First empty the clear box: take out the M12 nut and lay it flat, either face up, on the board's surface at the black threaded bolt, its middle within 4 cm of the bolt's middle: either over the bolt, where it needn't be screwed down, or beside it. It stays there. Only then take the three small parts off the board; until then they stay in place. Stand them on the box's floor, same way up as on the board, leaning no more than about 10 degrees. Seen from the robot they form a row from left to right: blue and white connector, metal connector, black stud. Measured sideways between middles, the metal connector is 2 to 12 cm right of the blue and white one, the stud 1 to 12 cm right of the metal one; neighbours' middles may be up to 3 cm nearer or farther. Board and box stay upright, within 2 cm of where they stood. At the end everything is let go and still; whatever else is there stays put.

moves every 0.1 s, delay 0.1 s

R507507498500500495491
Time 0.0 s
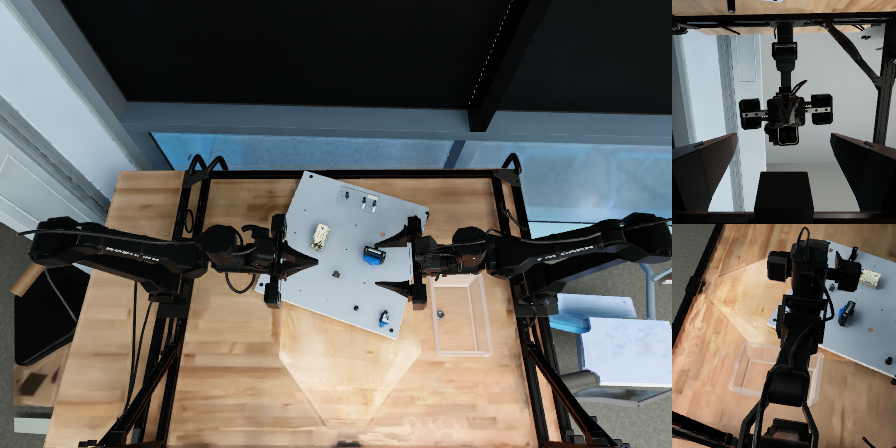C564 R519705323401517502498498400080

R514514498500500490491
R530528494500500480484
R542540491500500472489
R550547489500499466484
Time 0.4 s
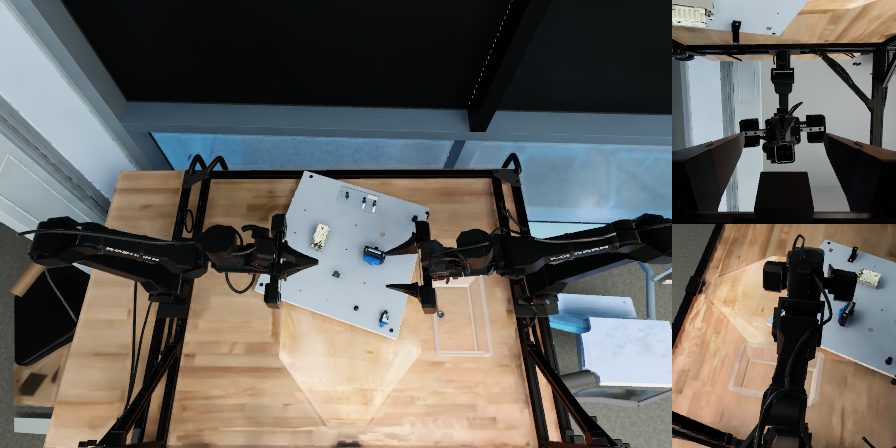C564 R527712321406535501498499400065

R553547489500499465489
R555549489501500464484
R555549488501500464489
R550553490500499466494
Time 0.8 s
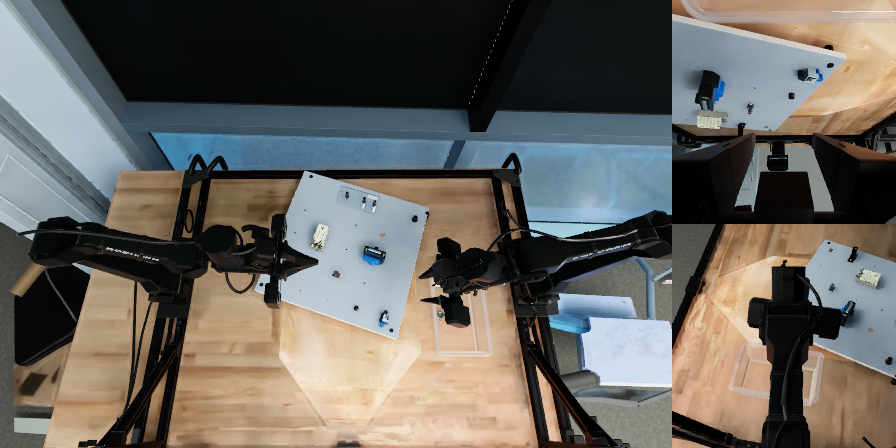C564 R549731315434575500499499400046

R545557491500499469500
R530556494500500479500
R516551496501500489500
R505534499500500497500
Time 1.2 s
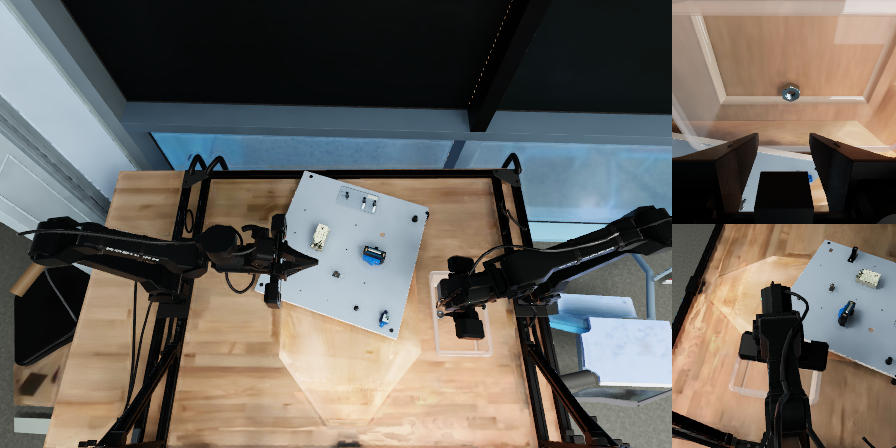C564 R565751312464593500499499400043

R502521500
R499509501
R500504501
hold
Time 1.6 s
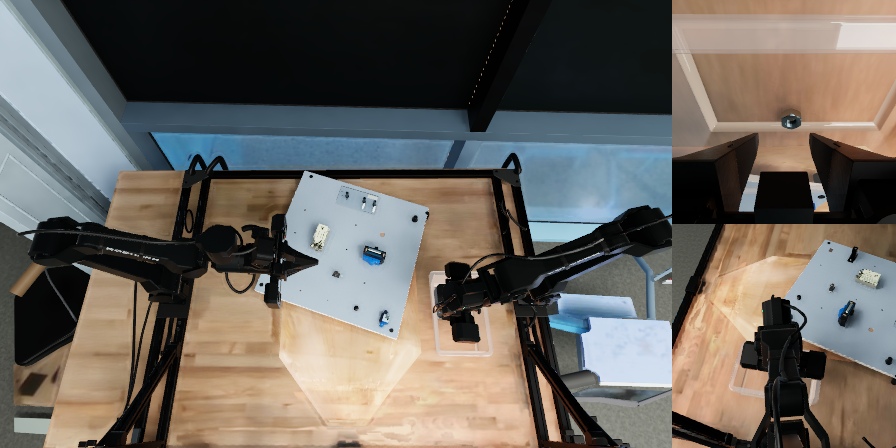C564 R565758312465594499499499400043

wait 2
R501504499501500495500
R500506498501500490500
R499508498500500487500
R500509498500500487500
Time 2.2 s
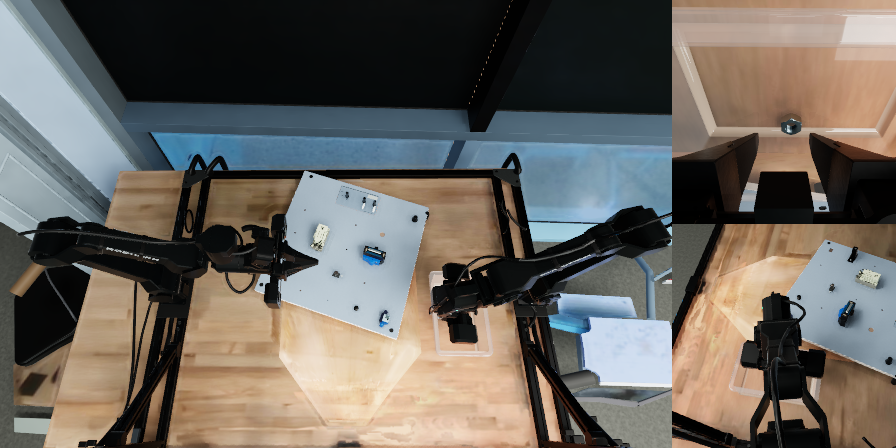C564 R565760312474596500499500400043

R500509498500500490500
R500509499501500493500
R499508499501500496500
R499506499
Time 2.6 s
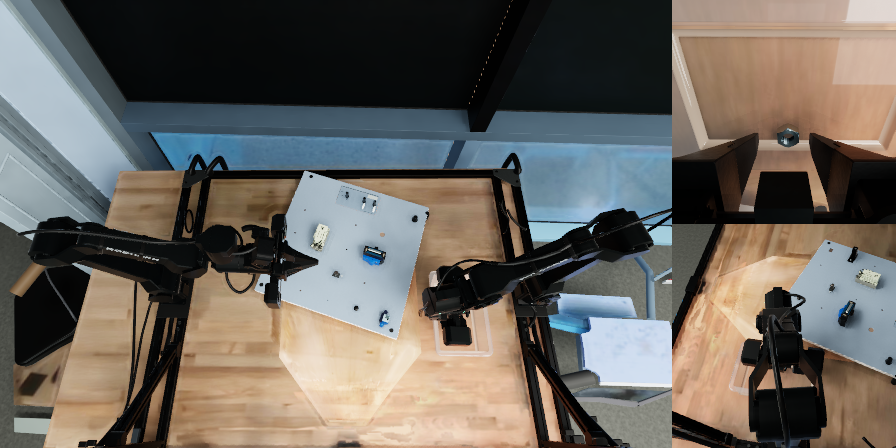C564 R566763311486599500499500400043

R500503500500500500460
R501502500500500500460
R500501500500500500470
R500500500500501500483
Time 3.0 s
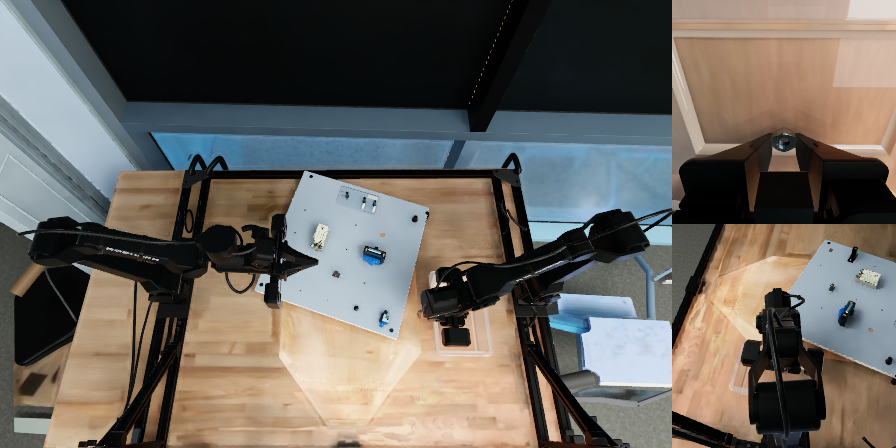C564 R565765311487599500499500400018

R500500501500501500483
R500500501500500500483
R500494500
R500489500
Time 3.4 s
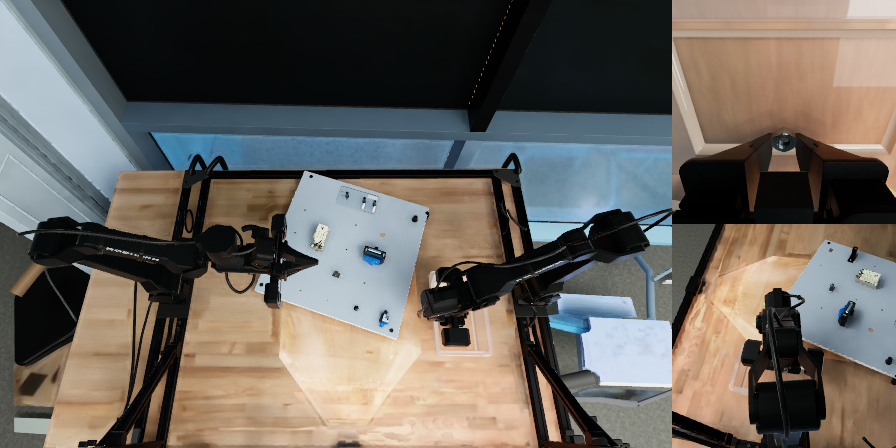C564 R565764311487599500498500400018

R500480500
R500474500
R500482500
R500494500
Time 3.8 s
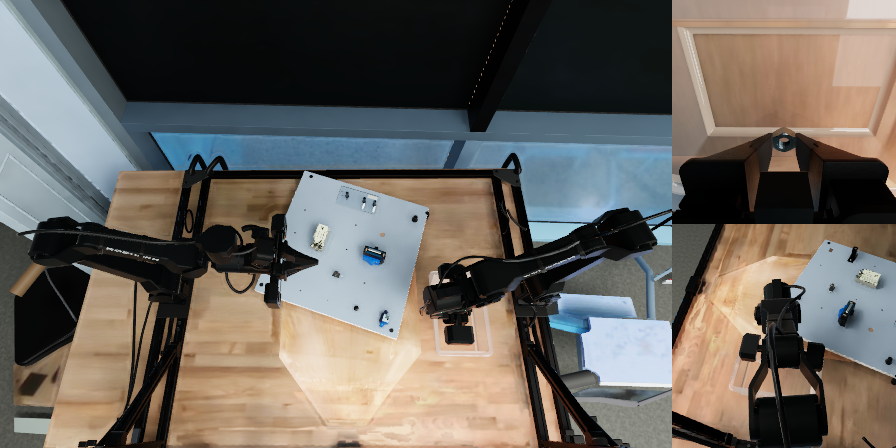C564 R566757311487599500499500400018

hold
hold
R500491500
R501483500
R497470500
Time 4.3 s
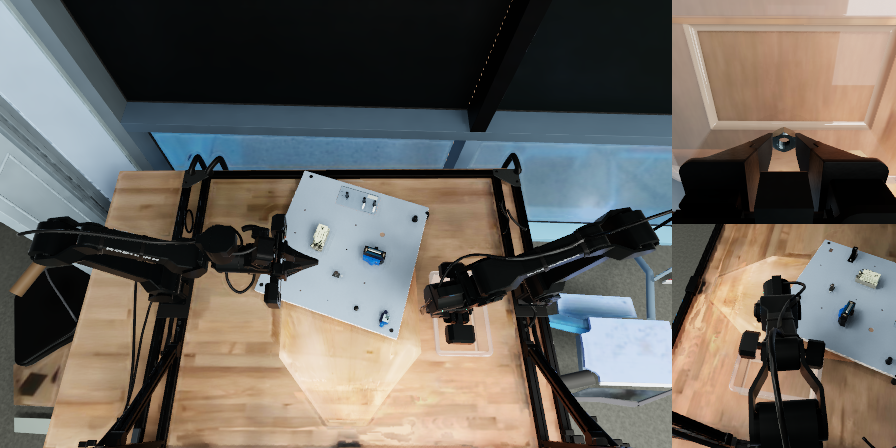C564 R565754311487599500499500400018

R493461501
R477468500
R467481500
R452499499
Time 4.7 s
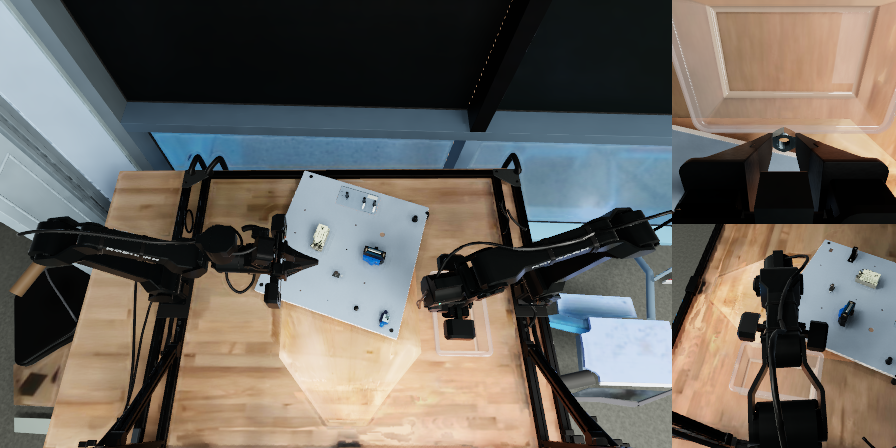C564 R560742311487599500499500400018

R442509499
R437515499
R436514499
R442513499
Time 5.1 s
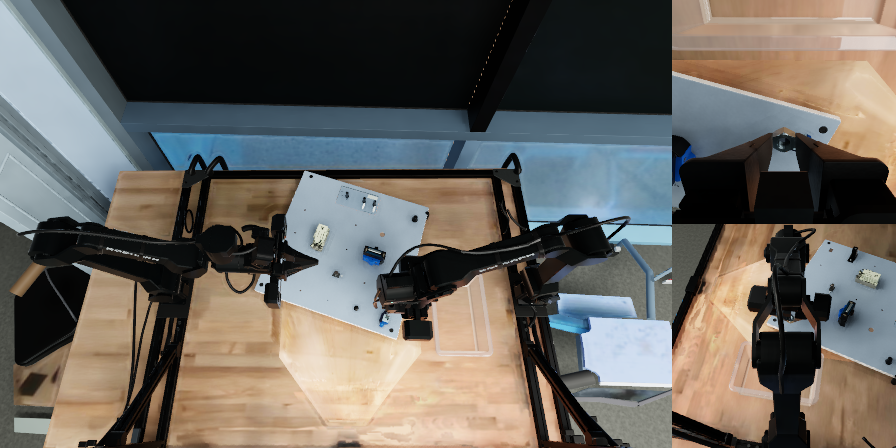C564 R537746311487599500499500400018

R448512499
R464513499
R477514500500501501490
R490514501
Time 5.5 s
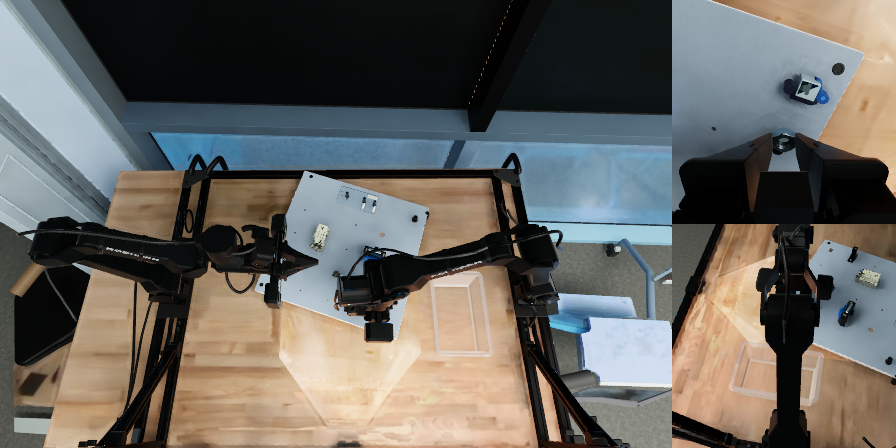C564 R519752311487599500498500400018

R496512500
R500509500
R501507500
R500503501500500500514
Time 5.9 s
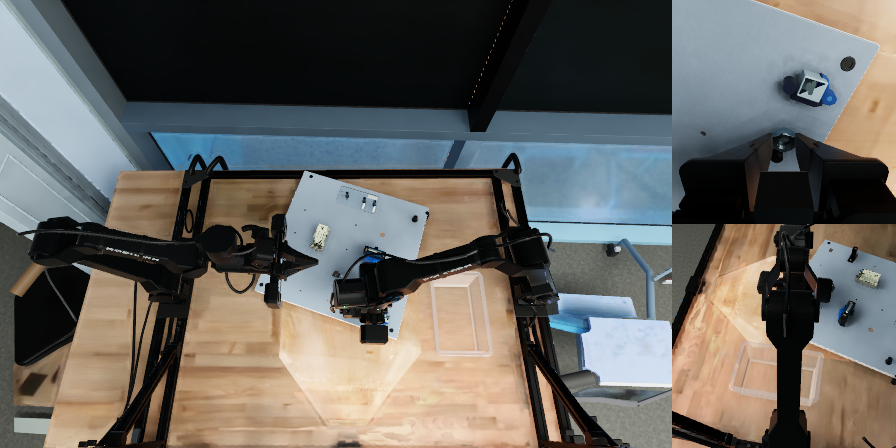C564 R518756311486599500498500400018

R500501501500500500514
R500500500500500500512
hold
hold
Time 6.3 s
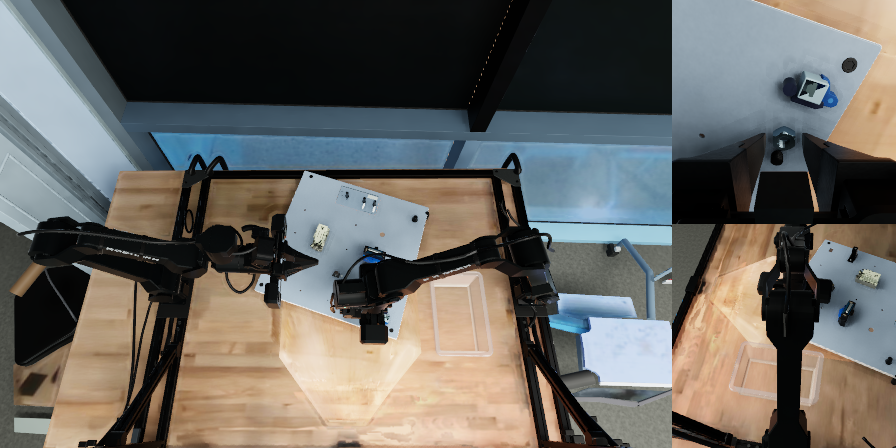C564 R518757311486599500498500400030

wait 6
R504498499499503499500
R508496497499507499500
R517492494499515497516
R524489491499520496516
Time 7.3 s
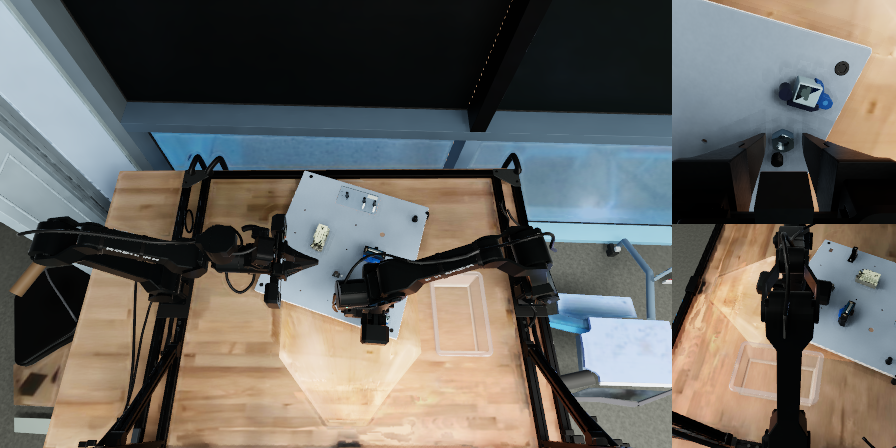C564 R520756310487599500491499400033

R523490491498519496526
R521492493498516496517
R513494496499511498510
R509496498500507499500
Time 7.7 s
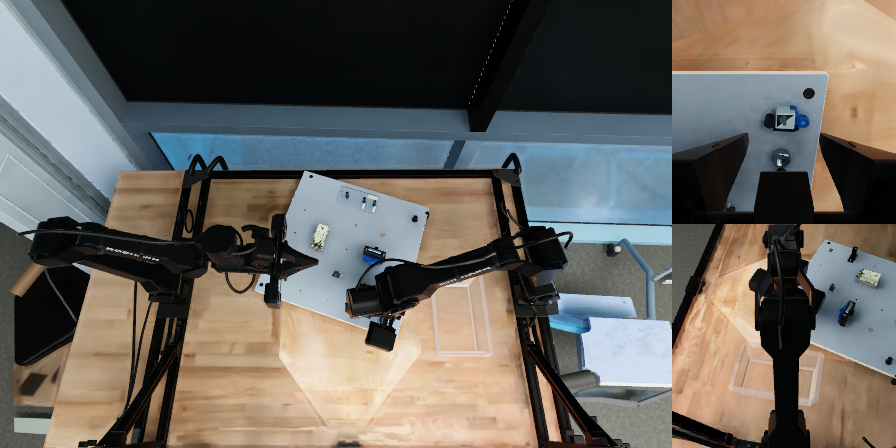C564 R528752307493600501468499405061

R504498499500503500500
hold
hold
hold
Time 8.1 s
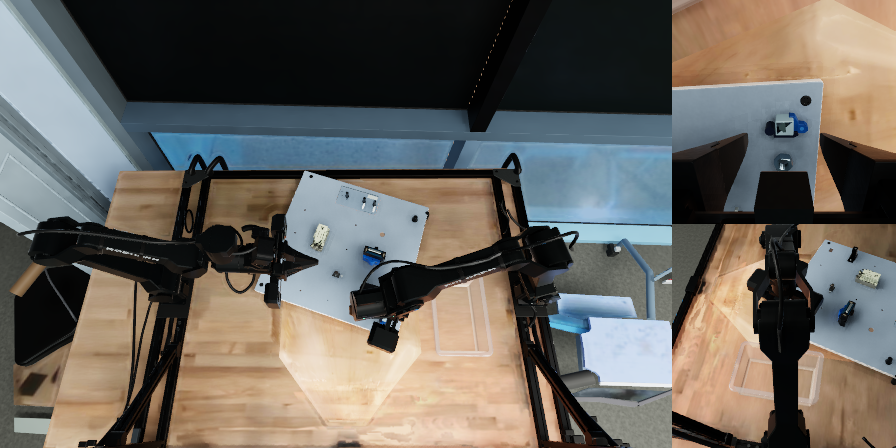C564 R529751306493600502464499407061

hold
R499506500
R497512500500501499500
R497514500
R498512500
R499509500
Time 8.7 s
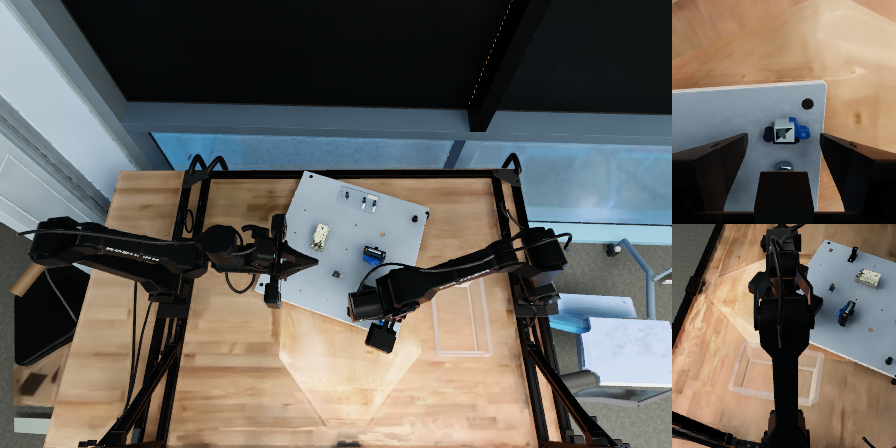C564 R529755306494600502463500407061

R500507499
R500503500500500500460
R500501500500500500460
R501501500500500500460
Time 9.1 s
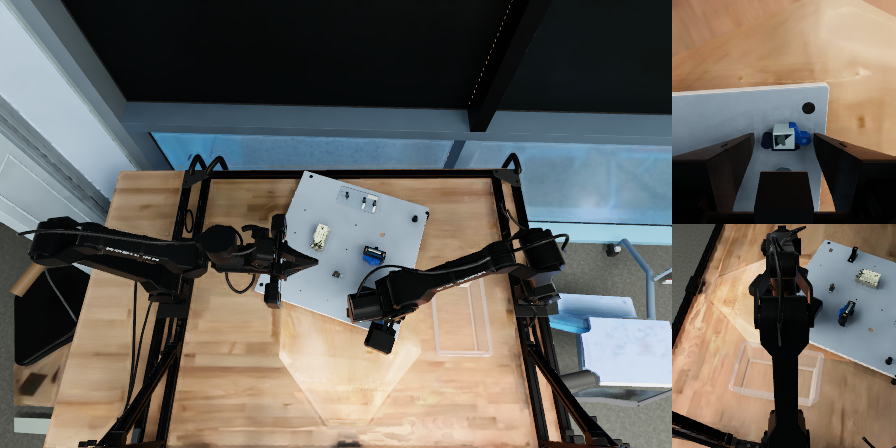C564 R528757306494600502463500407046

R500501501500500500460
R500500501500500500460
R500501501500500500460
R500495500
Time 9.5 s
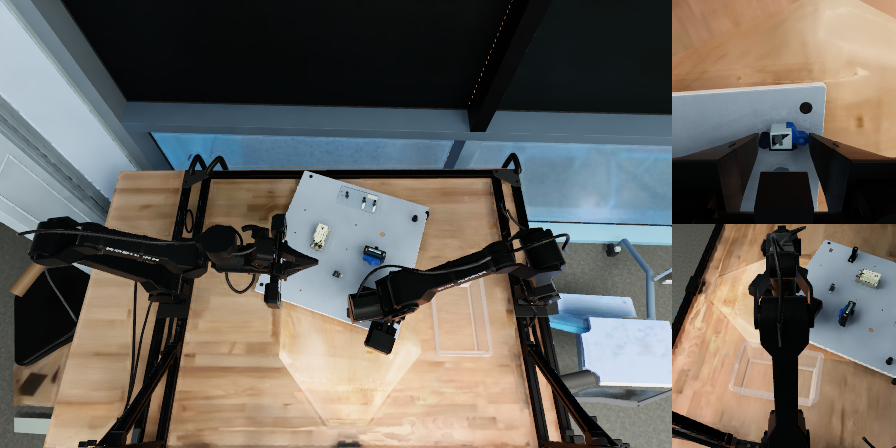C564 R528757306494600502463499407041

R501489500
R500479500
R499472500
R499481500
R500493500
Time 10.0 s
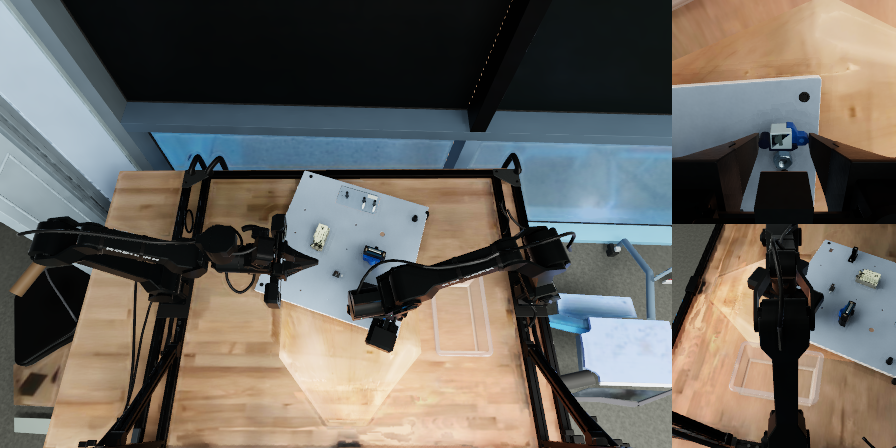C564 R529750306494600502463500407041

hold
hold
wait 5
R509498499500498500490
R518498498500496500490
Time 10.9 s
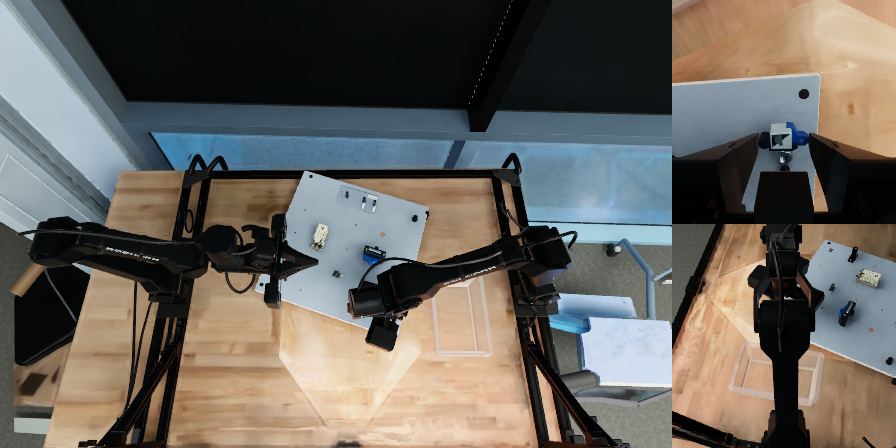C564 R529749306494600502463499407041

R538497496500491499490
R552495494500487500490
R563494494501484500490
R566492493501483500490
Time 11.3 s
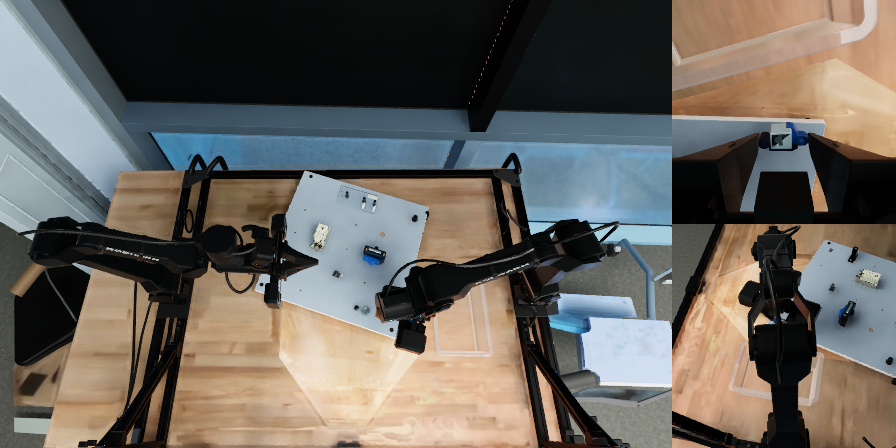C564 R545746304494600501476499403041

R562499493500485500490
R555507494500487500490
R537524497500492500490
R522537498500495500490
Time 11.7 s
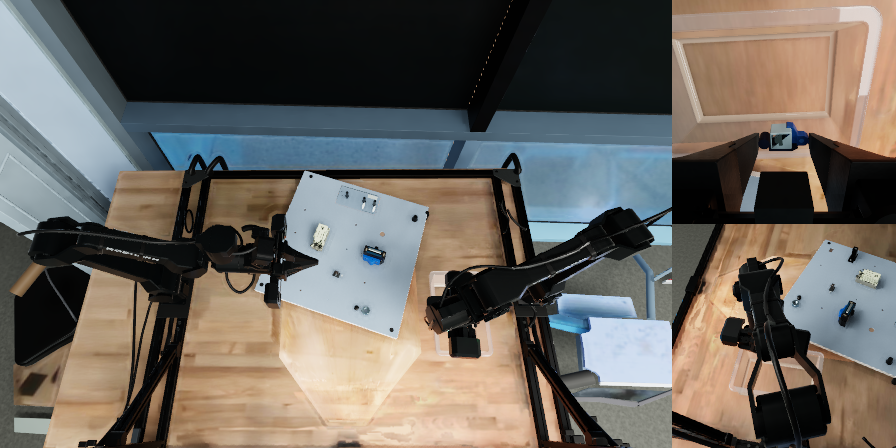C564 R568747302494600500495500400041

R508538499
R503531499
R499521499
R500515500
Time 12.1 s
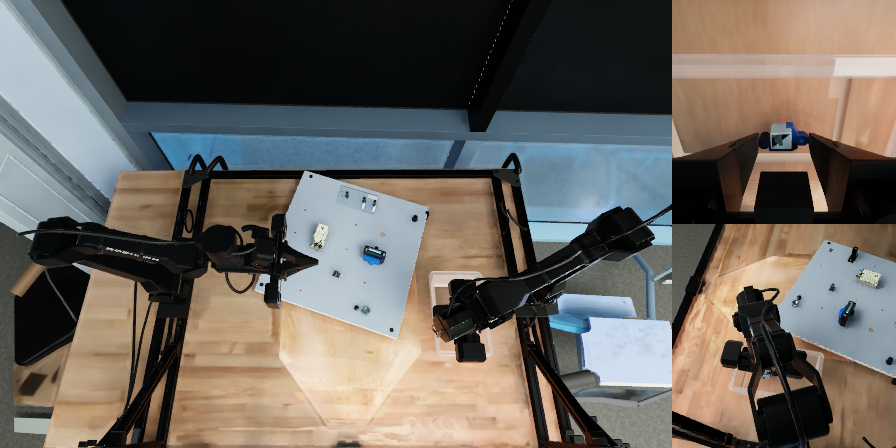C564 R572760301493600499498499400041

R500510500
R500508500
R500504500500500500514
R500501500500500500509
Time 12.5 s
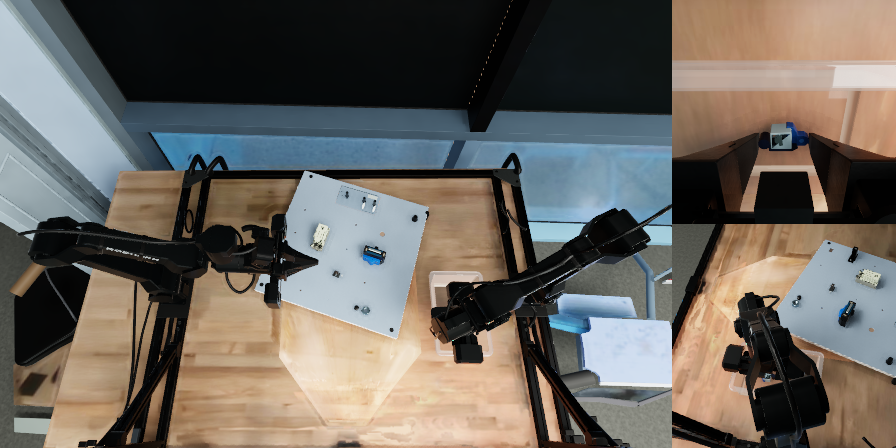C564 R572764301493600499498499400042

R500500500500500500508
hold
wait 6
R500491500
R500481500
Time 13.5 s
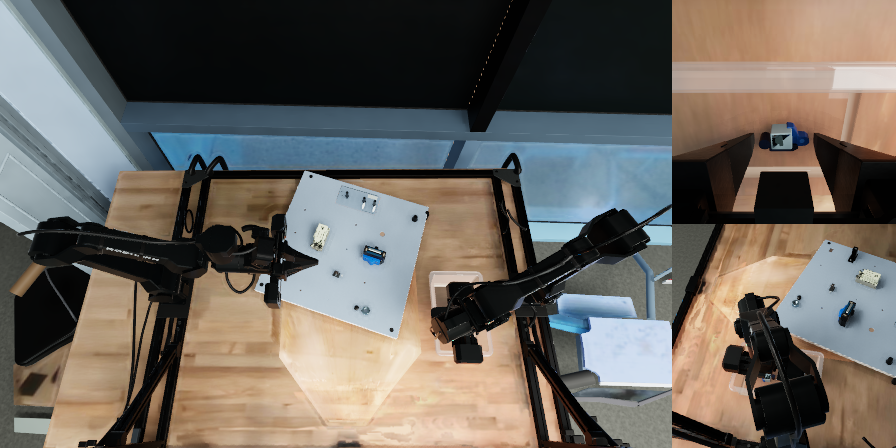C564 R572764301493600499498499400050

R498463501500501501495
R497451503500501502495
R482456509501503504493
R470468514501504505500
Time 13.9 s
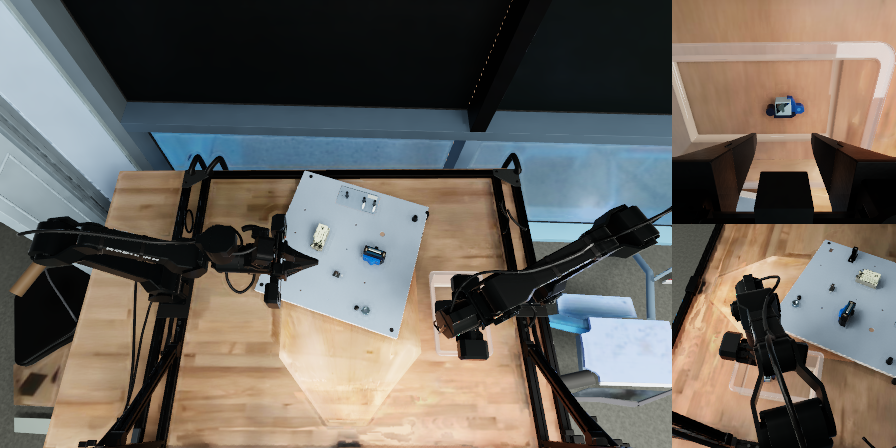C564 R570749302492600500497500400045

R454485522501506507494
R443496527502507510500
R437503530502508511493
R436503529502508511495
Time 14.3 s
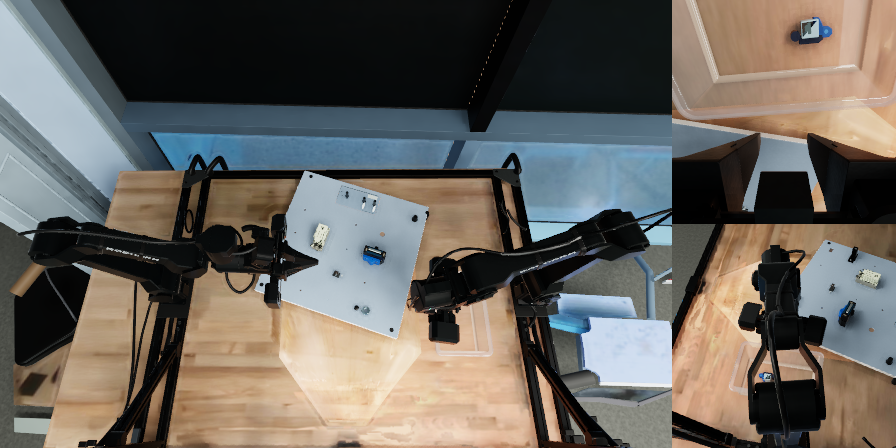C564 R552745311481598503488501401039

R436504530502509511500
R436503529502509511500
R436503530502509511500
R436502530502508511500
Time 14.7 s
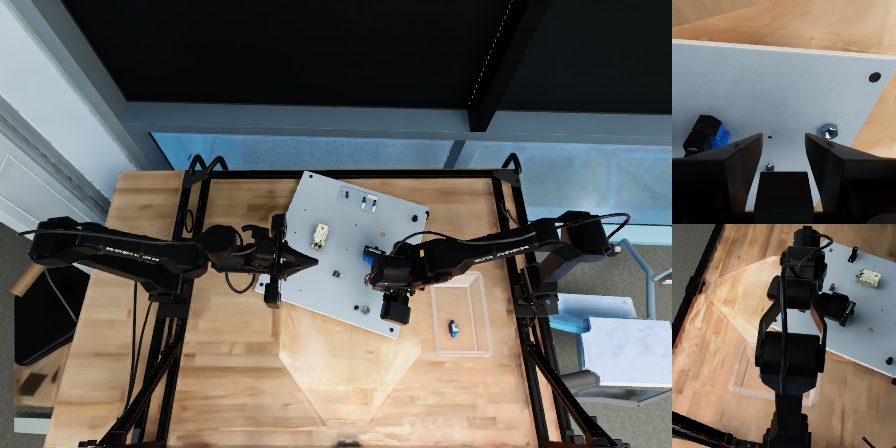C564 R526747323468594509475501403035

R446502525502507510500
R455501521501506508500
R470501513501504505500
R481501508500502503500
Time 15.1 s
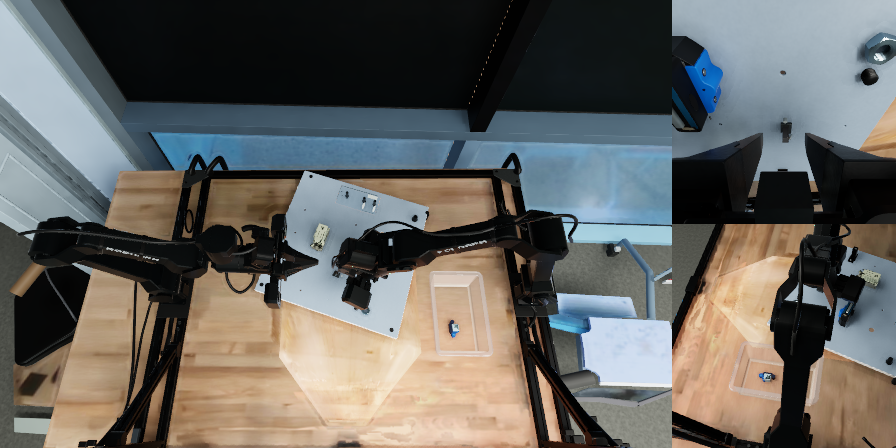C564 R506749333458589515467500406035

R493500503
R498500500
hold
hold
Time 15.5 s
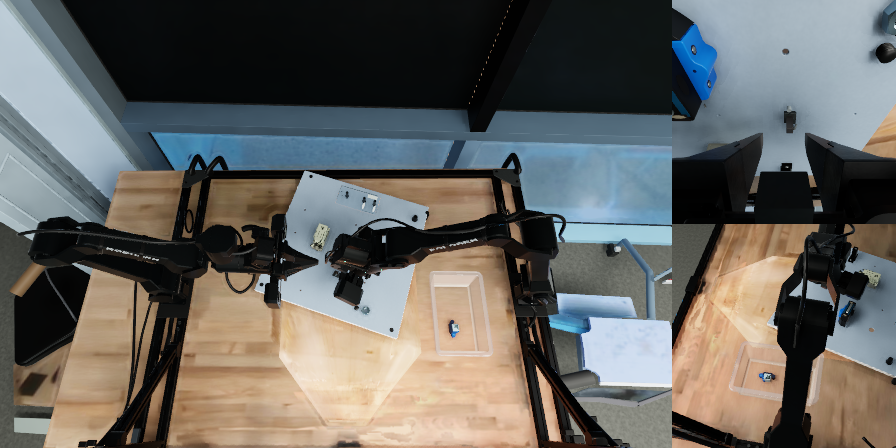C564 R503749335457589516465499406035

hold
R494505499
R488511499
R489513500
R492512500
R495509500
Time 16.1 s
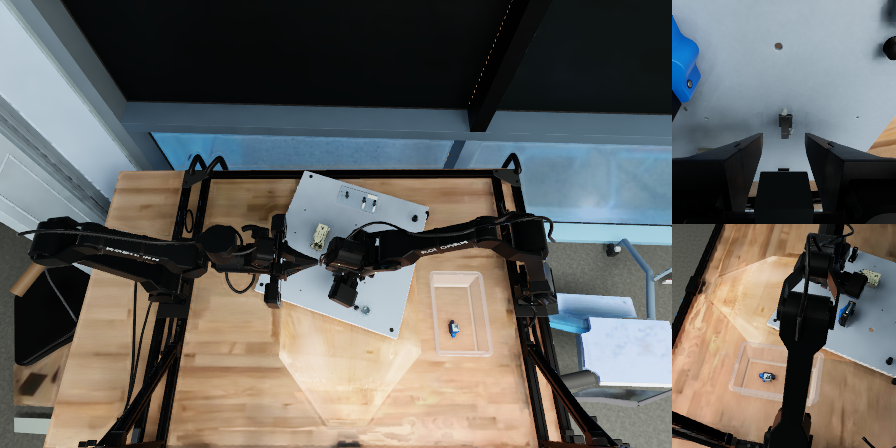C564 R500753335457589515465499406035

R497507501
R499503500501500501465
R500501501501500501465
R500500501500501500478
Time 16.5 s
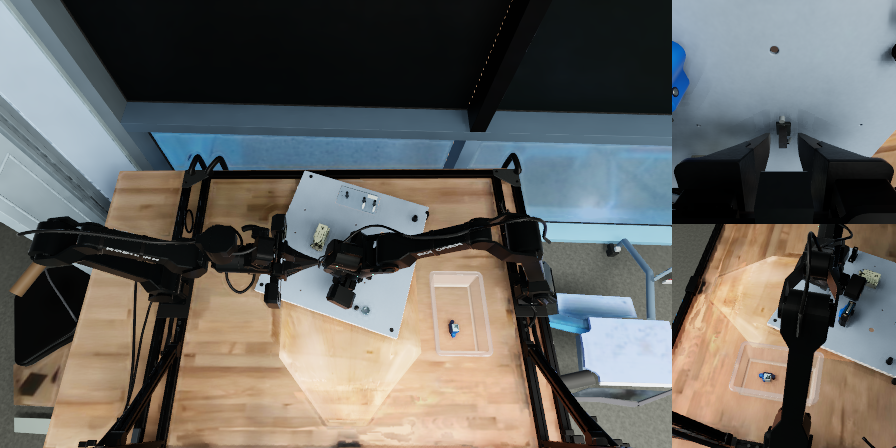C564 R499756335456588516466500406017

R500500501500500500490
R500500500500500500490
R500500500500500500490
R500497500
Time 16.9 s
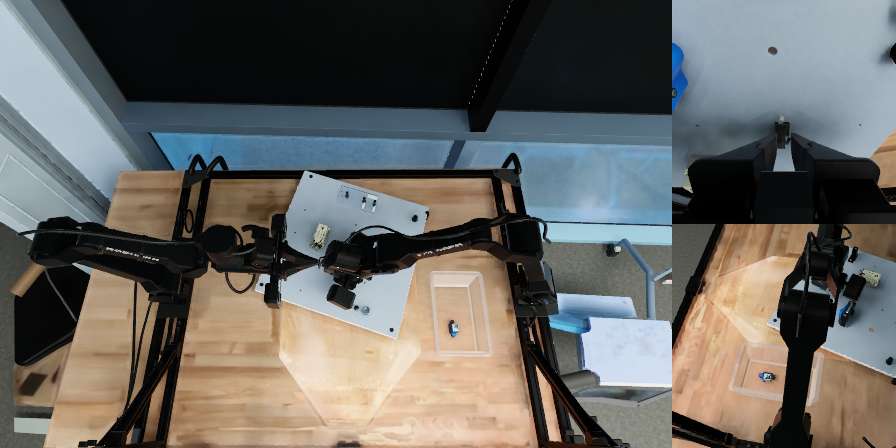C564 R499756335456588516465500406011

R500492500
R500489500
R501488500
R505484500
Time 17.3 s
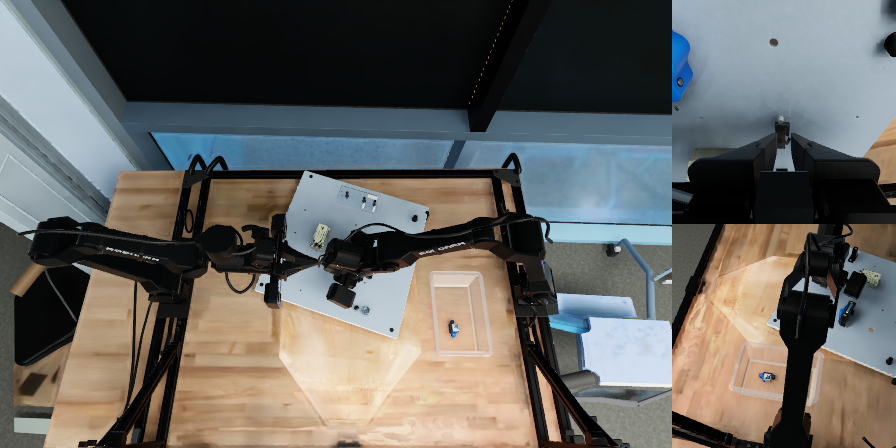C564 R499753335456588516465500406011

R508480500
R505485501
R502496501
hold
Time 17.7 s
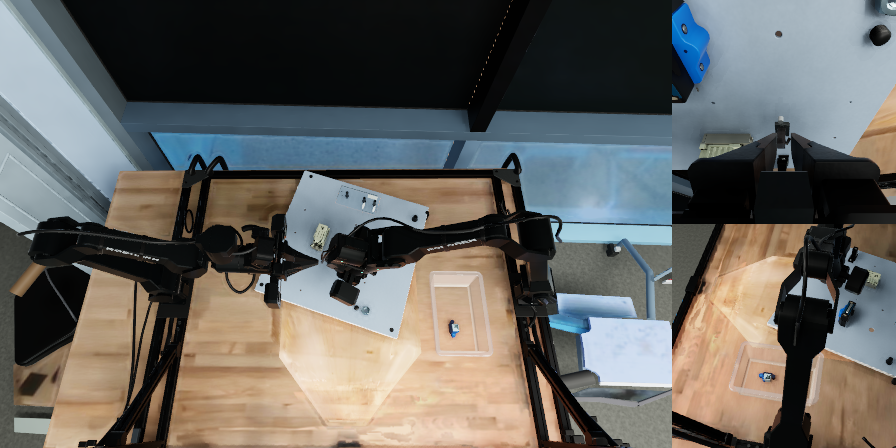C564 R501747335456588516465500406011

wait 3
R509500496500499500490
R517498494500497500490
R537498489500495499490
R551497484500493498490
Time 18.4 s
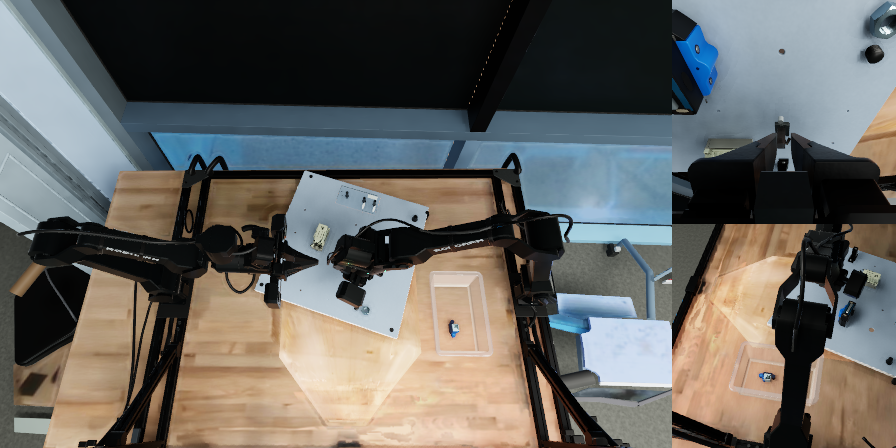C564 R506747333456588515467500406011

R562498481500491497490
R564496480500491498490
R567497479500491498490
R567497479500491498490
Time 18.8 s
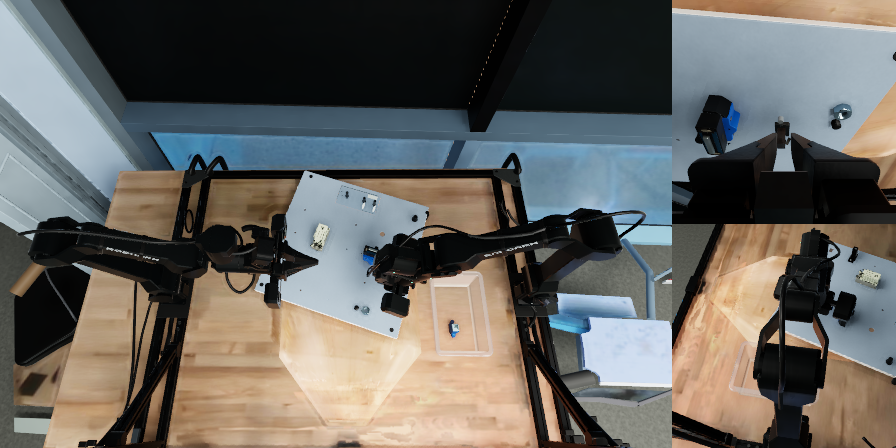C564 R530744325457590510479500402011

R567497479500490498490
R567496479499490498490
R561502481499492498490
R555509483499493498490
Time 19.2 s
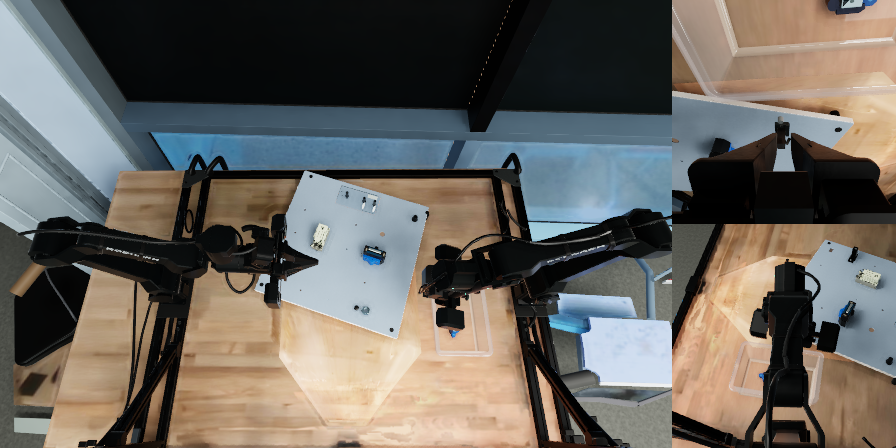C564 R556742316458591503492500400011

R538525488500495499490
R524538493500497499490
R510539497
R503532499
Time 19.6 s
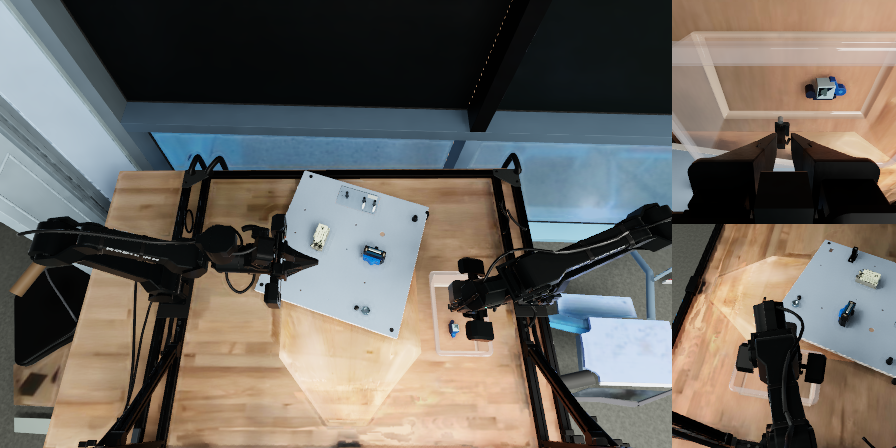C564 R570753312460592501498500400011

R500522500
R499516500
R499510500
R500507500
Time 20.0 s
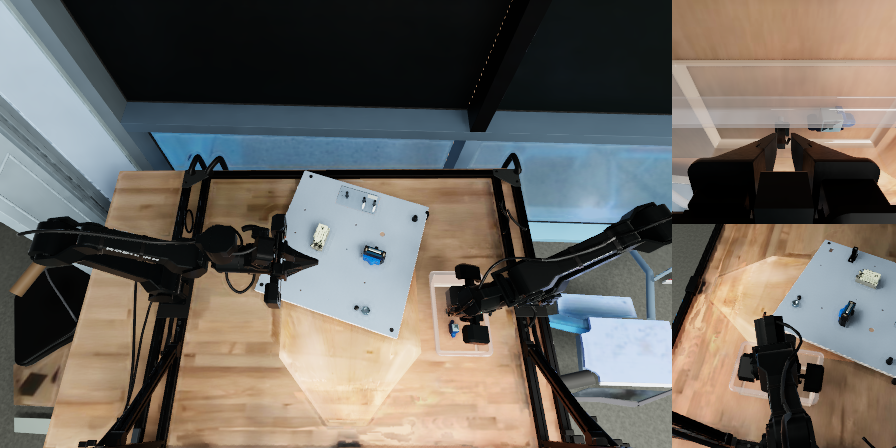C564 R571761312459591500498500400011

R500503500500500500514
R500501500500500500510
R500500500500499500508
hold
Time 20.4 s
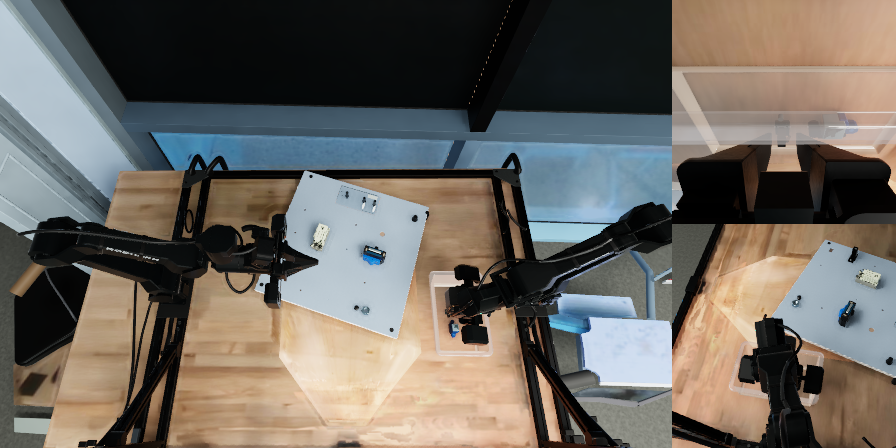C564 R571763312460591500498500400020

hold
hold
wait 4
R500490500
R501480500
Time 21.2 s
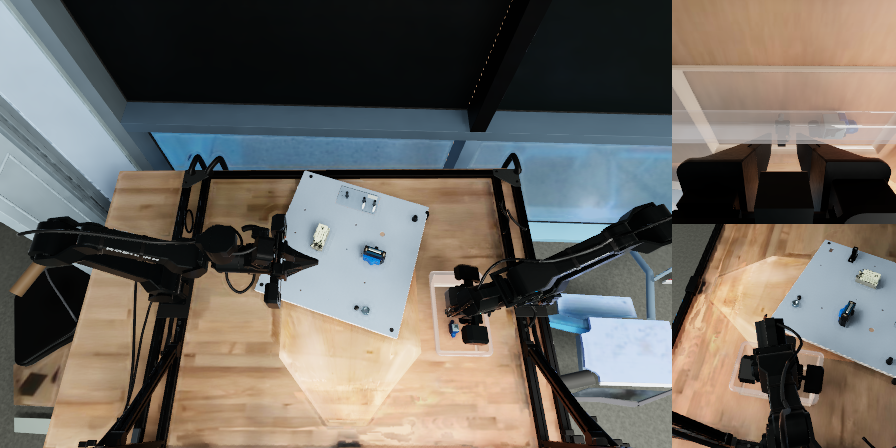C564 R571762312459591500499500400020

R499464504500500499500
R498453509
R493460525501500496508
R489474540501500494508
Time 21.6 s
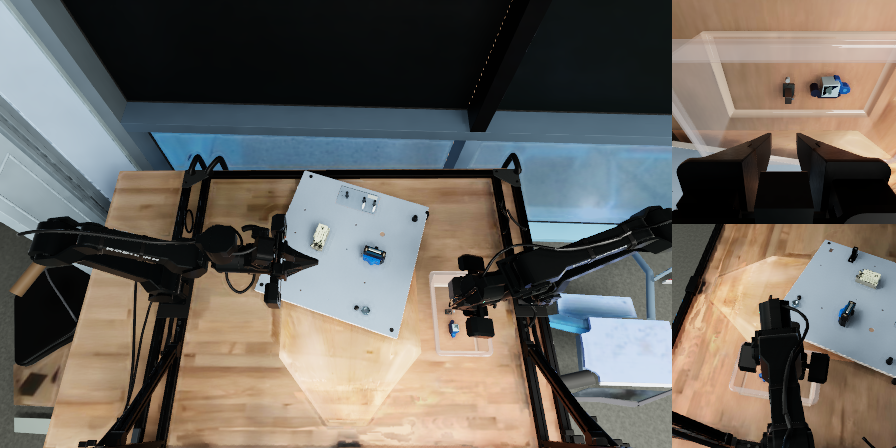C564 R570748315461592501498500400021

R484491556501500492509
R482501564501500490505
R481506569502500489507
R481506569501499489505
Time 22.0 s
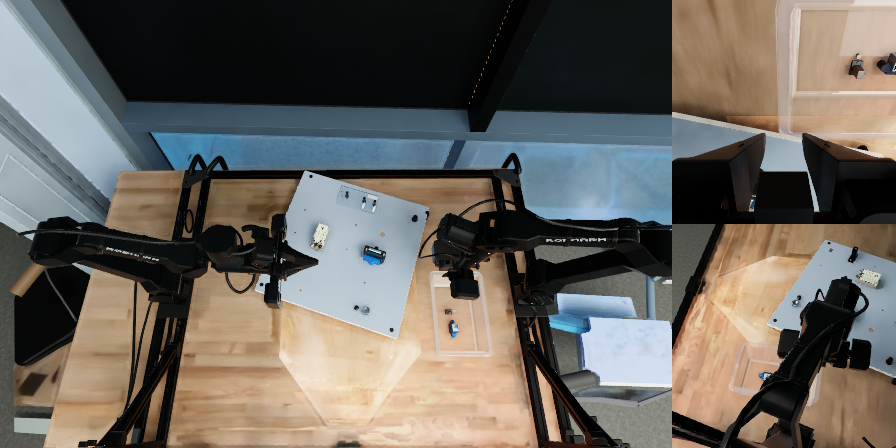C564 R564744336472596500498500400032

R480505569501500490500
R481505567501500489500
R484506557500500490500
R487504548500500492500
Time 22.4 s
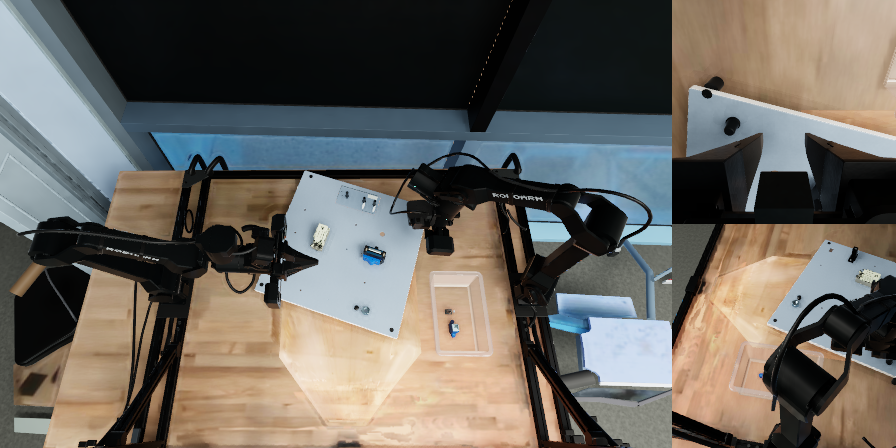C564 R557747363486599500498500400035

R492507528500500495500
R496511514500500497500
R499508504
R500503501
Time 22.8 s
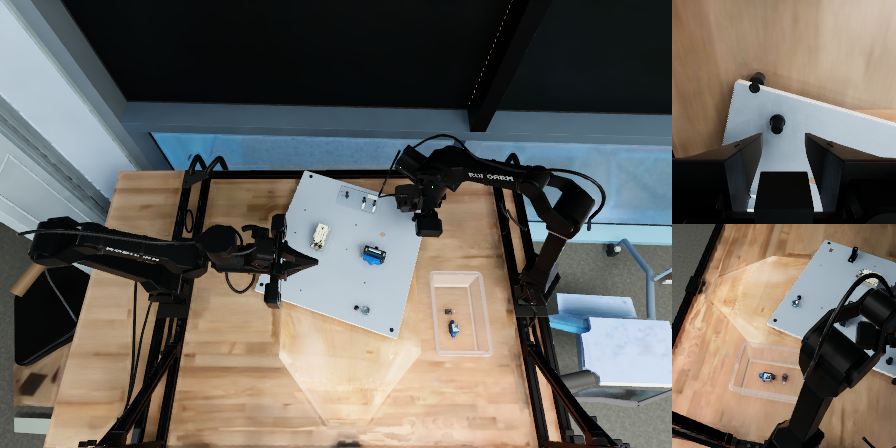C564 R554750373492600500498500400035

hold
hold
R499507503
R498513505
R498515504
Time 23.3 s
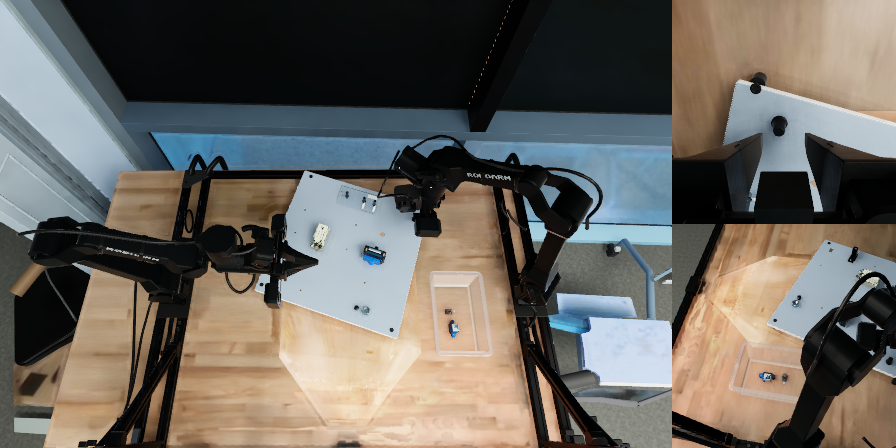C564 R554752374492600500498500400035

R498513502
R499510501
R499507500
R500503500500500499465
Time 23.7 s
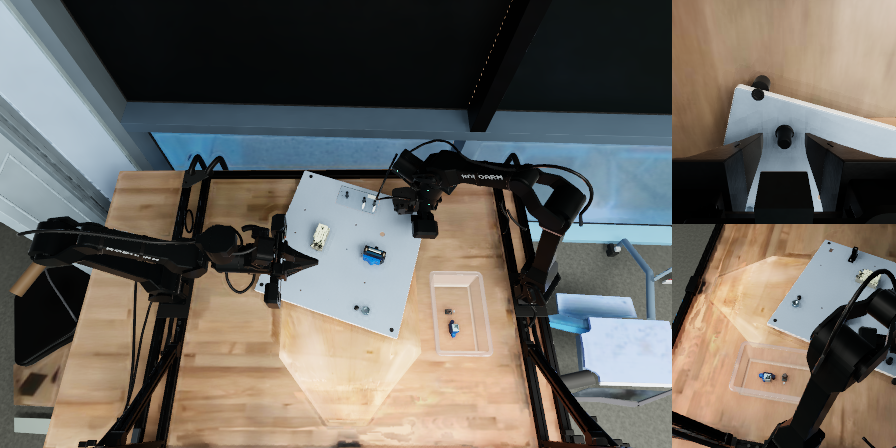C564 R553756375492600500498500400035

R500501500500500499465
R500500501500500500477
R500501500500500500486
R500501500500500500486
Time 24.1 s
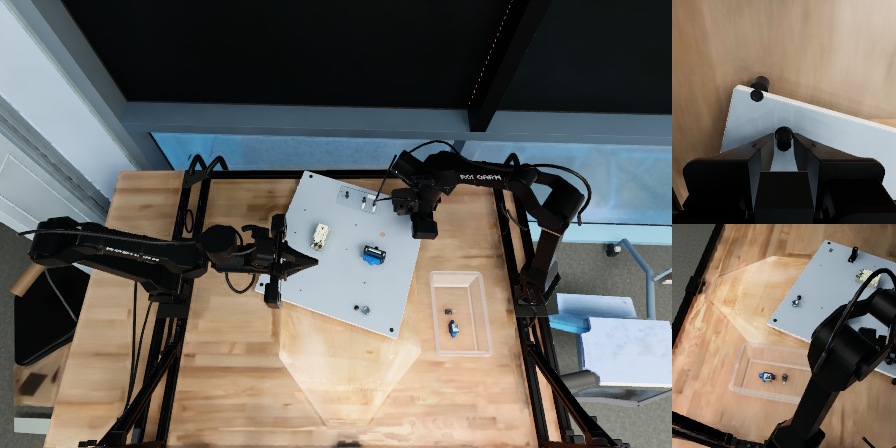C564 R553757375493600500498500400015

R501501500500500500486
R500495500
R500489500
R500479500
R500472500
R500482500
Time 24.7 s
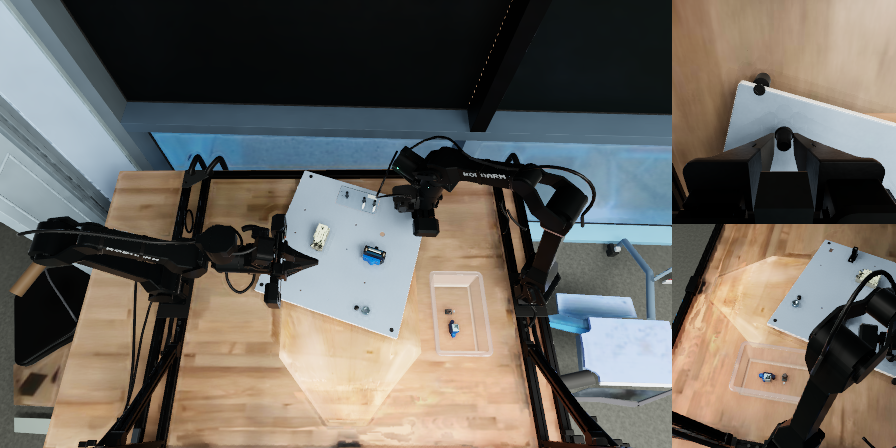C564 R554752375493600500498500400015

R499494500
hold
hold
hold
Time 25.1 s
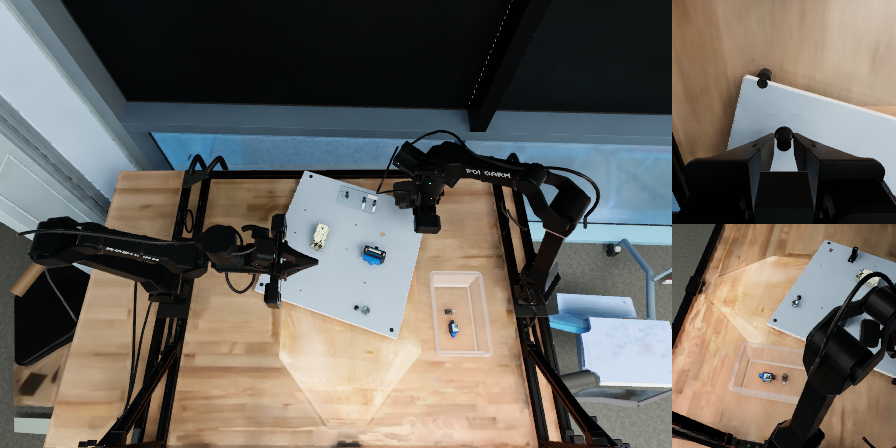C564 R553749375493600500498500400015

hold
R503499491
R507499482
R513497463
R518496450
R523496439
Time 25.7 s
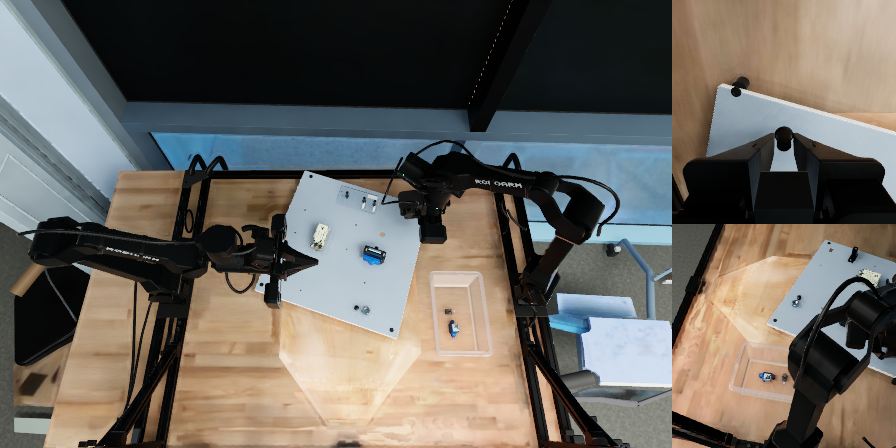C564 R557747365493600500499500400015

R524495436499501500490
R524494434
R524493434498501501490
R523501440
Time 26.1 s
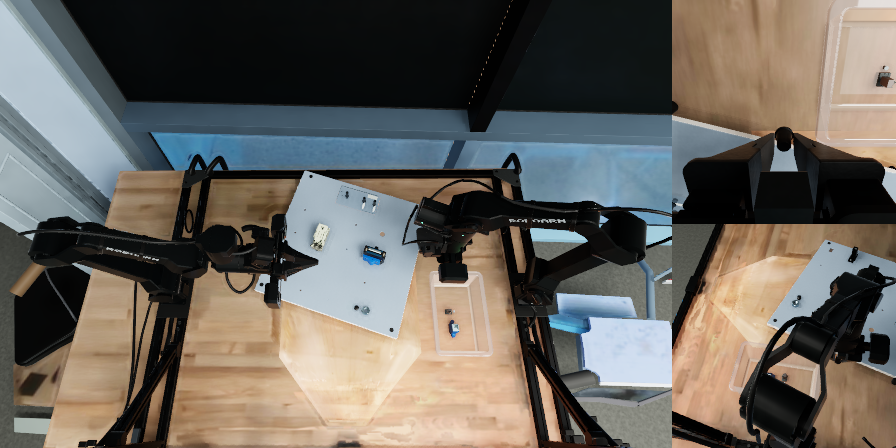C564 R565745339493600500498500400015

R520507446
R514525462
R508538476
R503538491
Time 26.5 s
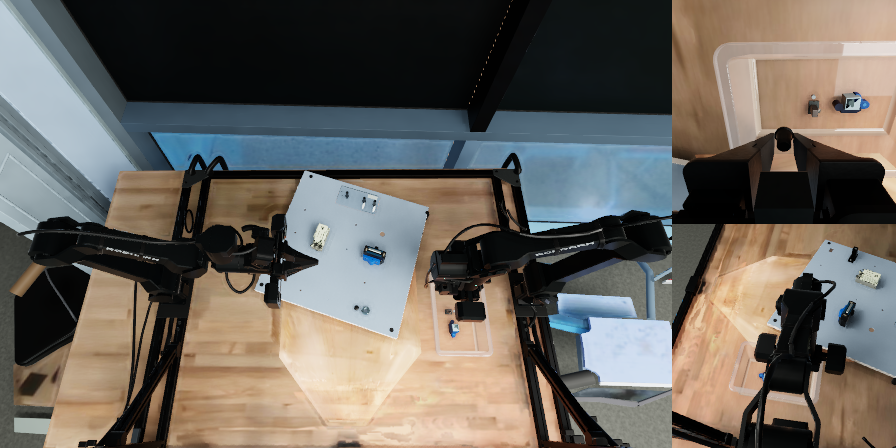C564 R572750321493600500498500400015

R500532498
R500522501
R500516500
R500510500
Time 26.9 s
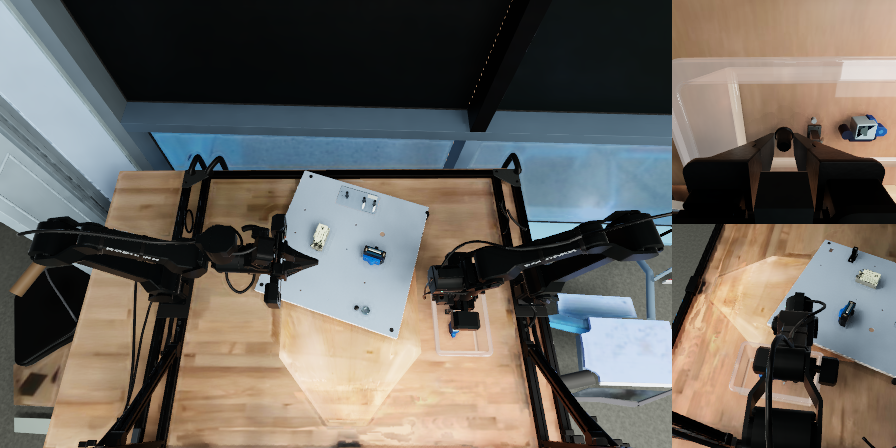C564 R573762319493600500497500400015

R500507500
R500504500499500500514
R500501500499500500510
R500500500500500500508
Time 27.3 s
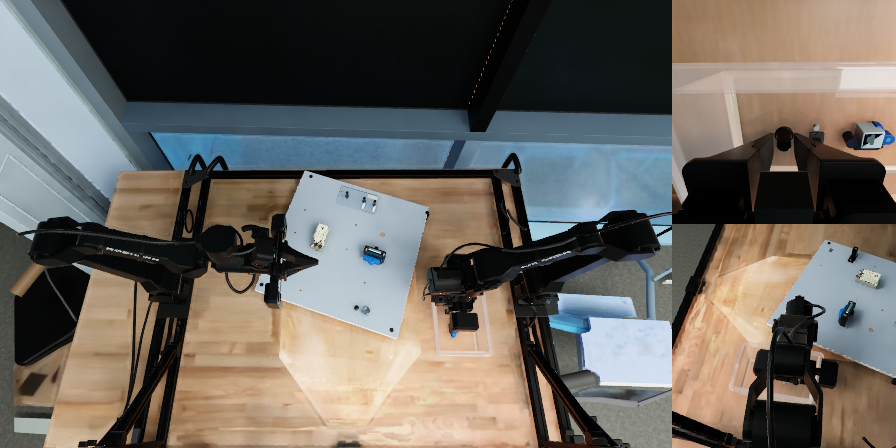C564 R573764319493600500497500400020

hold
hold
hold
hold
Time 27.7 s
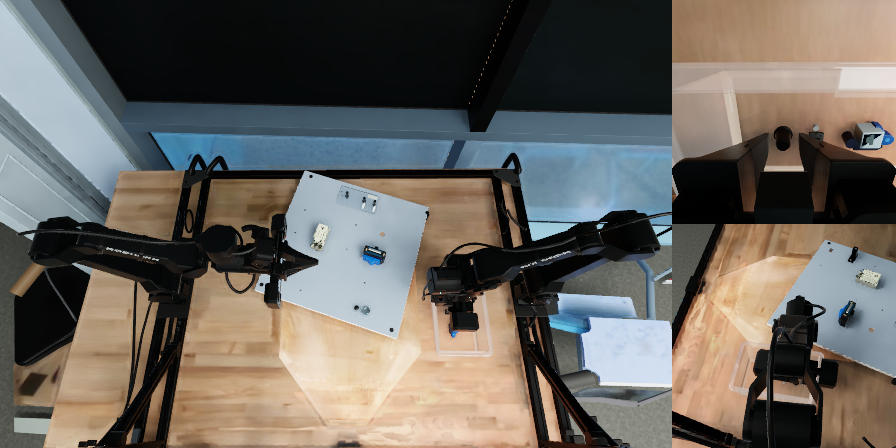C564 R573764319493600500498500400024

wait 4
R500491500
R501482500
R500464500
R501451501
R498450512500500500536
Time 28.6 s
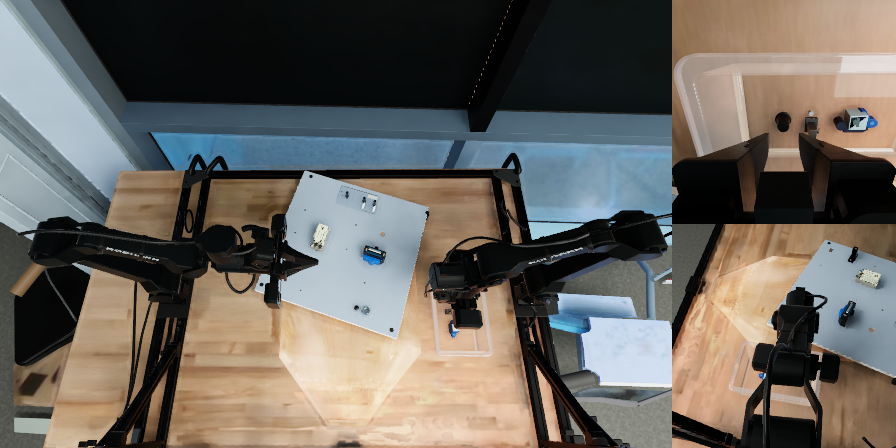C564 R573754319493600500498500400024

R496457522501500500536
R493470532501500500525
R492479536501500500506
R494490529
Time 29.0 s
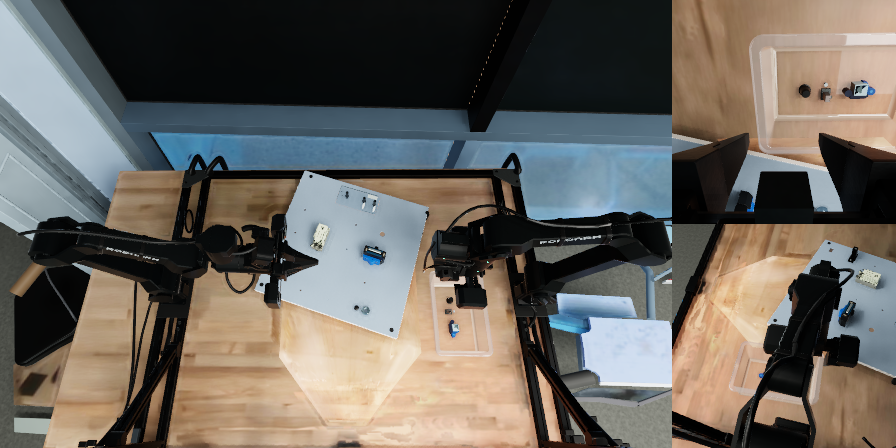C564 R571739329493600500497500400059

R496493517
R499497507
R499499502
hold
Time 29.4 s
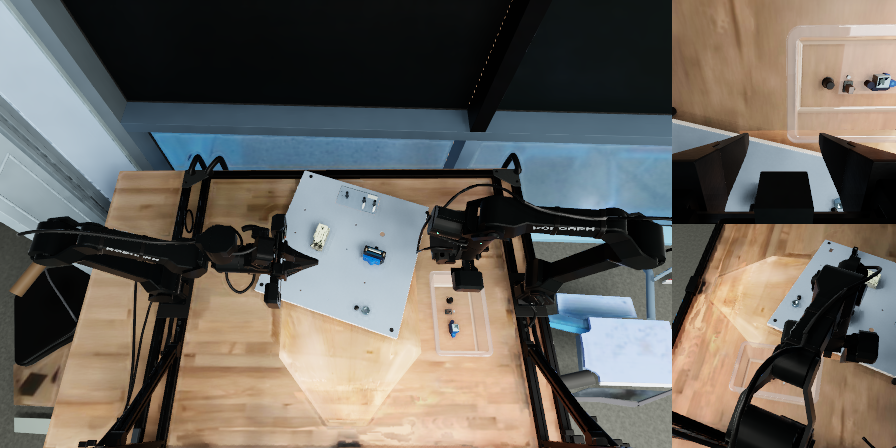C564 R569737335493600500497500400060

hold
hold
hold
hold
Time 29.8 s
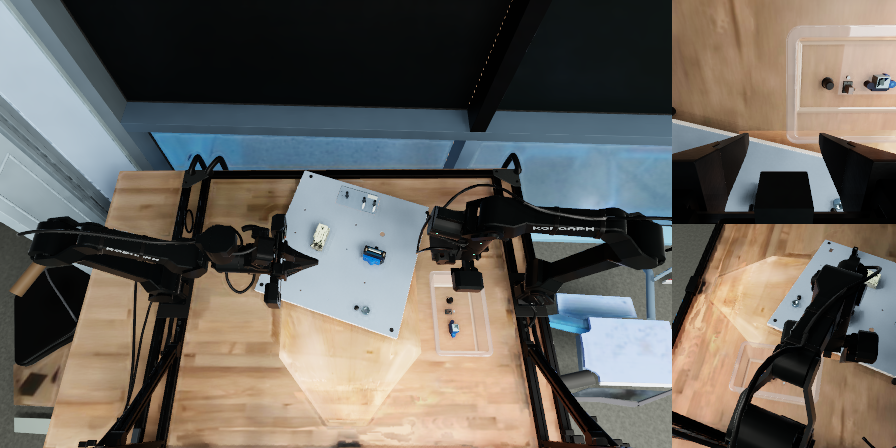C564 R569737335493600500497500400060

hold
hold
hold
hold
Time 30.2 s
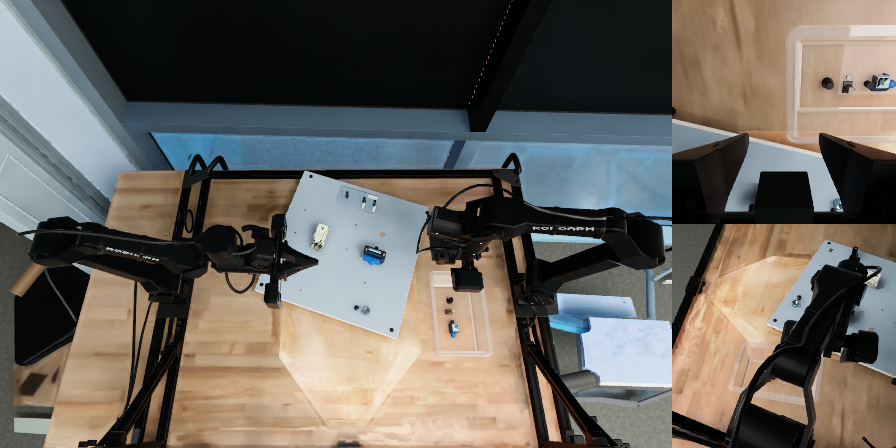C564 R569737335493600500497500400060

hold
hold
hold
hold
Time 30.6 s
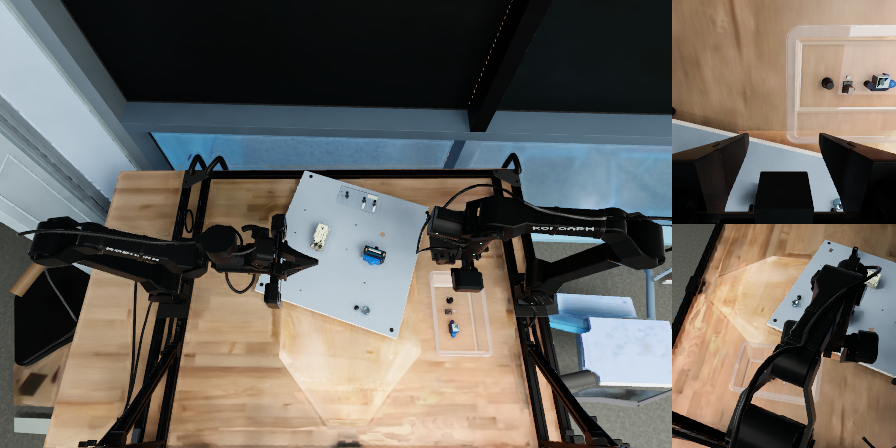C564 R569737335493600500497500400060

done
